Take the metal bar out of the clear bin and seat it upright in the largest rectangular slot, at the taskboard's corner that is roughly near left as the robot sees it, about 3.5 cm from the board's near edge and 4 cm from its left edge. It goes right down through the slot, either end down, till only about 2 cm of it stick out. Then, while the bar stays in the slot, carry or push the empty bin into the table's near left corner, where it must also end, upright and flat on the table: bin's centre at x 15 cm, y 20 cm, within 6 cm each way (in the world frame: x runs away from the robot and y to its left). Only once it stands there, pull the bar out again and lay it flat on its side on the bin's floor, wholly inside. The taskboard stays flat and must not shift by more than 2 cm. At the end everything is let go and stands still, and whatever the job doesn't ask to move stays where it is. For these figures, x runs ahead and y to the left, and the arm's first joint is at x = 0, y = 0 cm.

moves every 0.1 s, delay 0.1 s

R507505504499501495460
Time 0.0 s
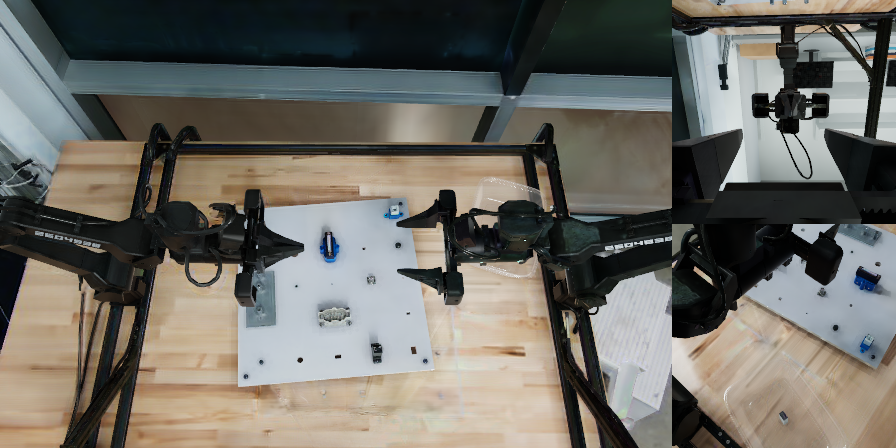C565 R529693330401510501498499400080

R515510507498501489460
R522516512497502484470
R525518513497502481489
R527520514497503480500
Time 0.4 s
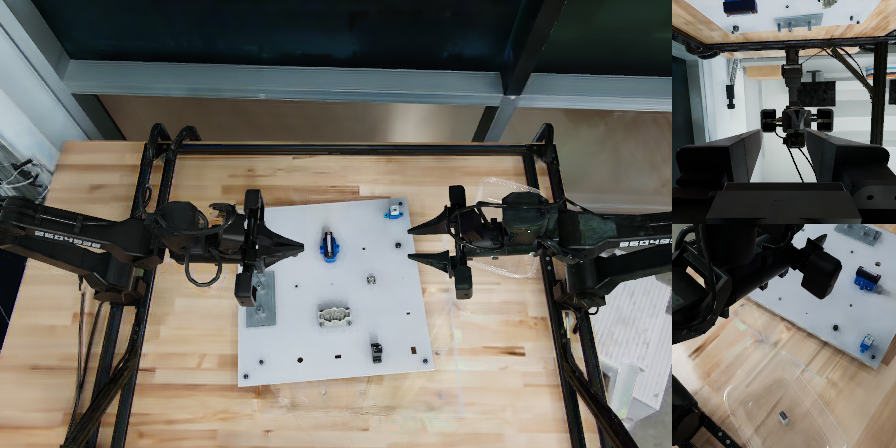C565 R537698335404529504495496400040

R527519513497503480500
R527519513497503480500
R528519514497502480500
R528520514497502480500
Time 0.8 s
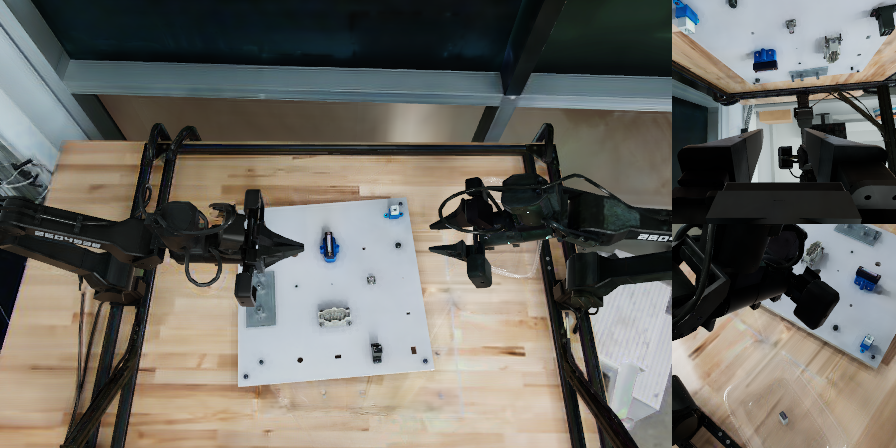C565 R547704339414551506490494401039

R528520514497503480500
R528521513497503480500
R529522514497503480500
R529522514497502480500
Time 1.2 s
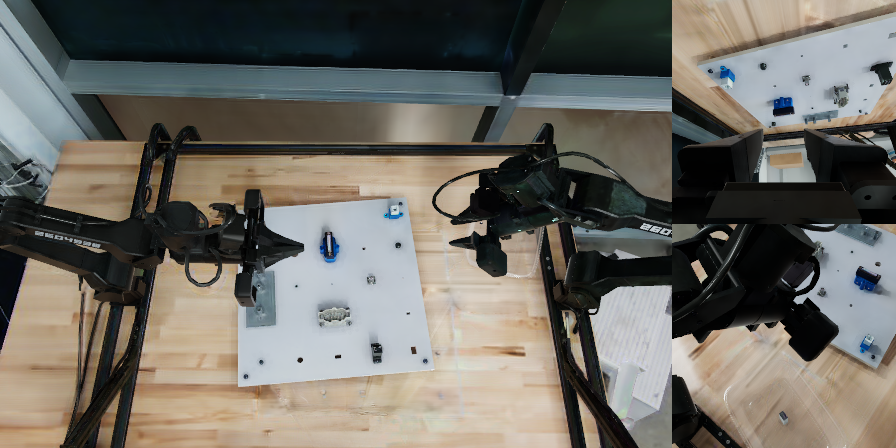C565 R559712346434575506484493402039

R529522514496502481500
R518513508498501488500
R518513508498502488500
R523518511497502485500
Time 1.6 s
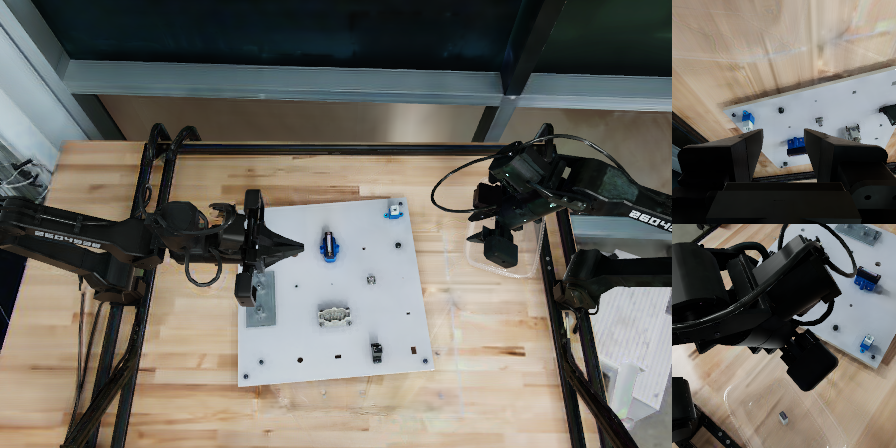C565 R567717350449586504481494402039

R519515510498502488500
R519515509498501488500
R523519511498502486500
R521517510498502487500
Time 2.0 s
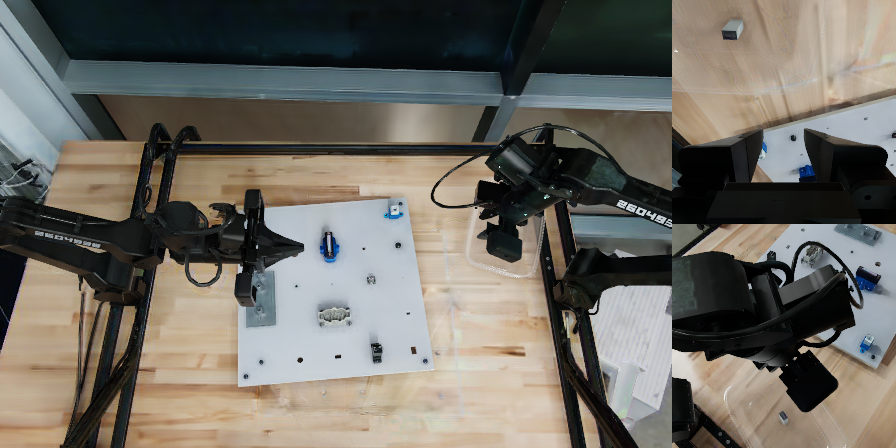C565 R577725354468595502476494403039

R521518510498502488500
R523519511498502487500
R523520511498502487500
R513511505499501492500
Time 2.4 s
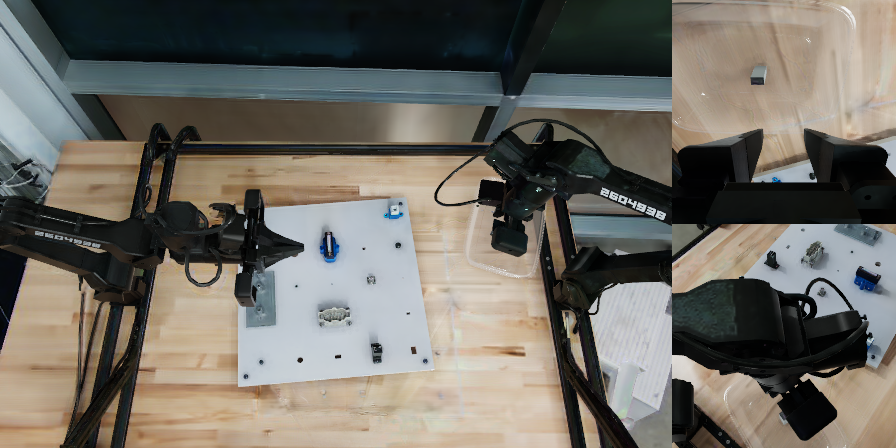C565 R585731359484599501474497403039

R510509504499501495500
R511510504499501494500
R511511505498501494500
R509509504499500495500
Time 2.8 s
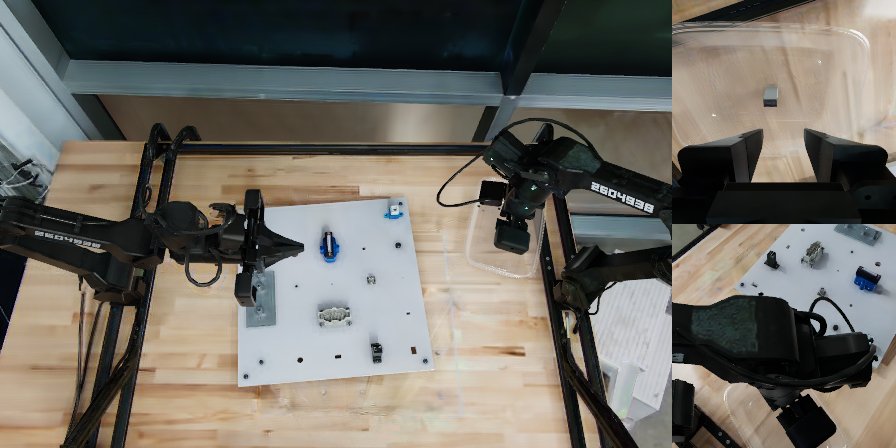C565 R588734360491600500472497404039

R508508503499500496500
R506507502499500497500
R506505502499501497500
R505505501
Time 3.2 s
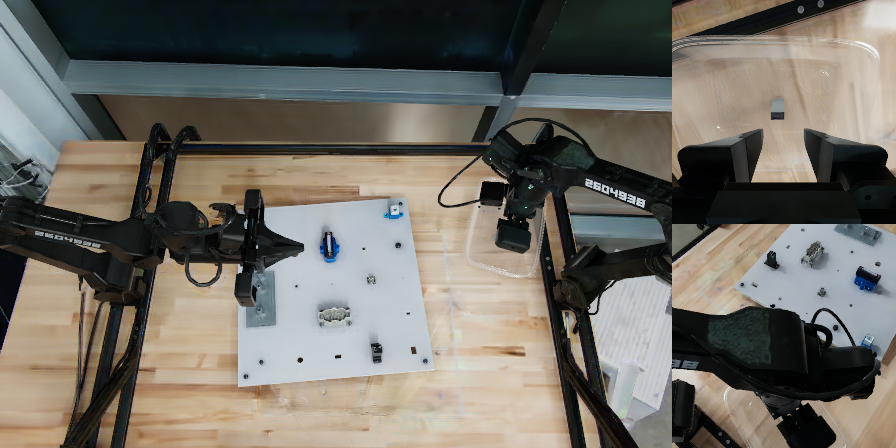C565 R591737362496600499472497404039

R505505502499500497500
R504505502
R503503501500500498500
R502502500
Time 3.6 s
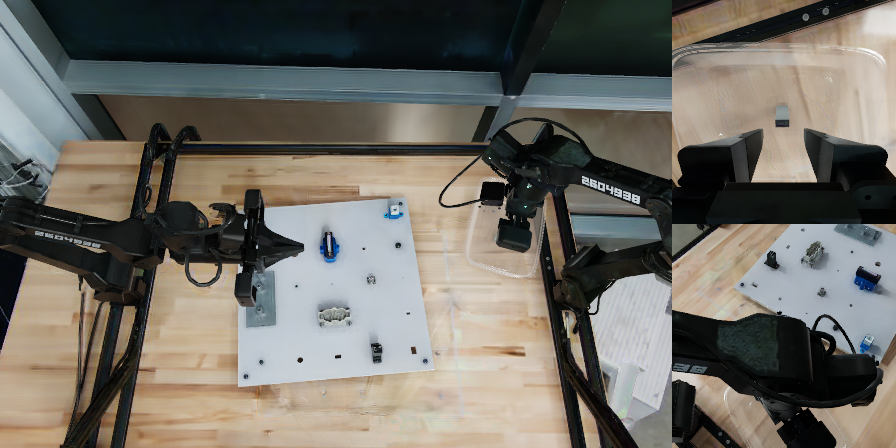C565 R593739363498600498472498404039

hold
hold
hold
R507501496499508499500
R512501493500516500500
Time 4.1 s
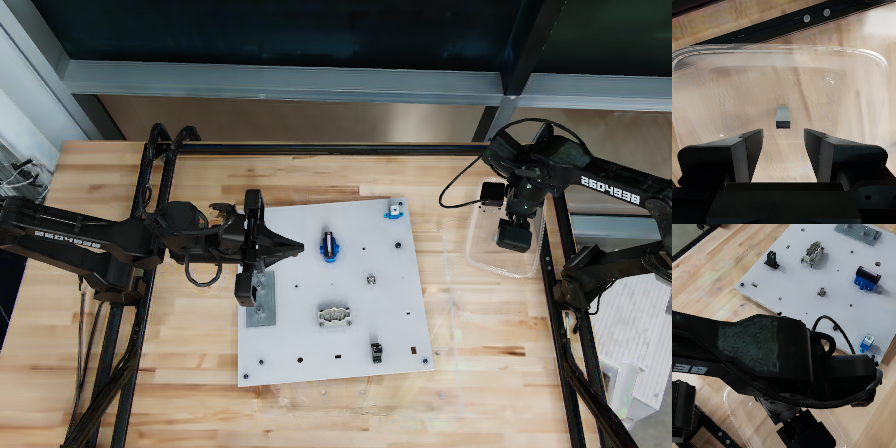C565 R593739362499600498470498405039

R515500491500520500500
R515500491500520500500
R515500491500520500500
R514501491500520500500
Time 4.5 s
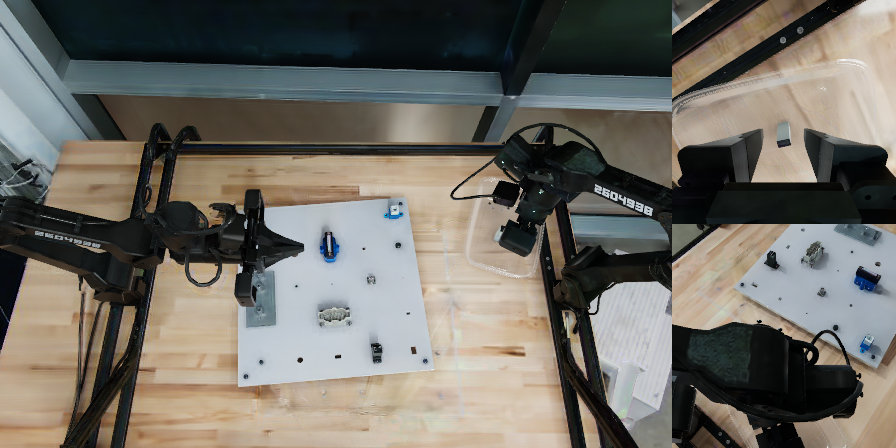C565 R600739359499600499444498417039

R514500492500521500500
R515500492499521500500
R514500492499520500500
R514501491500520500500
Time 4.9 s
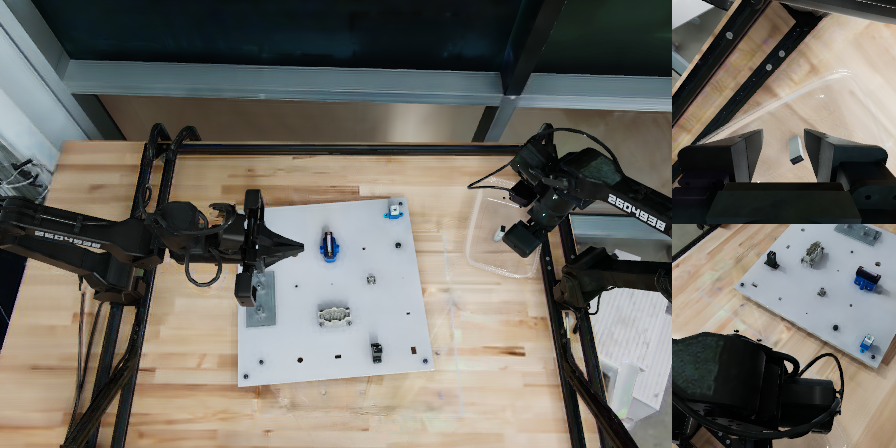C565 R605739355499600499423499436039

R514501491500520500500
R514500491500520500500
R514500491500520500500
R514500492500520500500
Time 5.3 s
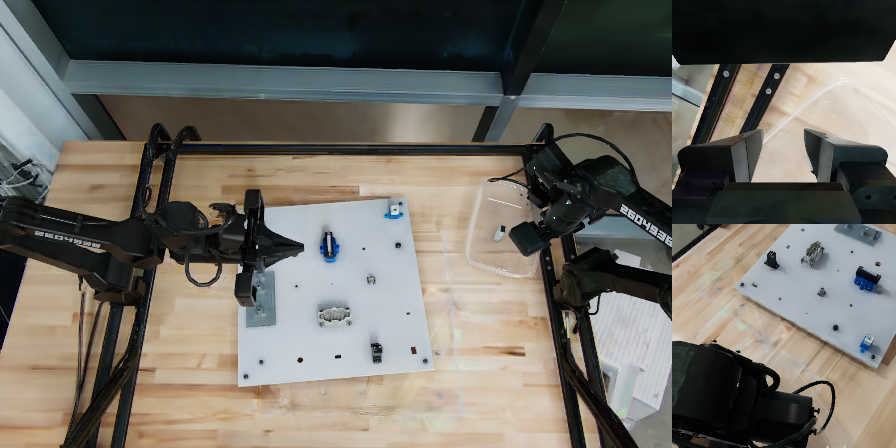C565 R611738352499600500408499460039

R514500492500520500500
R514500491499520500500
R514506491499520500500
R513511492500517500500
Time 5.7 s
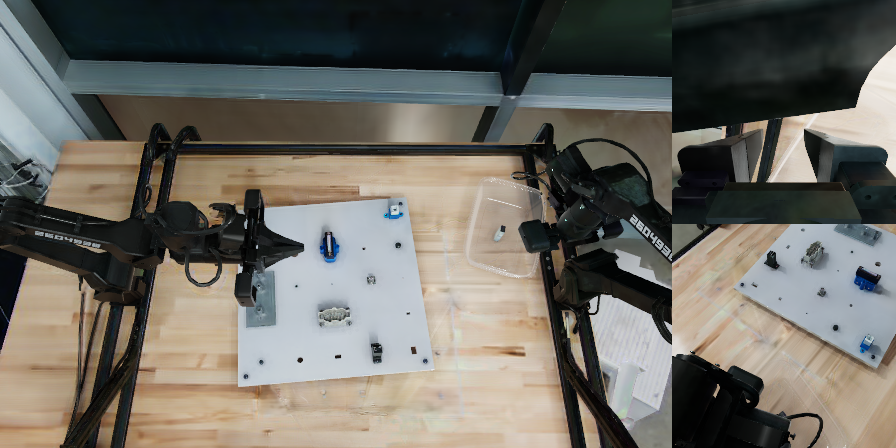C565 R616739348499600500401499487039

R508509495500510500500
R503509498500504500500
R500510500
R500511500
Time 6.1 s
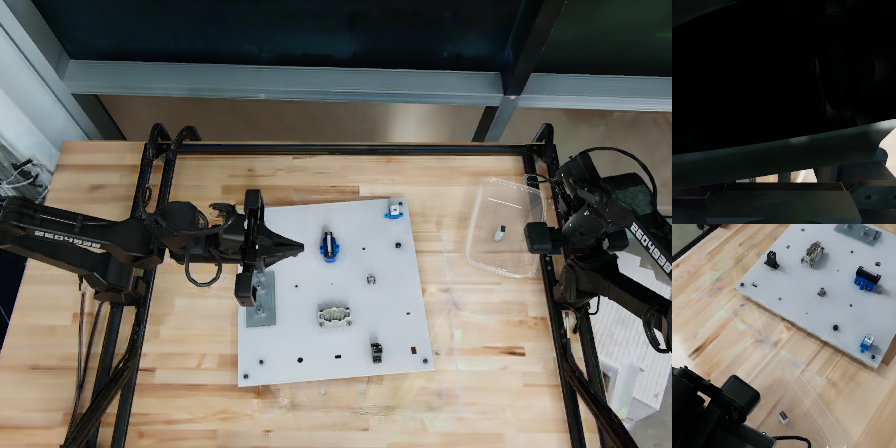C565 R619743347499600500400499496039

R500508500
R500507500
R500506499
R500506500
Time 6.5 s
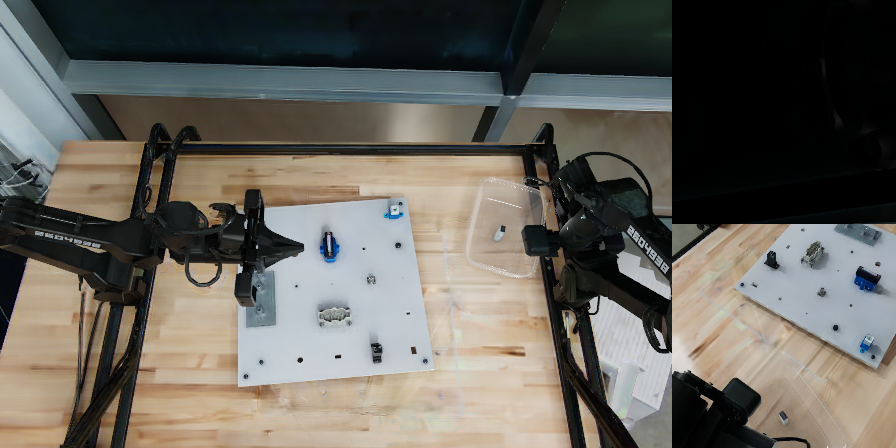C565 R618746347499600501400499496039

R500506500
R500505500
R500503499
hold
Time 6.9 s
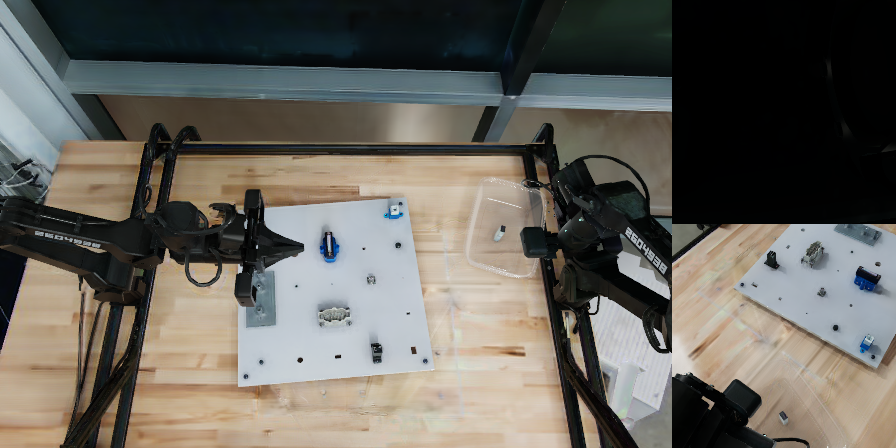C565 R618748347499600501400499496039

hold
hold
R500500500500500500461
R500500500500500500461
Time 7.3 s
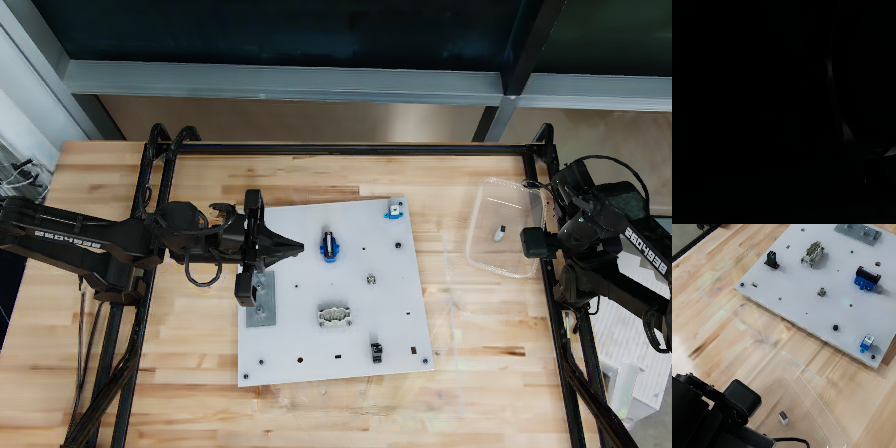C565 R618748347499600501400499496027

R500500500500500500474
R500500500500500500493
hold
hold
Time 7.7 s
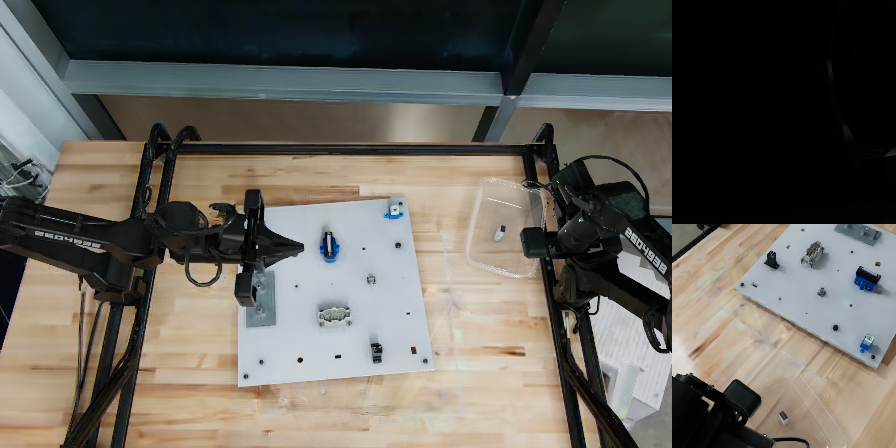C565 R618748347499600501400499496000

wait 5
R500484500500500500538
R500469500500500500538
R494471503500492500530
R489481505500485500511
R485492509500481500500
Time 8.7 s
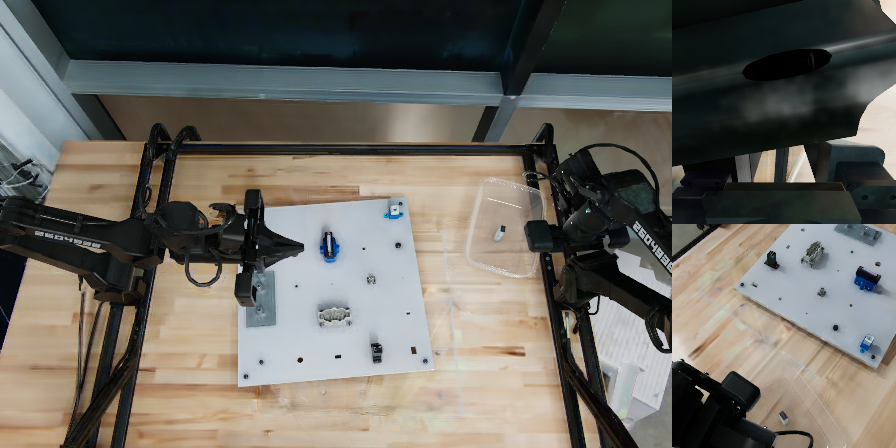C565 R617739348499600501401499490037

R485497508500480500500
R485500508500480500500
R486500508500480500500
R486499509500480500500
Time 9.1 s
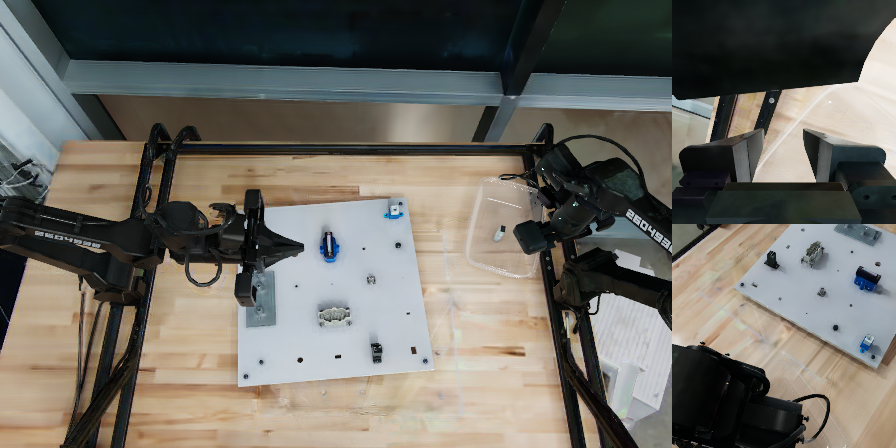C565 R611738351499600500407499464038

R486499509500480500500
R486500508500480500500
R486500508500480500500
R485500508500480500500
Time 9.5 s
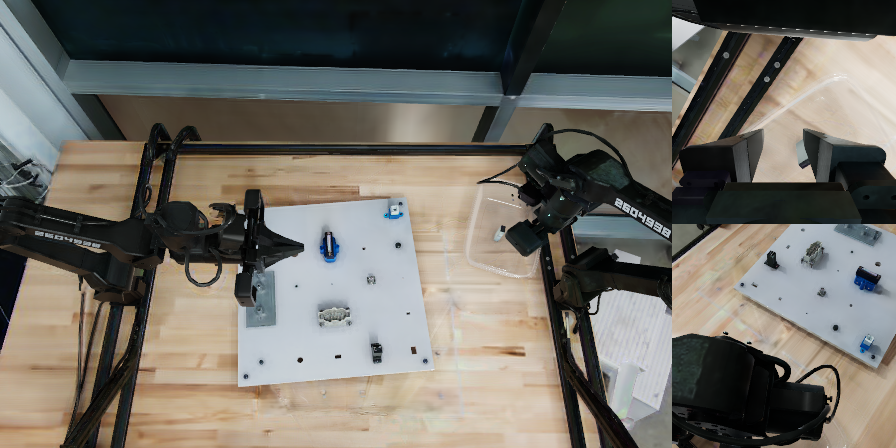C565 R605738355499600499422499437038

R485499508500480500500
R486499508500480500500
R486500508501480500500
R485500508500480500500
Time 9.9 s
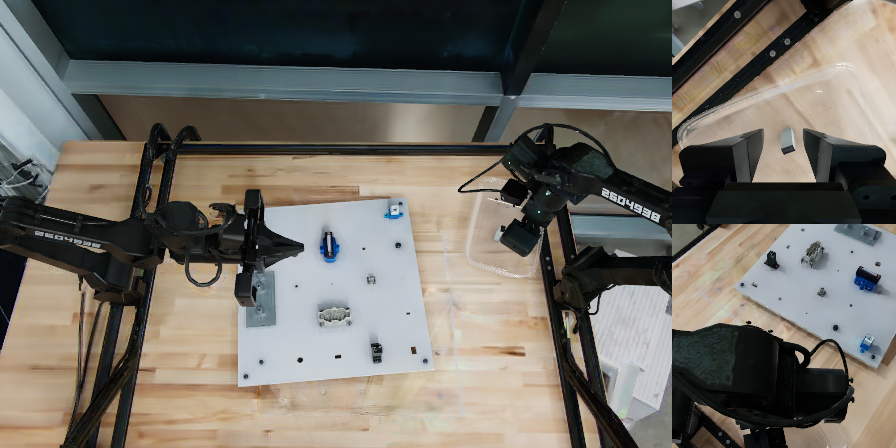C565 R600737358499600499440498420038

R485500508500480500500
R486507508500481500500
R487512508500483500500
R491510505500489500500
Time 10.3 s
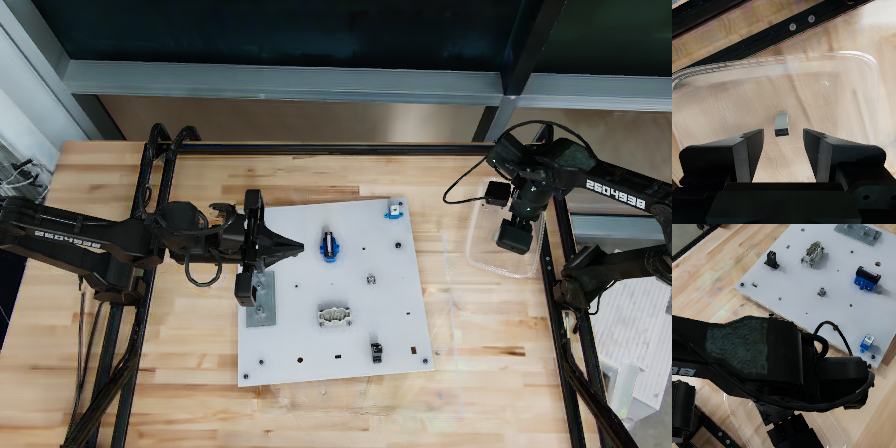C565 R594739361499600498463498407038

R496510502500495500500
R500511500
R501511500
R500509500
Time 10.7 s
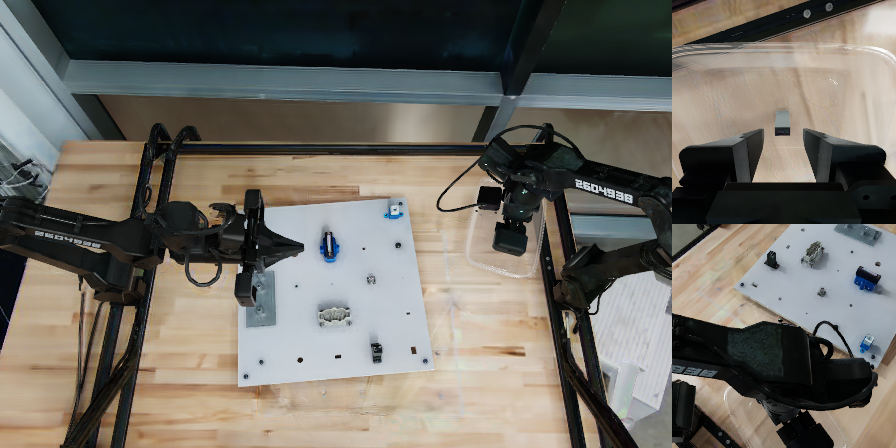C565 R593744362499600498470498405038

R500507500
R500506500
R500506499
R500506500
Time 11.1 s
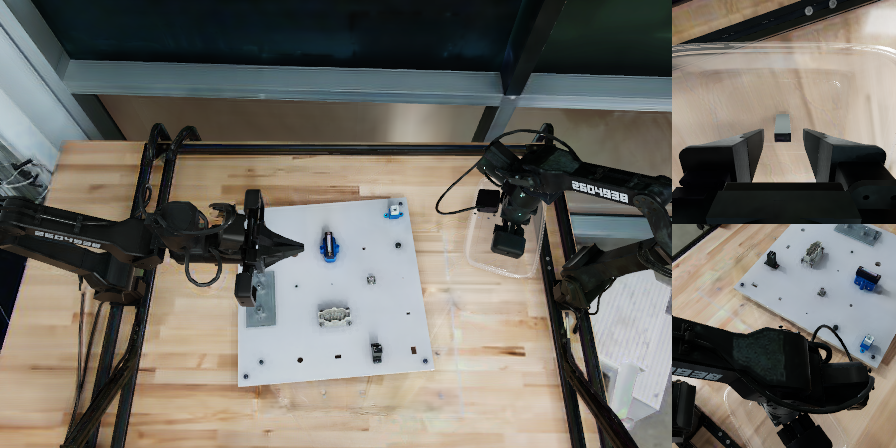C565 R593746362499600498470498405038

R500506500
R500503500
hold
hold
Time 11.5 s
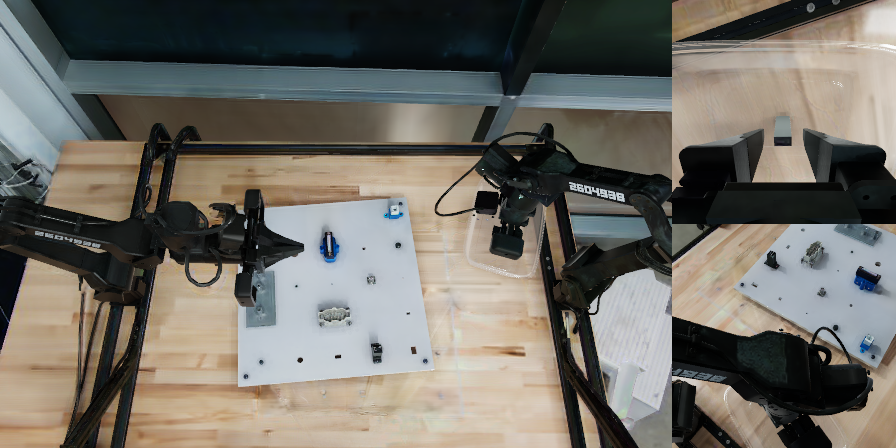C565 R592748362499600498470498405038

hold
R500500499500499500463
R500501499500499500463
R500500500500500500474
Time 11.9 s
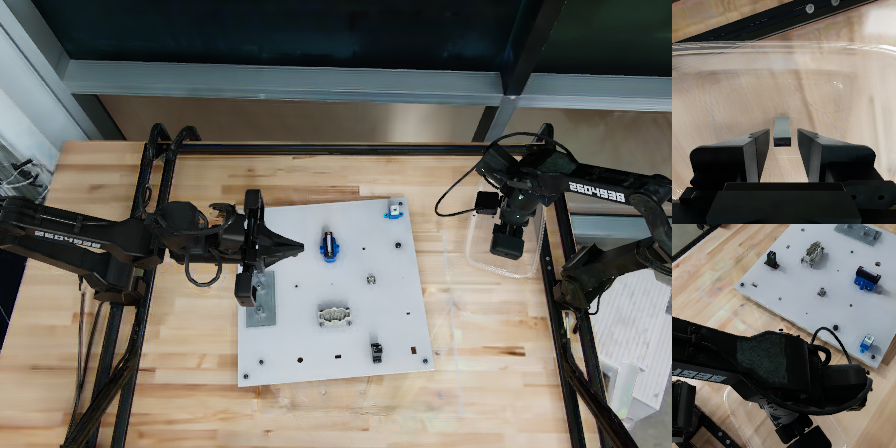C565 R593748362499600498470498405016

R501500500500500500485
R500500500500500500485
R500500500500500500485
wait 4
R500484500
R500467499
R498451496
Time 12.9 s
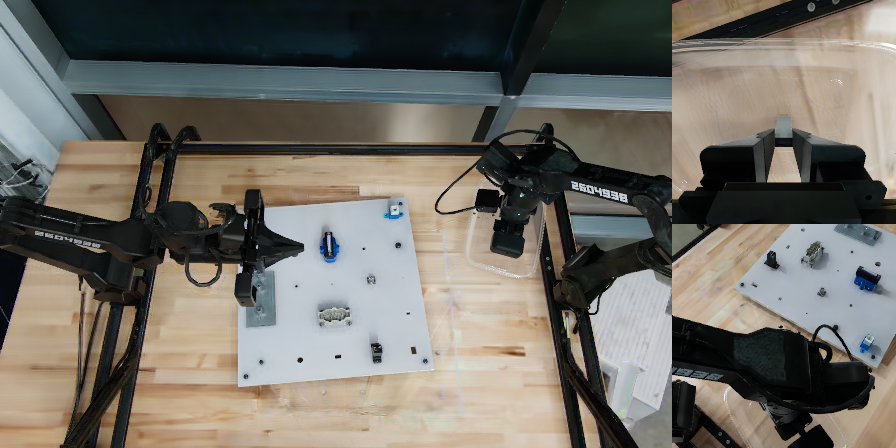C565 R592744363499600499470499404016

R496445494500499501490
R488461485499497502490
R481481476498495502490
R477491471498494502490
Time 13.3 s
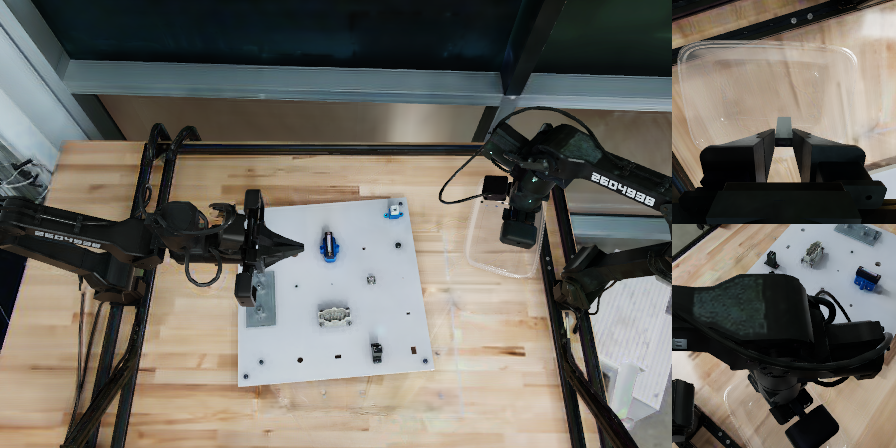C565 R589727358498600497474497403016

R485493482499497501490
R485497481499497501490
R481499476499496502490
R476499471499494503490
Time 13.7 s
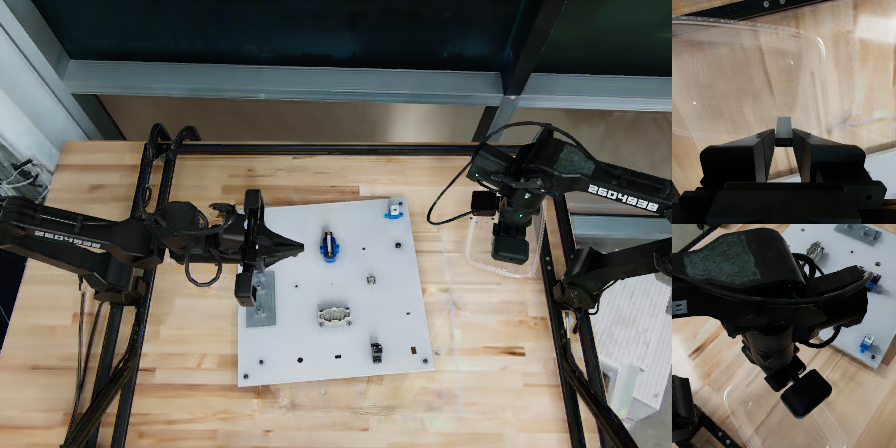C565 R581725348497600496481495402016

R483499481499497502490
R484499480499497501490
R480500476498495502490
R476500471498494503490
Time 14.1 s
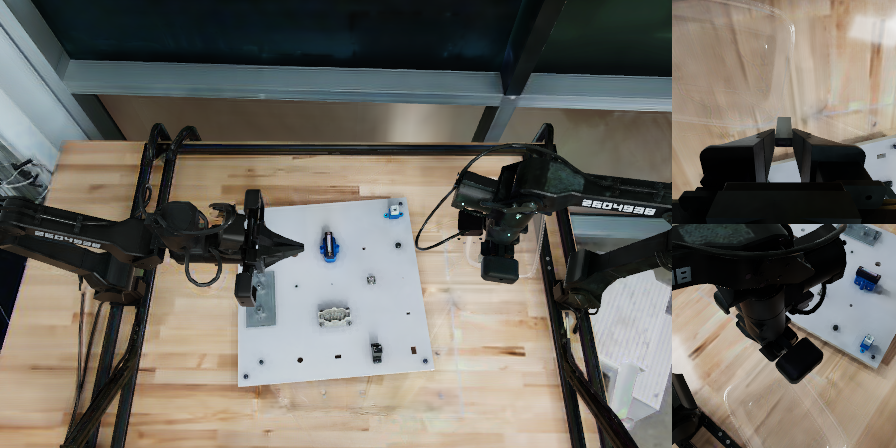C565 R573725339495600494487493401016

R483500480499497502490
R483500479499496501490
R480501476499496501490
R477502471498495502490
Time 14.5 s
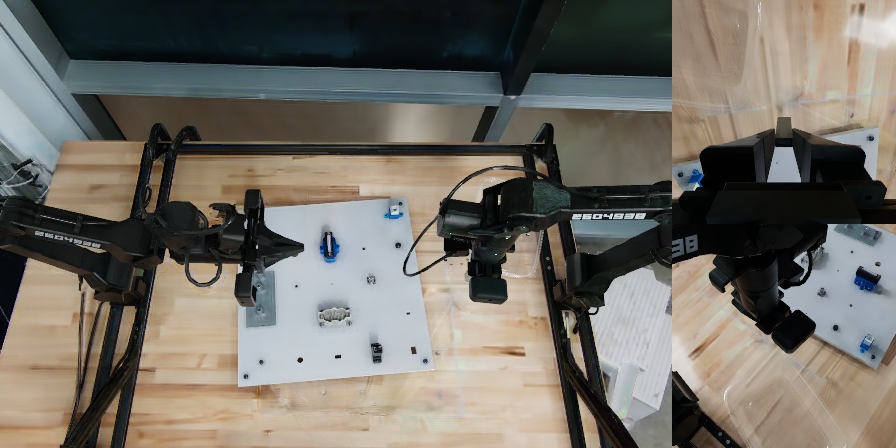C565 R567726331493599492492492401016

R484502480499497502490
R483502480499497502490
R479503476499496502490
R476503471498495502490
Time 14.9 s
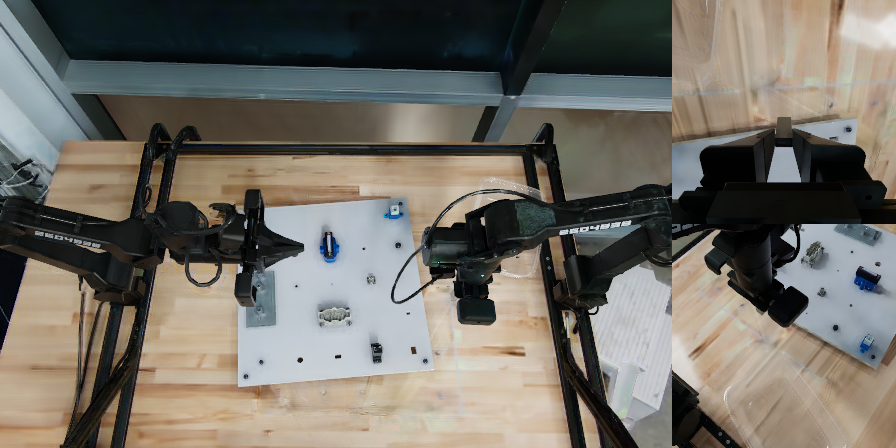C565 R560727321491599490498490401016

R484502480499496502490
R484504480499496501490
R480507476499496502490
R478508473498496502490
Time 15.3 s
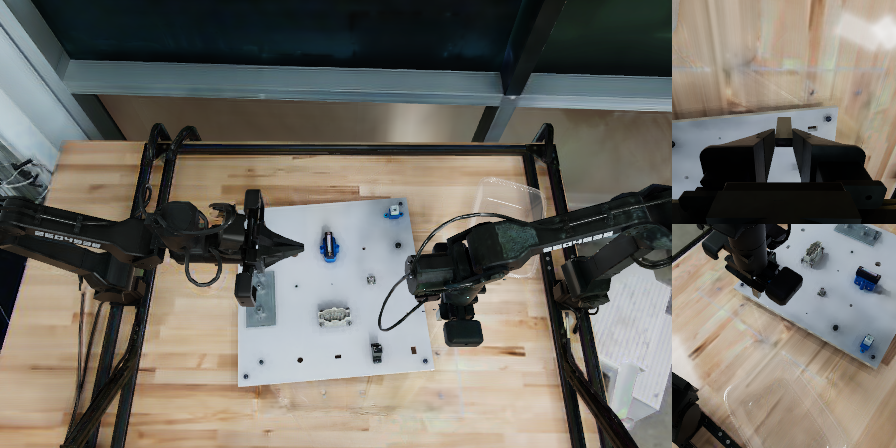C565 R551730311490599488506489401016

R484505480498497501490
R488508486
R490511489
R491512490500499501490
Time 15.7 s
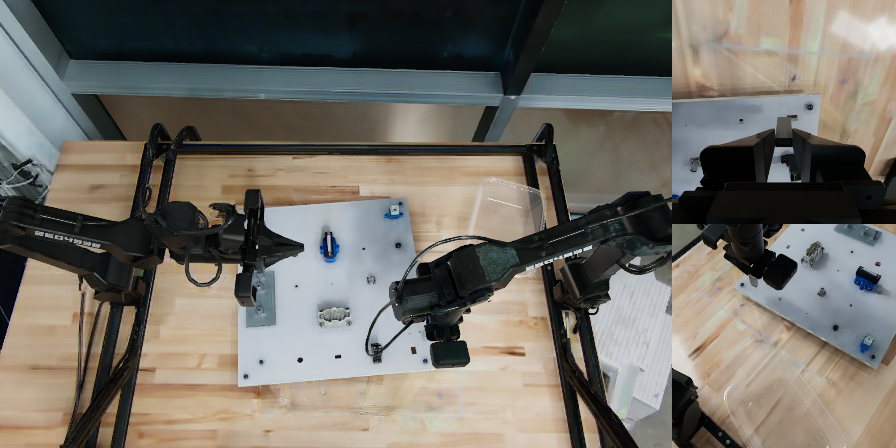C565 R546734304490598486508487401016

R493509492
R495507494
R496506496
R496505497
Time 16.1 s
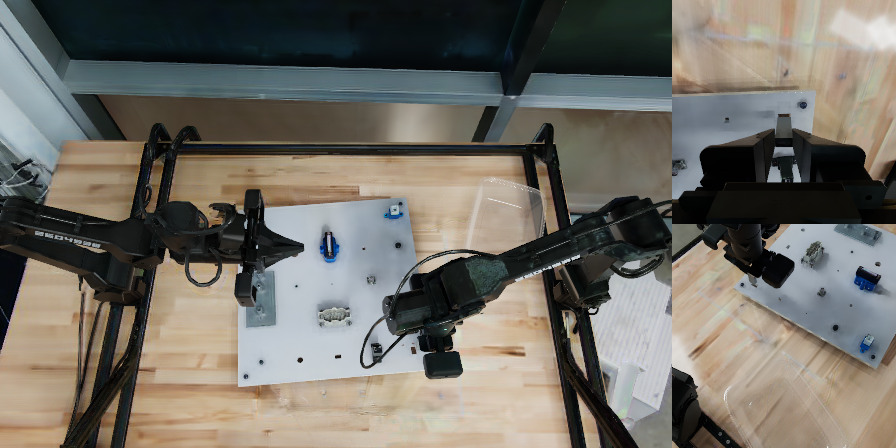C565 R544737301489598486509487401016

R497504497500499501490
R497503496
R497504497
R496503497
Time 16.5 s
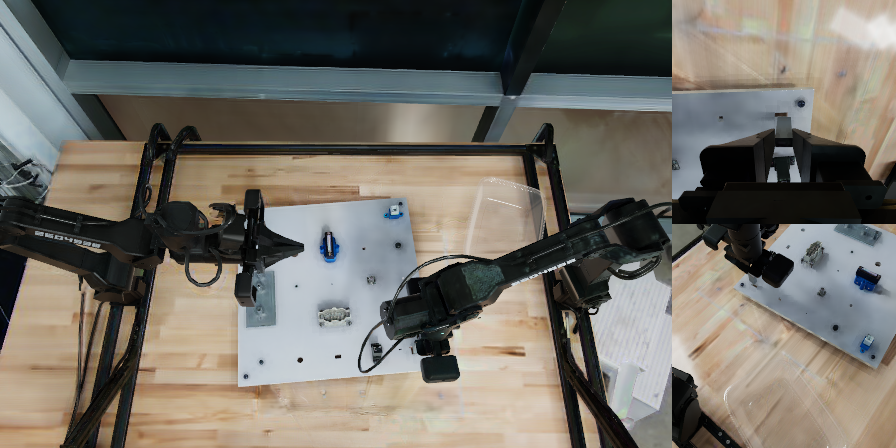C565 R543738300489598486510487401016

R498502498
hold
hold
hold
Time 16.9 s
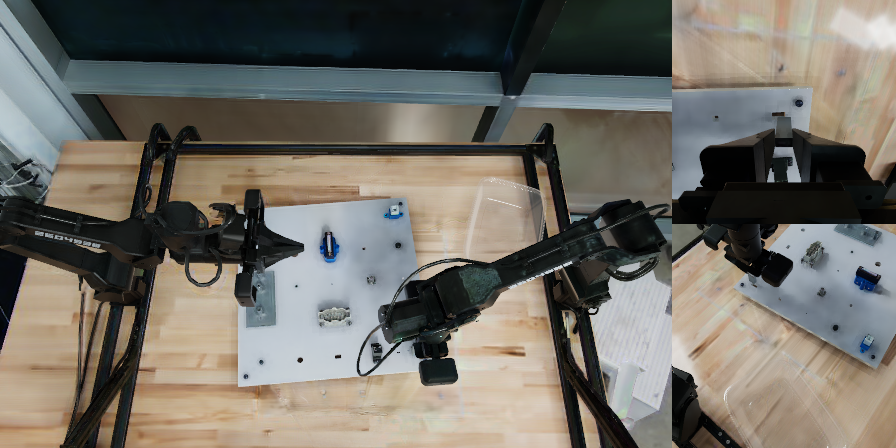C565 R542739299489598486510487401016

hold
R499502500
R498504500
R498505500
R499506500
R500505500
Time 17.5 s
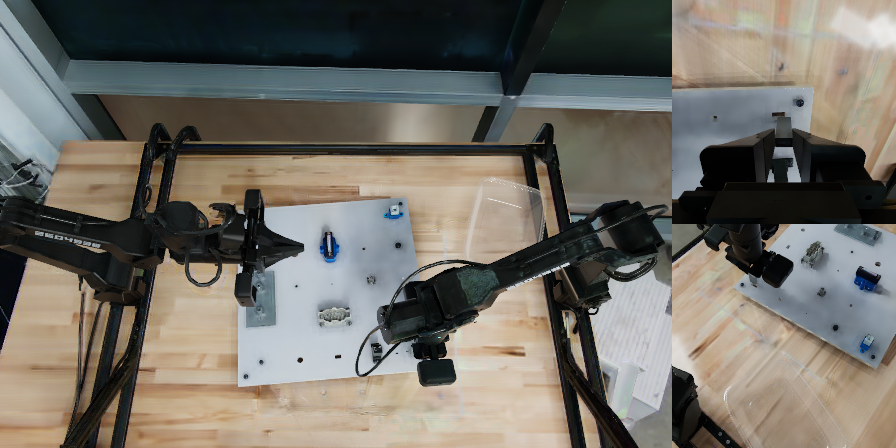C565 R541741299488598486510487401016

R501505500
R500500500
R500500500
hold
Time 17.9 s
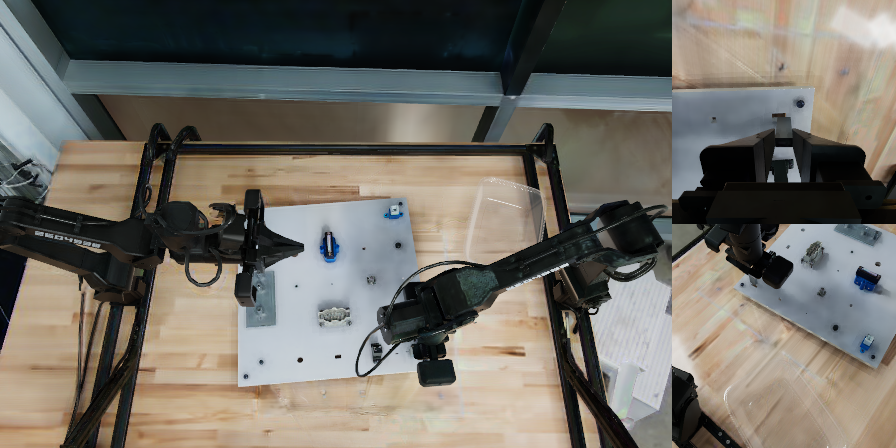C565 R541741299488598486510487401016

hold
hold
R502501502
R503501504
R504502505
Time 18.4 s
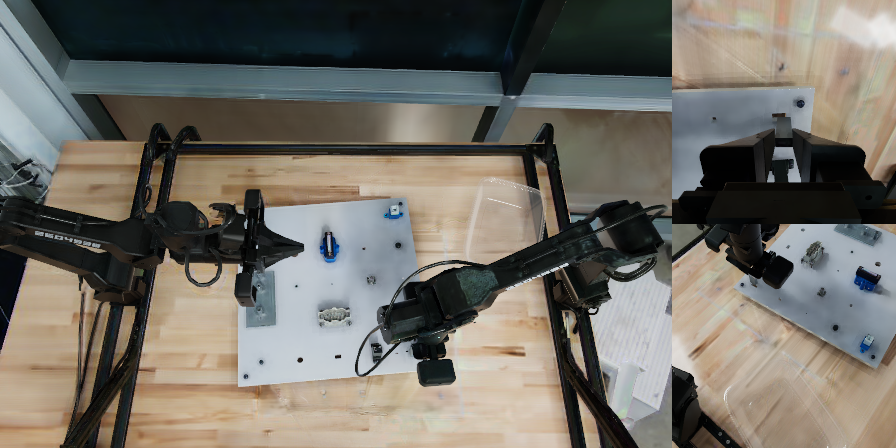C565 R542741300488598485510487401016

R504503505
R504503506
R504503506
R503502504
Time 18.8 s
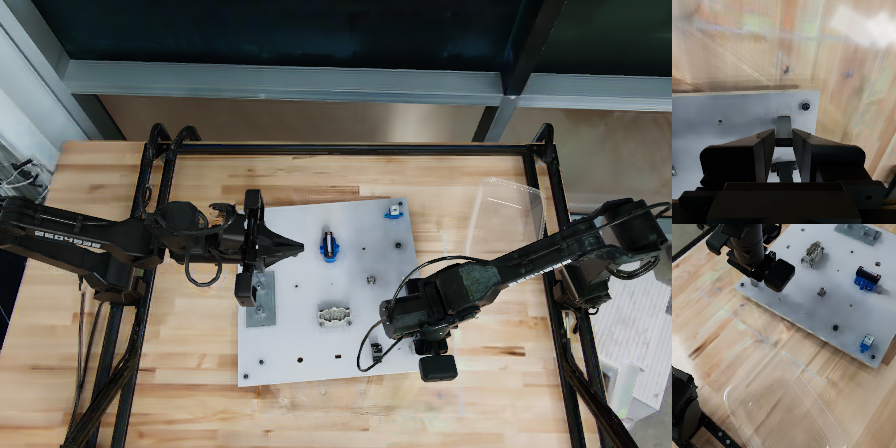C565 R542741301487598484510486402016

R502503501504500496490
R500503500508500493490
R499504499509500492490
R499504499508501493490
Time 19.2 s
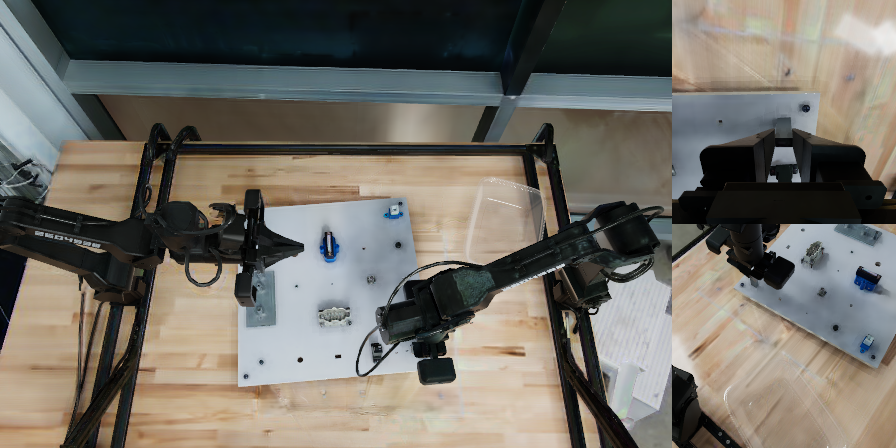C565 R542742301494600492510492401016

R499502498507501494490
R499504498504500496490
R499505499
R500507500
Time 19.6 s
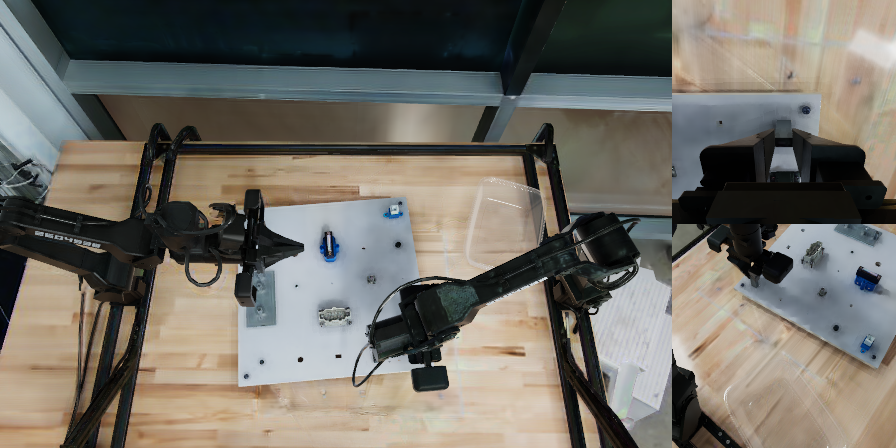C565 R542744300500600498509498400016

R500506499
R500506499
R500505500
R500506500
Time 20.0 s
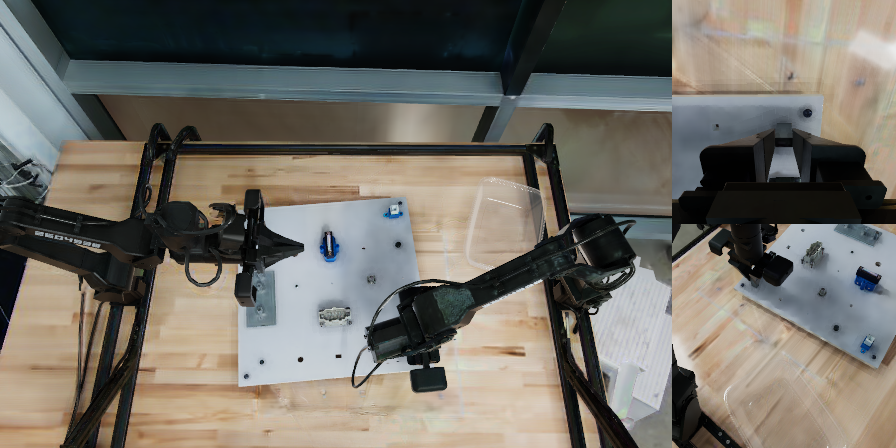C565 R541746300500600499509499400016

R501506500
R501506500
R500505500
R501503500
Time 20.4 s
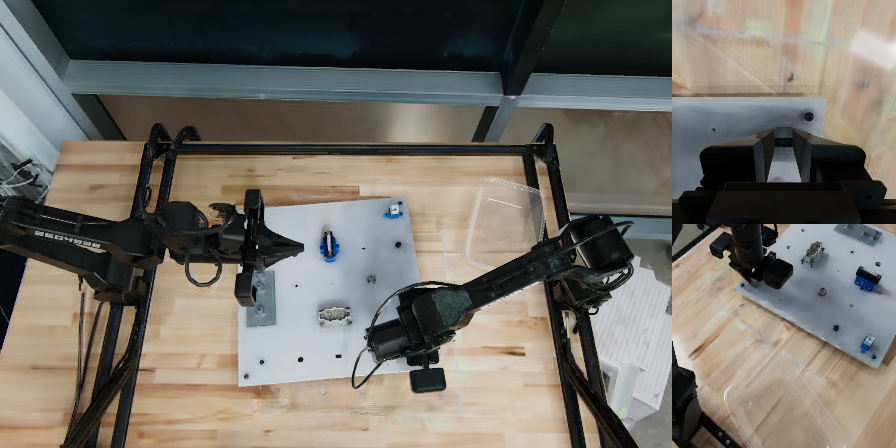C565 R542748300500600499509499400016

hold
hold
hold
R500499500500500500533
R500499500500500500533
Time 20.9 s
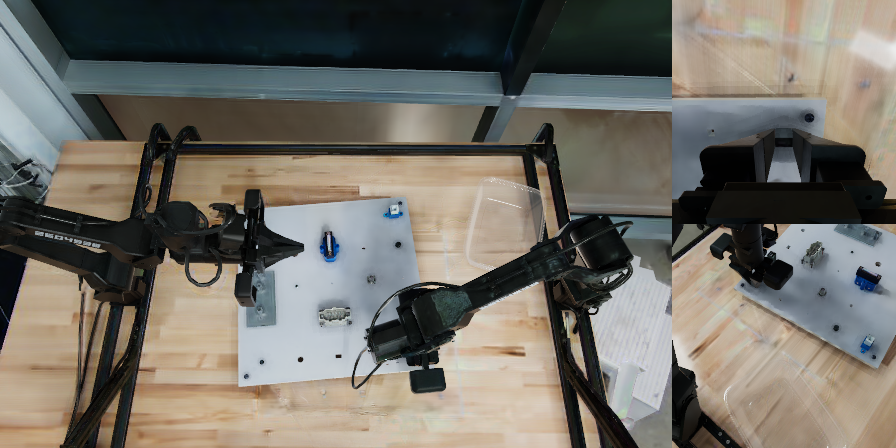C565 R542749300500600499509499400020

R500482500500500501528
R502466500500500500509
R514460511504504500500
R528464523508508499500
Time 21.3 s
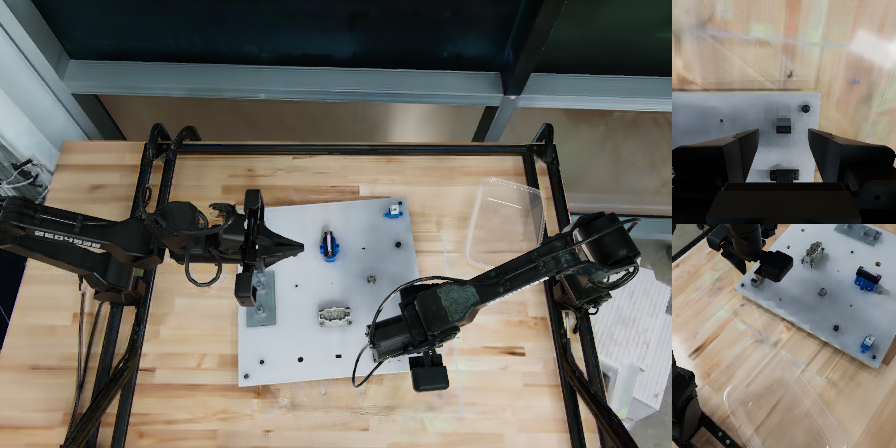C565 R544738301500600500508500400047

R532480527510510499500
R531493525509509499500
R529500524508508499500
R520499517506506500500
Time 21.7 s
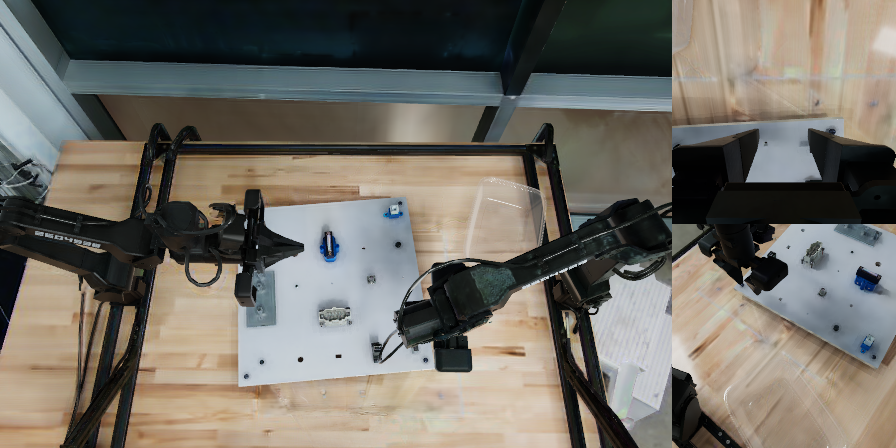C565 R556733311502599513496513401047

R520500517506506500500
R525500521507507499500
R529500524508508499500
R521500517506506499500
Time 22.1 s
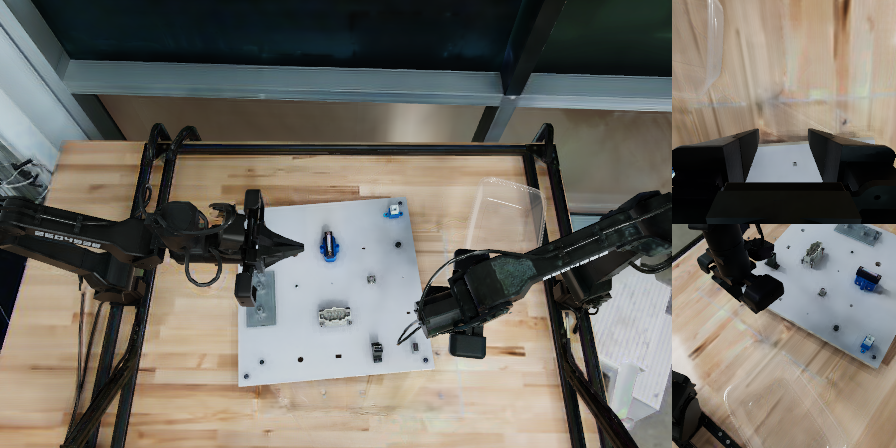C565 R565732319504597522487523403047

R521501517506506499500
R525502520507506500500
R528502523508507499500
R521502517506506499500
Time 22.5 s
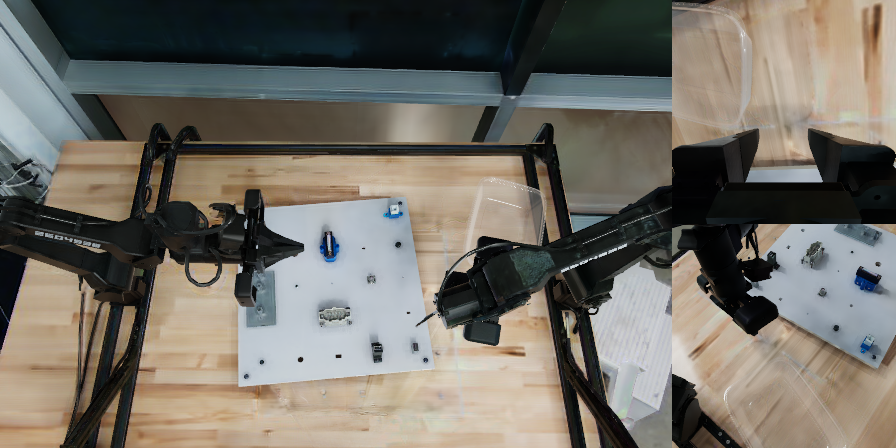C565 R573733325506595530481530407047

R515504513503504500500
R513507511502503500500
R512507510502502500500
R510506508502501500500
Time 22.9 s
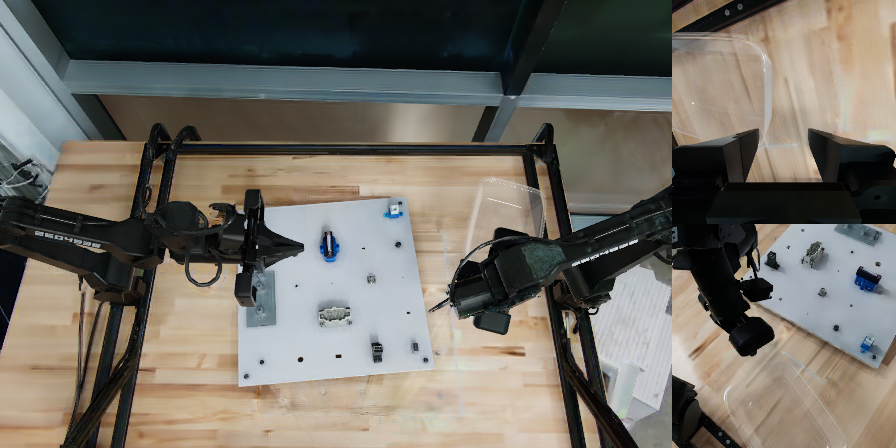C565 R581735331509593535475536410047

R508505507
R507504506501501500500
R505503504
R504502503501501500500
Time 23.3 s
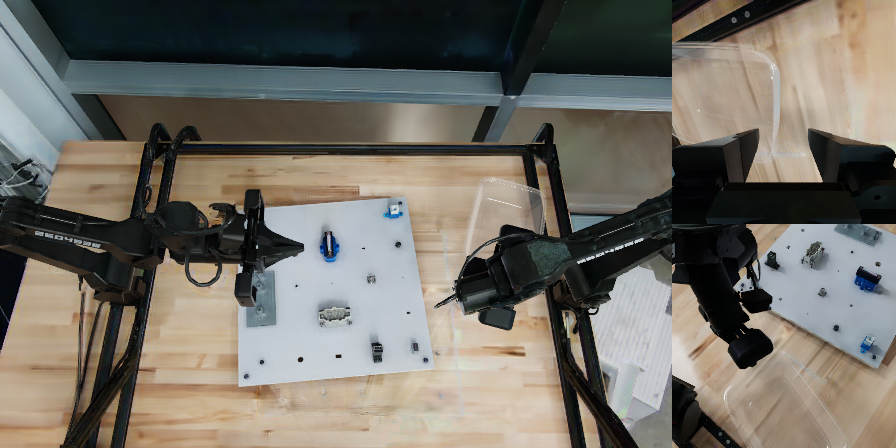C565 R583736333509593536475537411047

R504502503
R504502504501501500500
R504503504
R503502502
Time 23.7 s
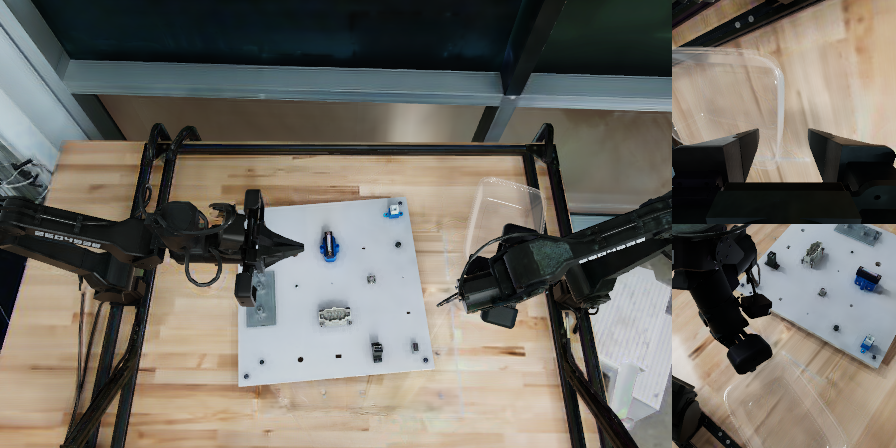C565 R585737334510592537474538411047

hold
hold
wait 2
R500508503
R501514506
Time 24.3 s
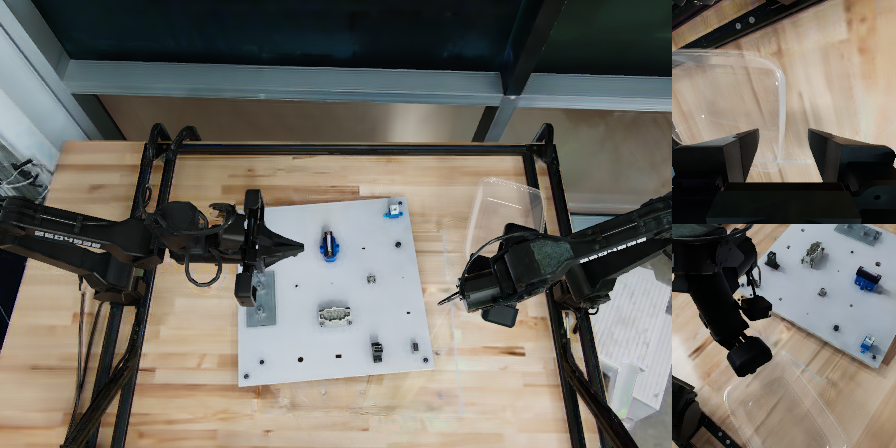C565 R585738335510592537473538412047

R502516507
R502510504
R501508504
R501508503
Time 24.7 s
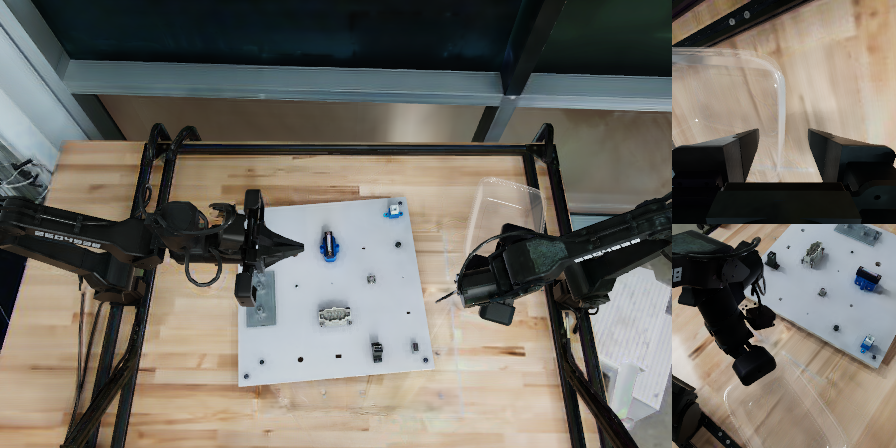C565 R586743337510592537473538412047

R501508503
R501507502
R501506503
R501506503
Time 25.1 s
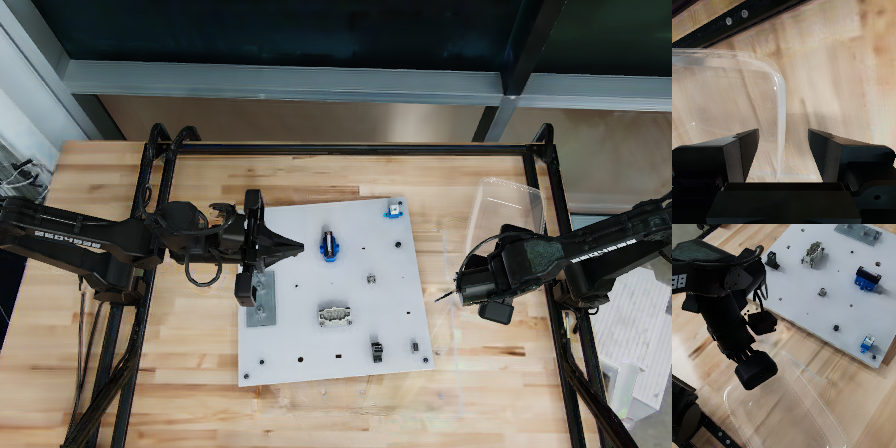C565 R586746338509592537473538411047

R500505502
R500505502
R500503501
hold
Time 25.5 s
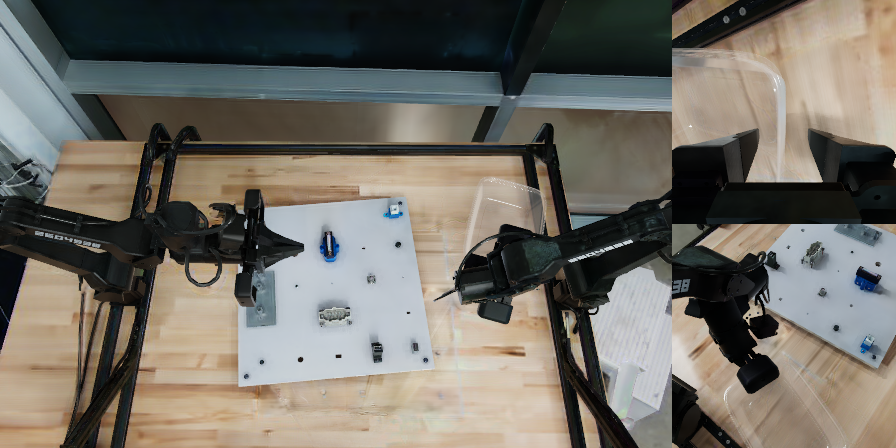C565 R586748339509593537473538411047

hold
hold
hold
R501500500500501500460
R501500500500501500460
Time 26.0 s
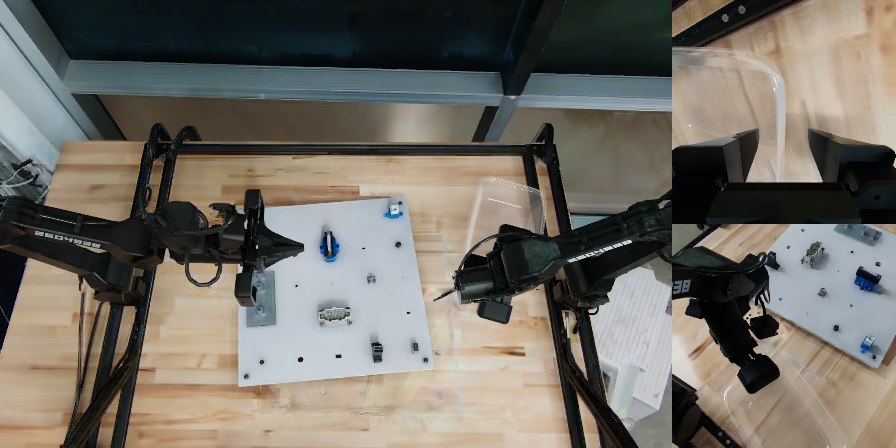C565 R586748339509593537473538411036

R500500500500500500465
R500500500500500500484
R500500500500500500495
R500500500500500500495
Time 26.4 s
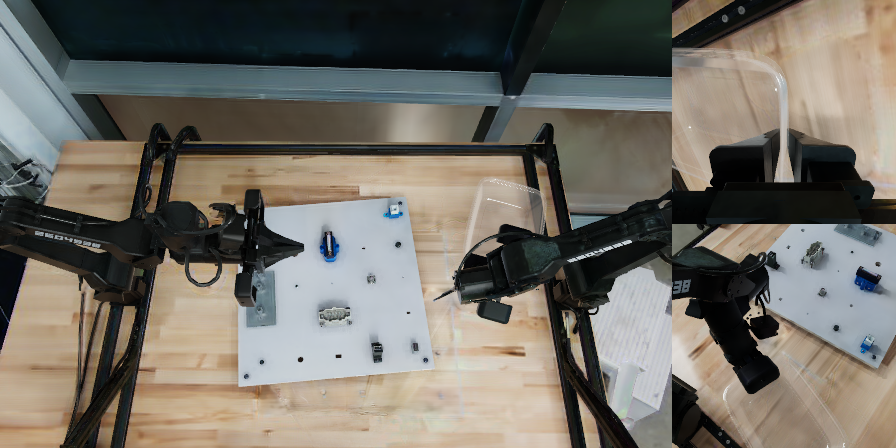C565 R586748339509592537473538412006

R500500500500500500495
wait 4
R498492495
R495484490
R490482479500499500496
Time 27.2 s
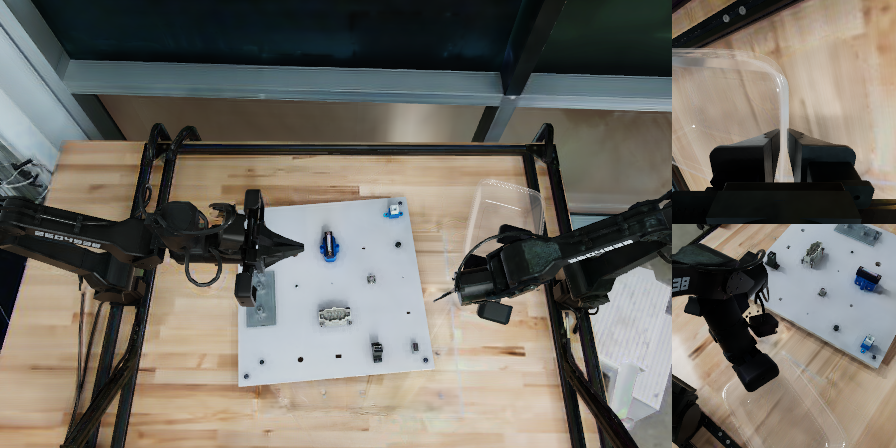C565 R585745337509592537473538412005

R487484472500497500496
R489488476
R490493476500497500496
R488497470499496500496
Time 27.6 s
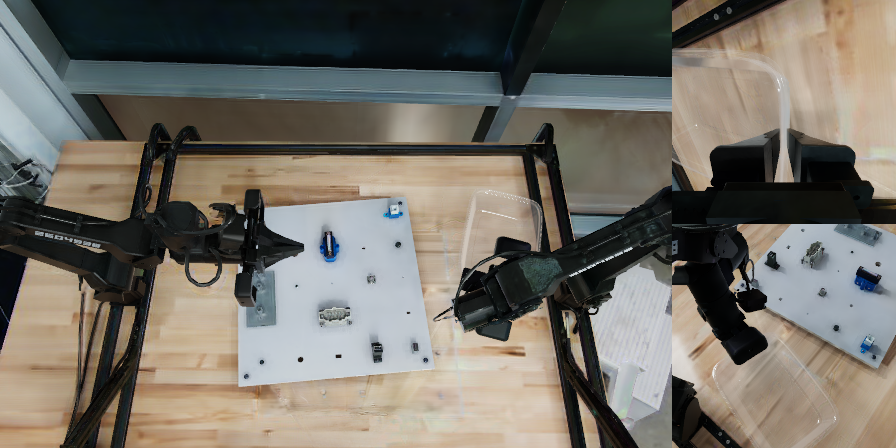C565 R581740328508592538477539411005

R486498465499495500496
R491499479
R495499479500497500496
R495499471500497500496
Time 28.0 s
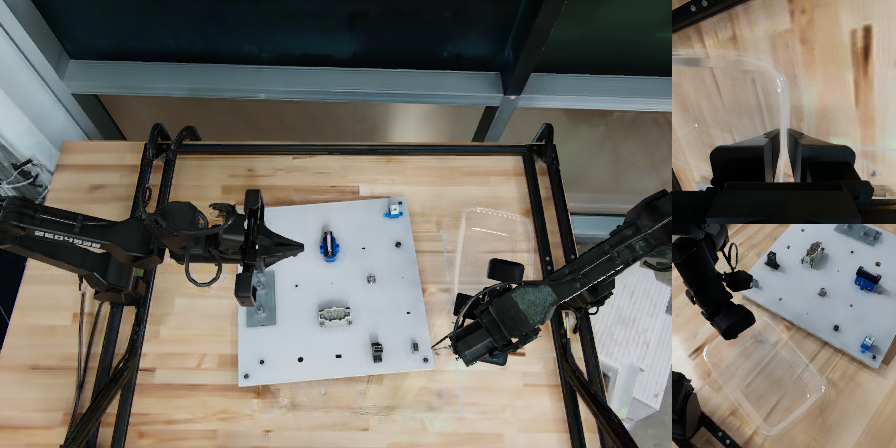C565 R577740318507592538481538409005

R493498462500496501496
R496499477
R499499478500498500496
R501500471500497499496
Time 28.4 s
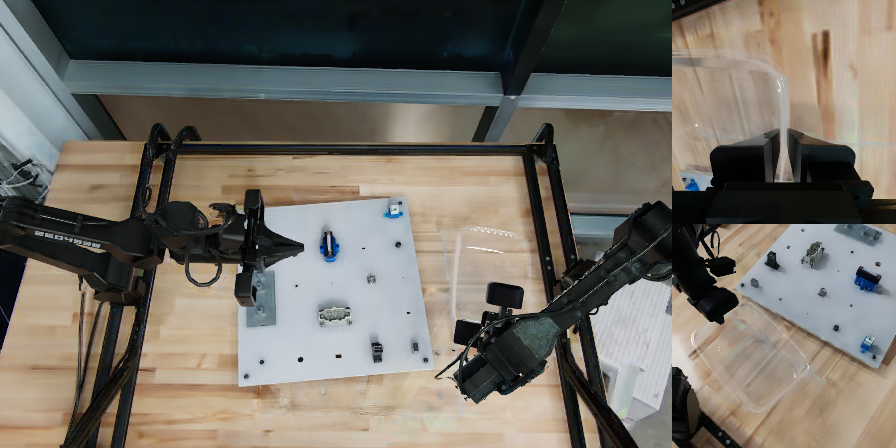C565 R576740307504592538485538409005

R502500462499496500496
R501500477
R502500478500498500496
R504500471500497500496
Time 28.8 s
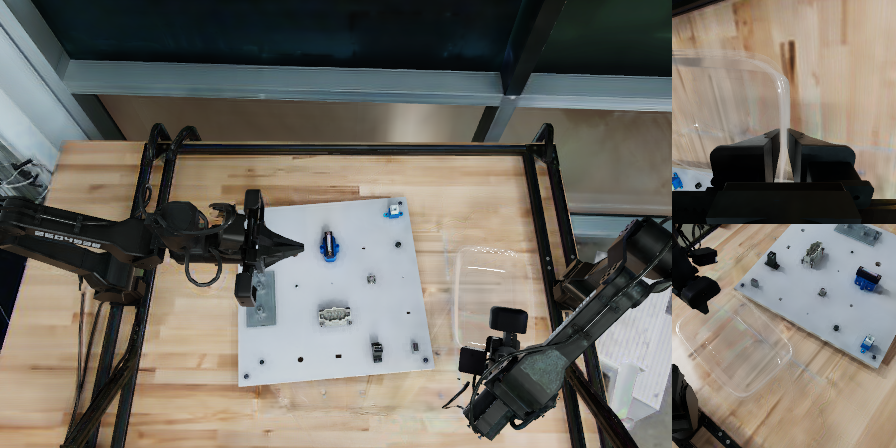C565 R576740295503592538489538408005

R506500462499496500496
R503500477
R504500478500499500496
R506500471500498500496
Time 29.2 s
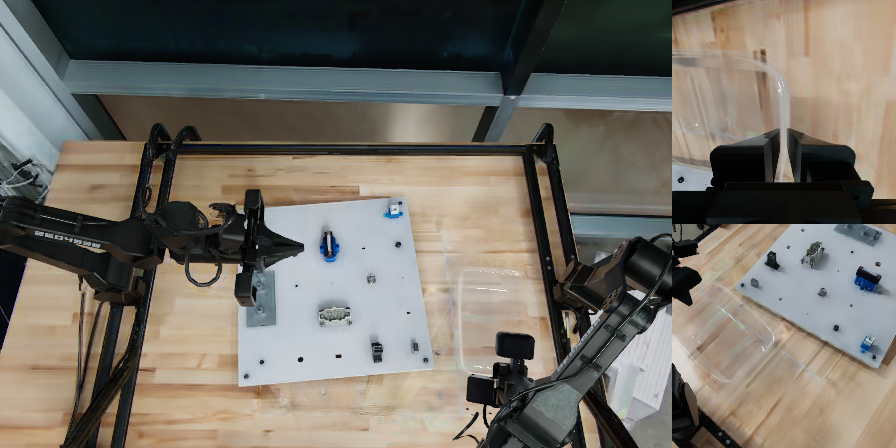C565 R578740284502592538493538408005

R508500463500497500496
R505500478
R505501478500498500496
R506502472500498500496
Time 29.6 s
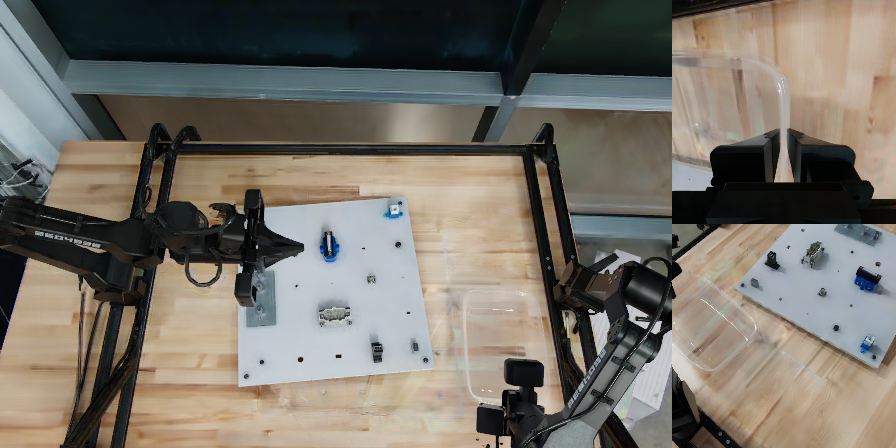C565 R580741273501592538496538408005

R507501466499497500496
R504500477
R502505484
R502509486
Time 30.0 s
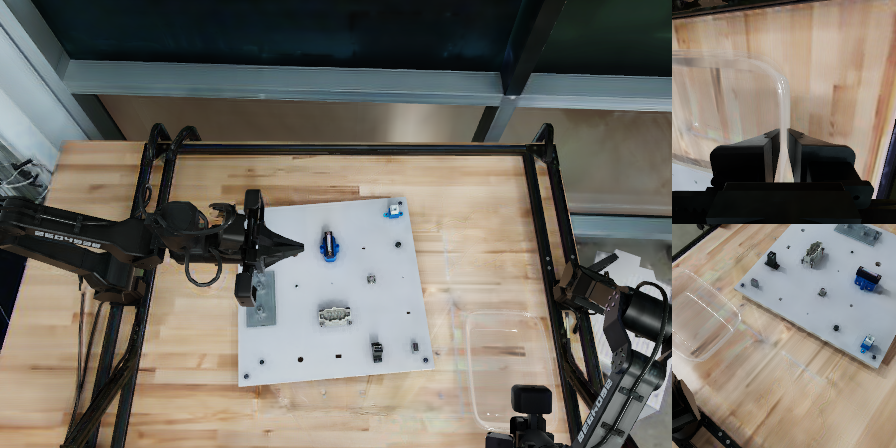C565 R582742263500593538498538408005

R503509487
R502507489
R501506491500499500496
R501505493
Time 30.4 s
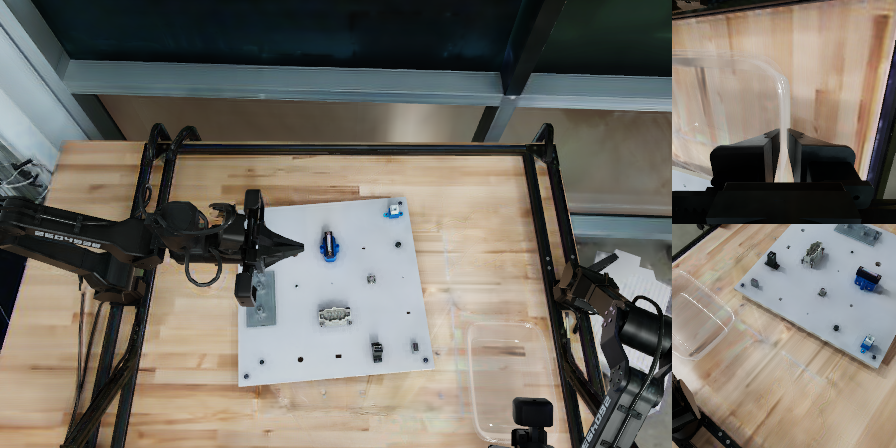C565 R583745258500592538499538408005

R501503494
R500503495
R500503494
R501503494
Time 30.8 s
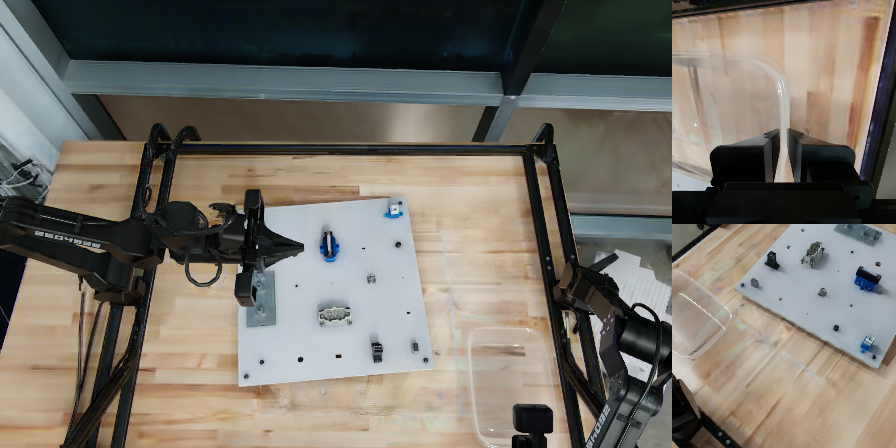C565 R584747256500592539499539408005

R501503495
R500502497
hold
hold
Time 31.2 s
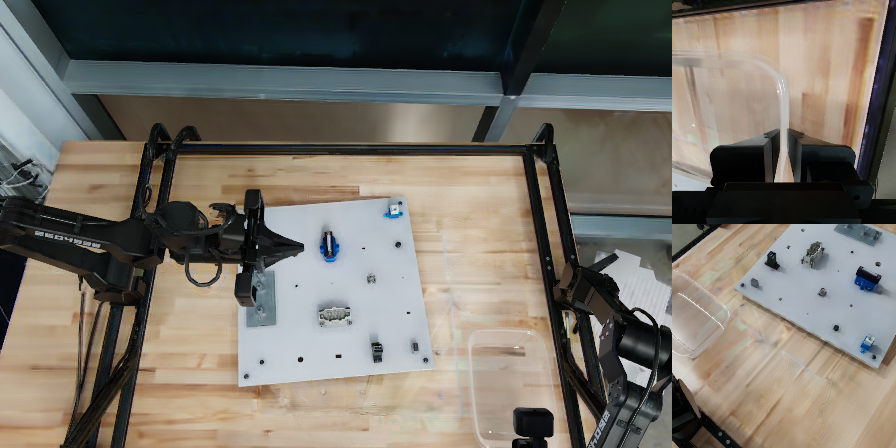C565 R584747256499592539499539408005

hold
R500500500499500500540
R500499500499500500540
R500490498498499503532
R500481497498498506512
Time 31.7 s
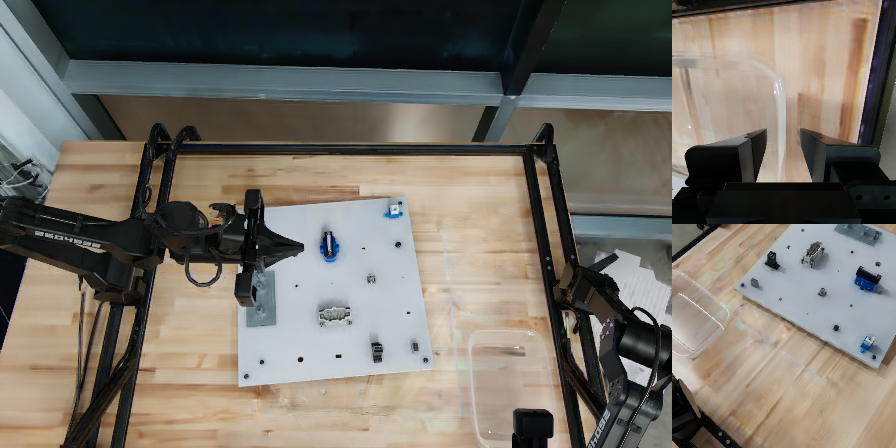C565 R584747255499593537499537407037

R497472498495497510500
R494469500494496512500
R485479512493496512500
R478491523494496512500
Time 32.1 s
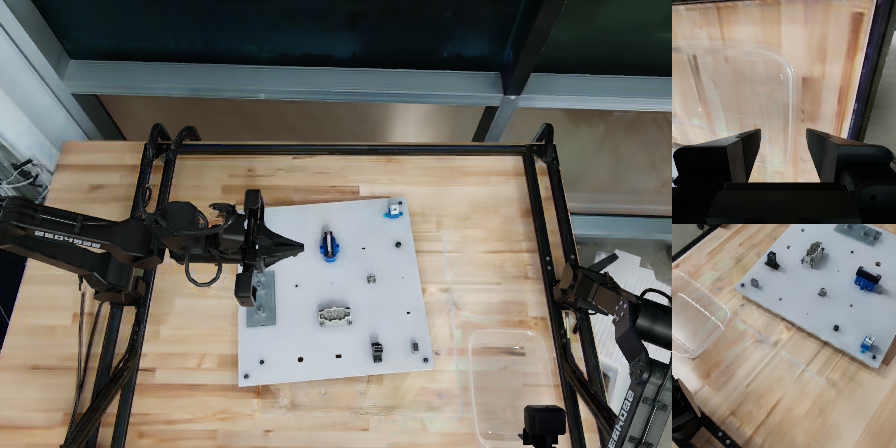C565 R582736256483594530498531405044

R478498525495497510500
R479498524495496510500
R478499527494496511500
R477500526495497511500
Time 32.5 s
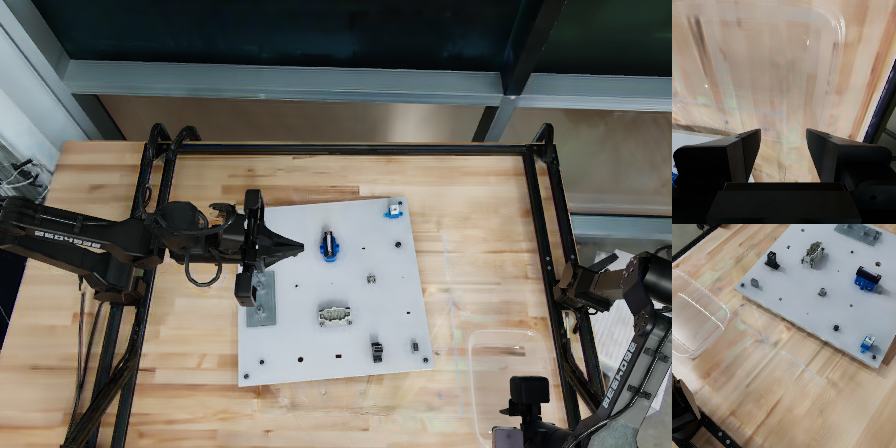C565 R574735265471593523500524403044

R477500527495497511500
R476499527494496511500
R478499526495496511500
R478499526495496511500
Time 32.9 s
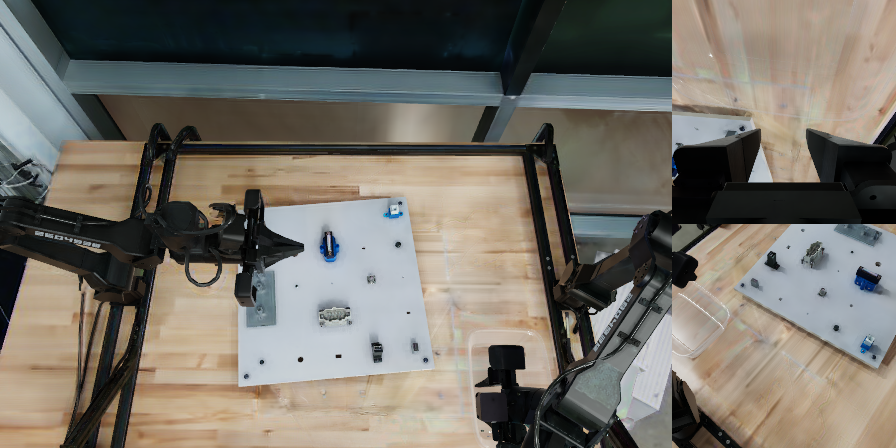C565 R564735277455588512502515401044

R477499528495496511500
R477499527495497511500
R478499526495497511500
R477500527494497511500
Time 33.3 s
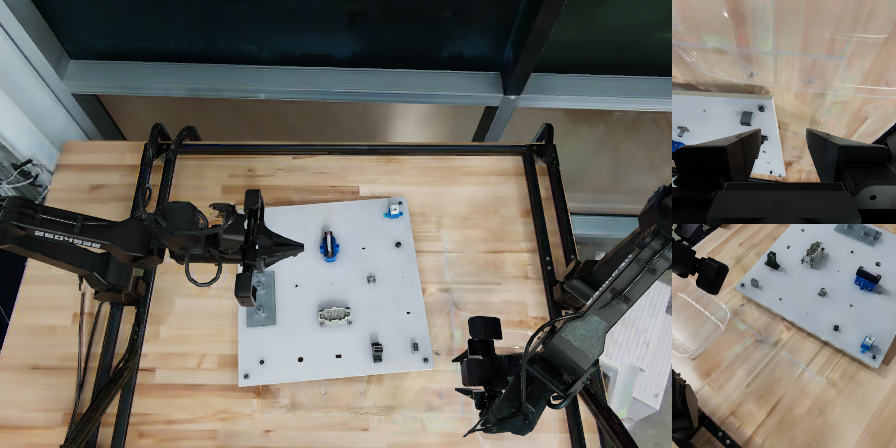C565 R555735287442581504504508400044

R478500526494496510500
R478507524495496509500
R478512521496497509500
R480513518497497508500
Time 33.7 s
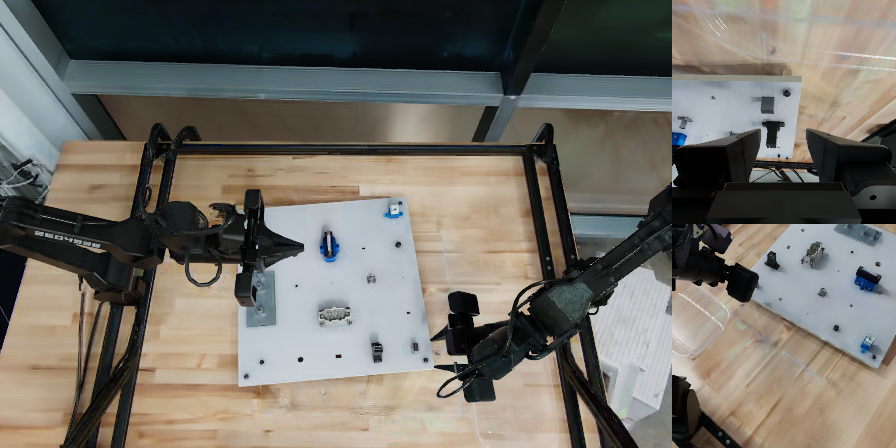C565 R546738297432573495509501400044

R488508511498498505500
R493511504
R495515500
R496516500
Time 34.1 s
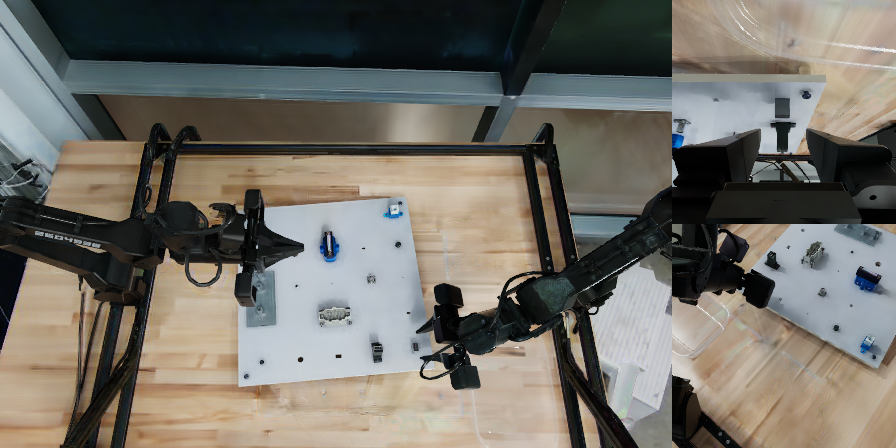C565 R542742300429570492511499401044

R497512500
R497510500
R497507500
R498507501
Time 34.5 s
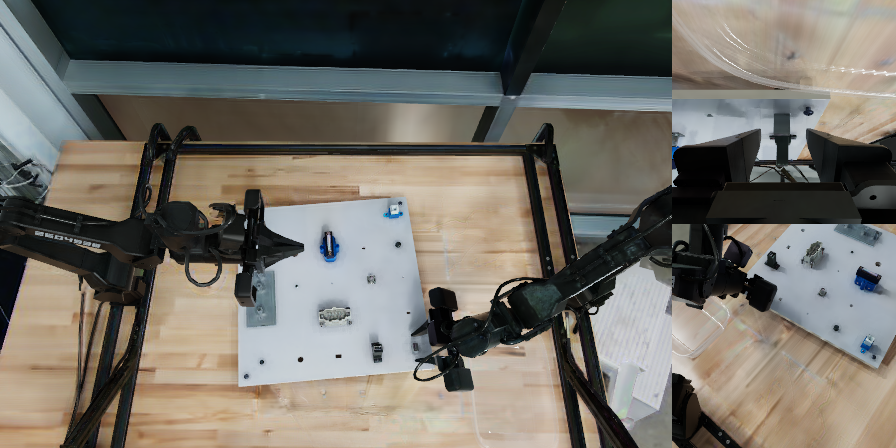C565 R541747300429570492510499401044

R499506501
R499506501
R499506500
R499505500
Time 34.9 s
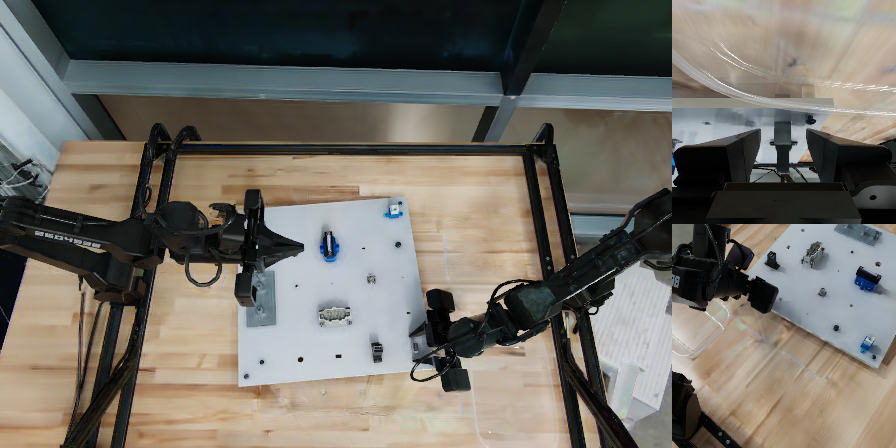C565 R541749300429570492510499401044

R500503500
hold
hold
hold
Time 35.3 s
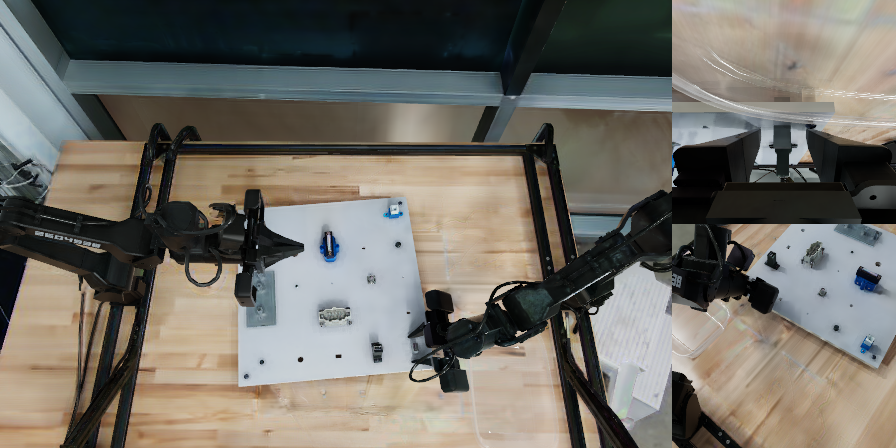C565 R540749300429570492510499401044

R500500501500500500460
R500500501500500500460
R500501500500500500468
R501501500500500500485
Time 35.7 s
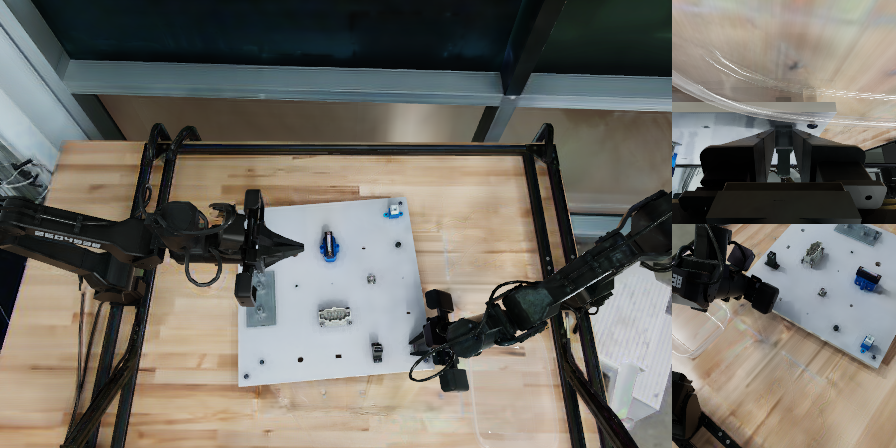C565 R540749300429570492510499401016

R500500500500500500485
R501500500500500500485
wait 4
R500490501
R500481500
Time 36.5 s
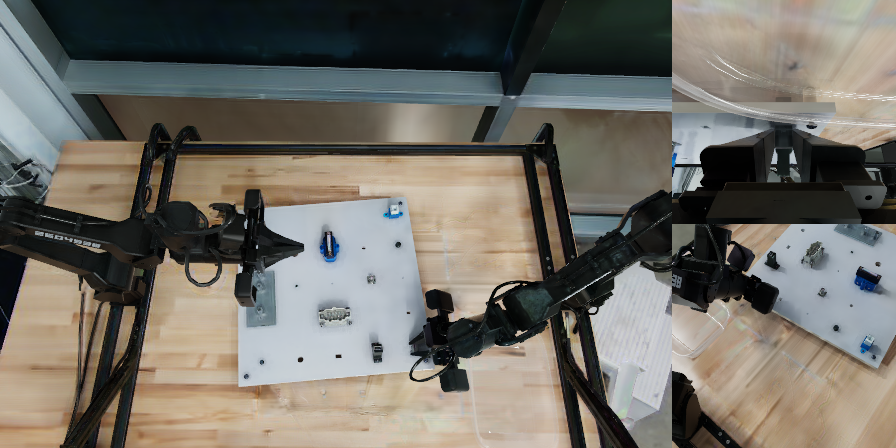C565 R540748300429569492510499401016

R500465499
R501457499
R511462495501499492490
R521473490502499485490
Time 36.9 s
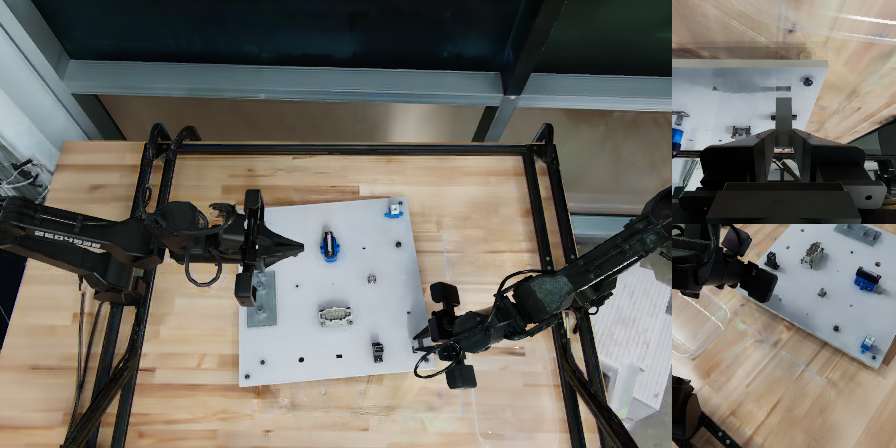C565 R542735299431572492511500401016

R527485488502499481490
R527491487501499482490
R527494487501498482490
R528496487502498481490
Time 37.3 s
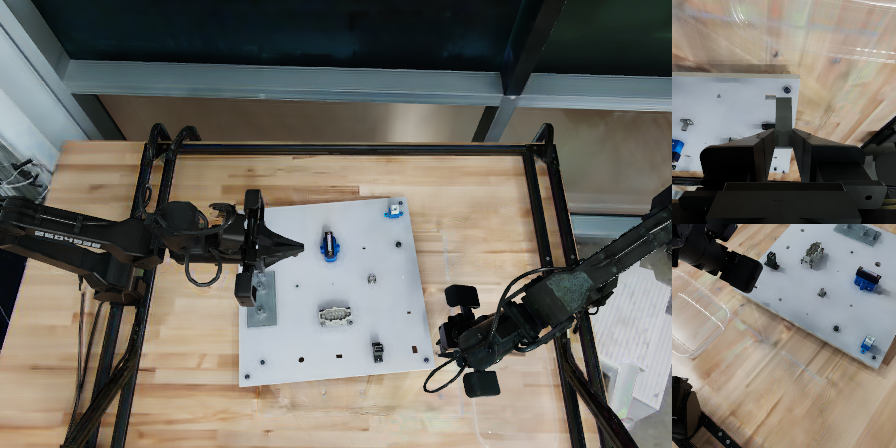C565 R553730294453588494513500401016

R529499487502499481490
R529502486502499481490
R530506486502499481490
R531509485502498482490
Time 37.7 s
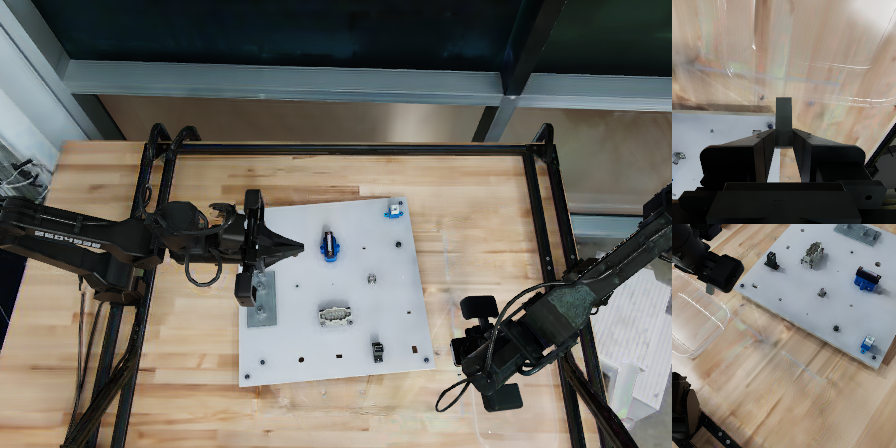C565 R564731290479598497514500401016

R531513485502499482490
R530515485501499482490
R519510490501499489490
R517513490501499490490
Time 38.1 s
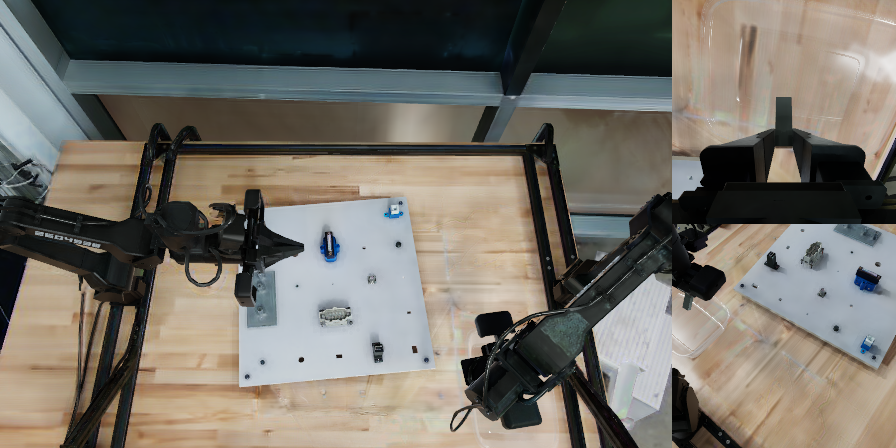C565 R576736284502600499515499401016

R520520489501499488490
R520521490501499488490
R510521494500500494490
R502522497
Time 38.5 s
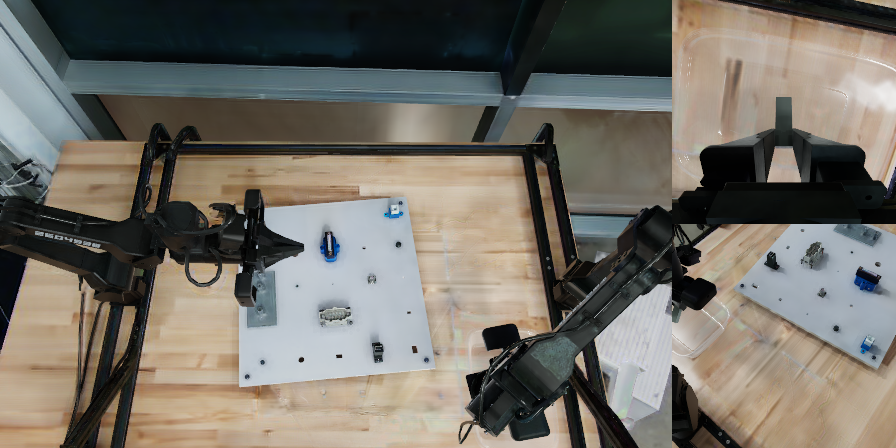C565 R582744281515599501517499401016

R500522498
R500517498500500499490
R500512498
R498509498
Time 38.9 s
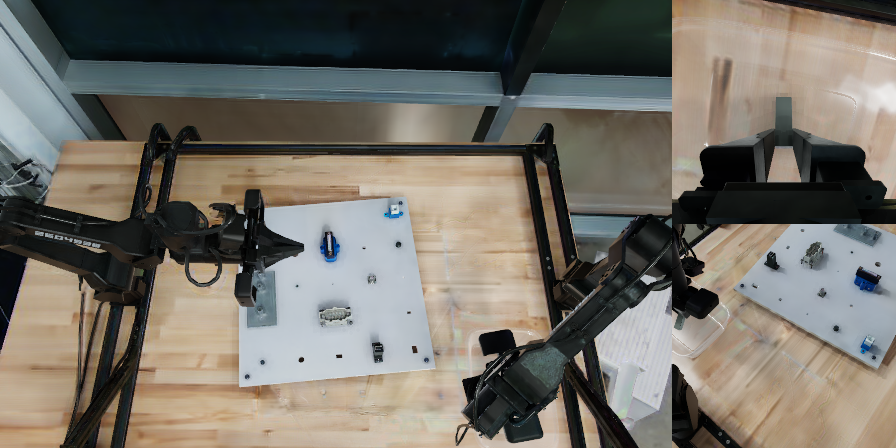C565 R582751281515599501516499401016

R496508498
R496507498
R496506499
R497506499
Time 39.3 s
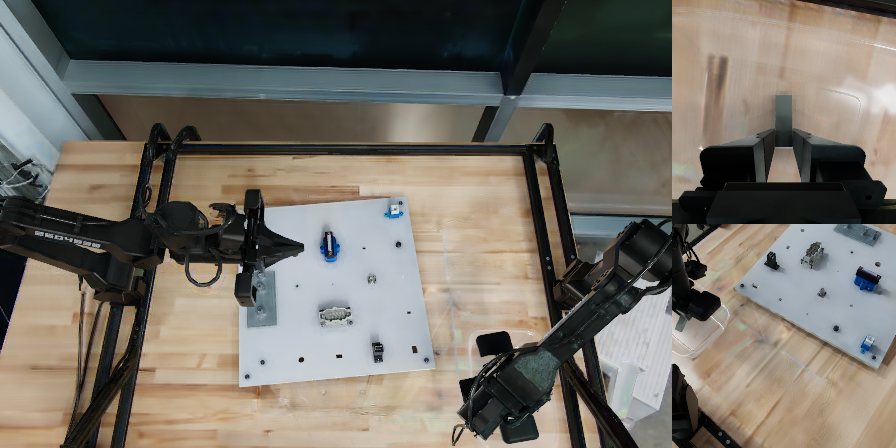C565 R582754281516599501516499401016

R497506499
R497506499
R498505499
R498503499
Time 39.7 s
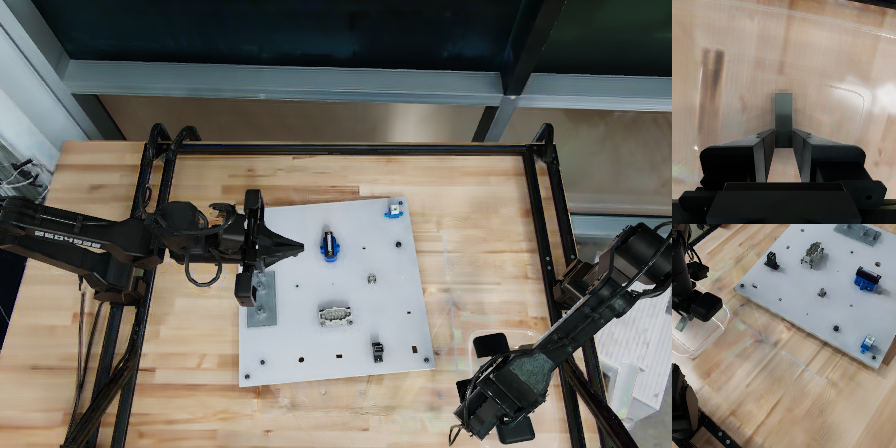C565 R581756281516599501516498401016

hold
hold
hold
hold
R500499499500500500521
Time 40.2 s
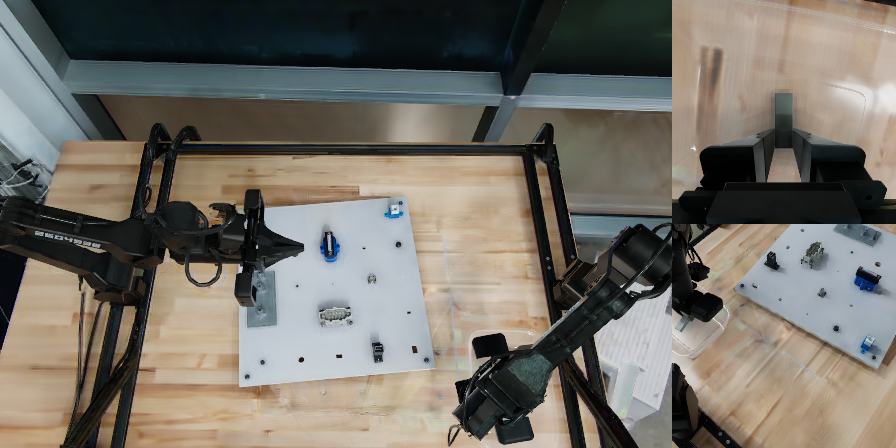C565 R581756281516599501516498401016

R500499499500500500521
R499489500500500501518
R499477500499500502500
R500464500499500506500
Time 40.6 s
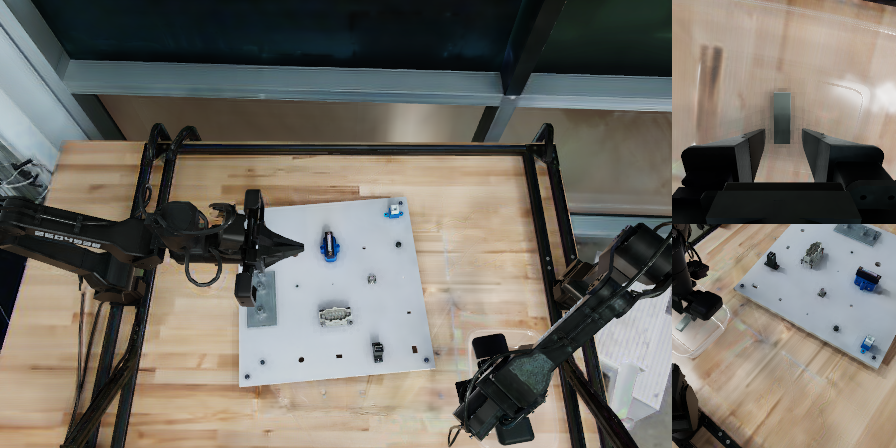C565 R580754280515599501516498401035

R500457500498500509500
R500452500498500511500
R500450501498500512500
R500469501499500508500
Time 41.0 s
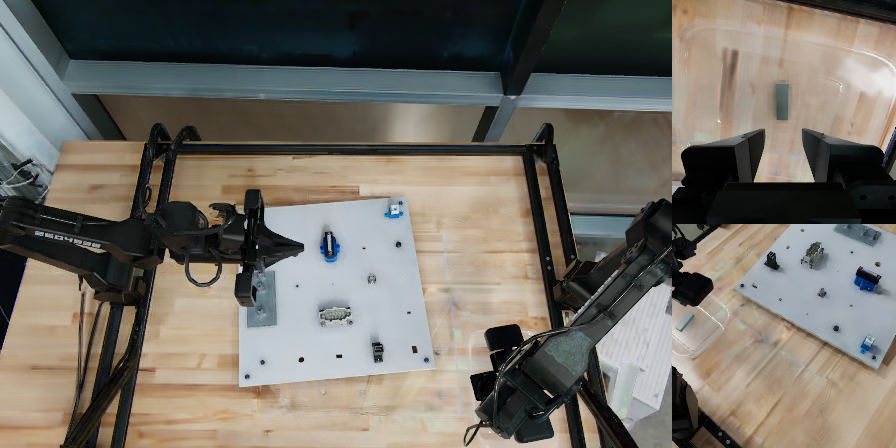C565 R580734280501600498517498401035

R500489500
hold
hold
hold
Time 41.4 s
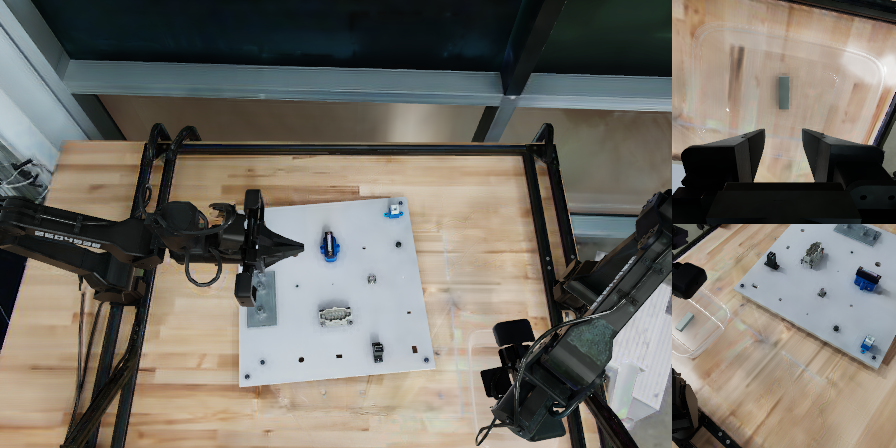C565 R580731281498600498517499401035

hold
hold
hold
hold
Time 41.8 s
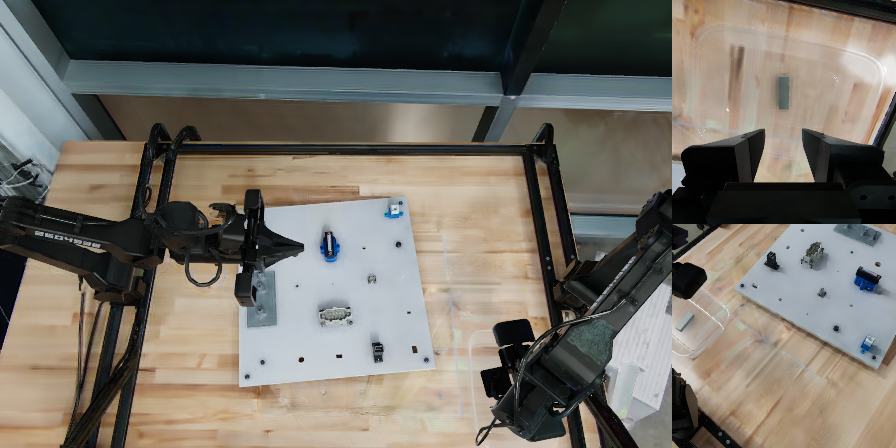C565 R580731281498600498517499401035

hold
hold
hold
hold
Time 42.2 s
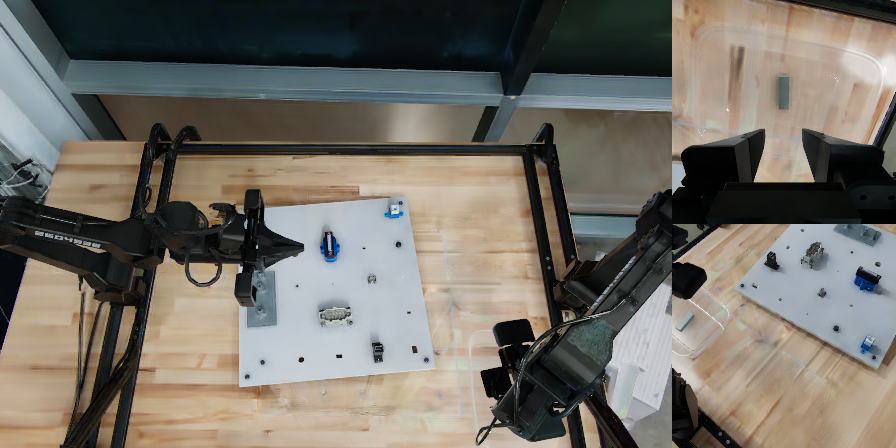C565 R580731281498600498517499401035

hold
hold
hold
hold
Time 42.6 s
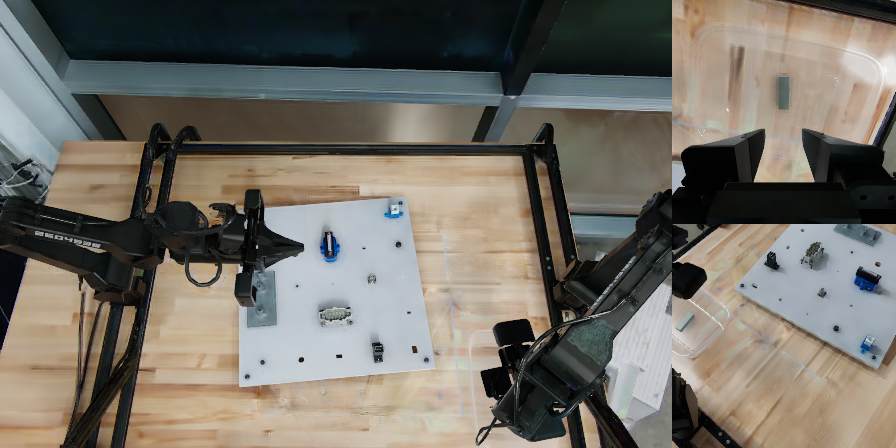C565 R580731281498600498517499401035

done
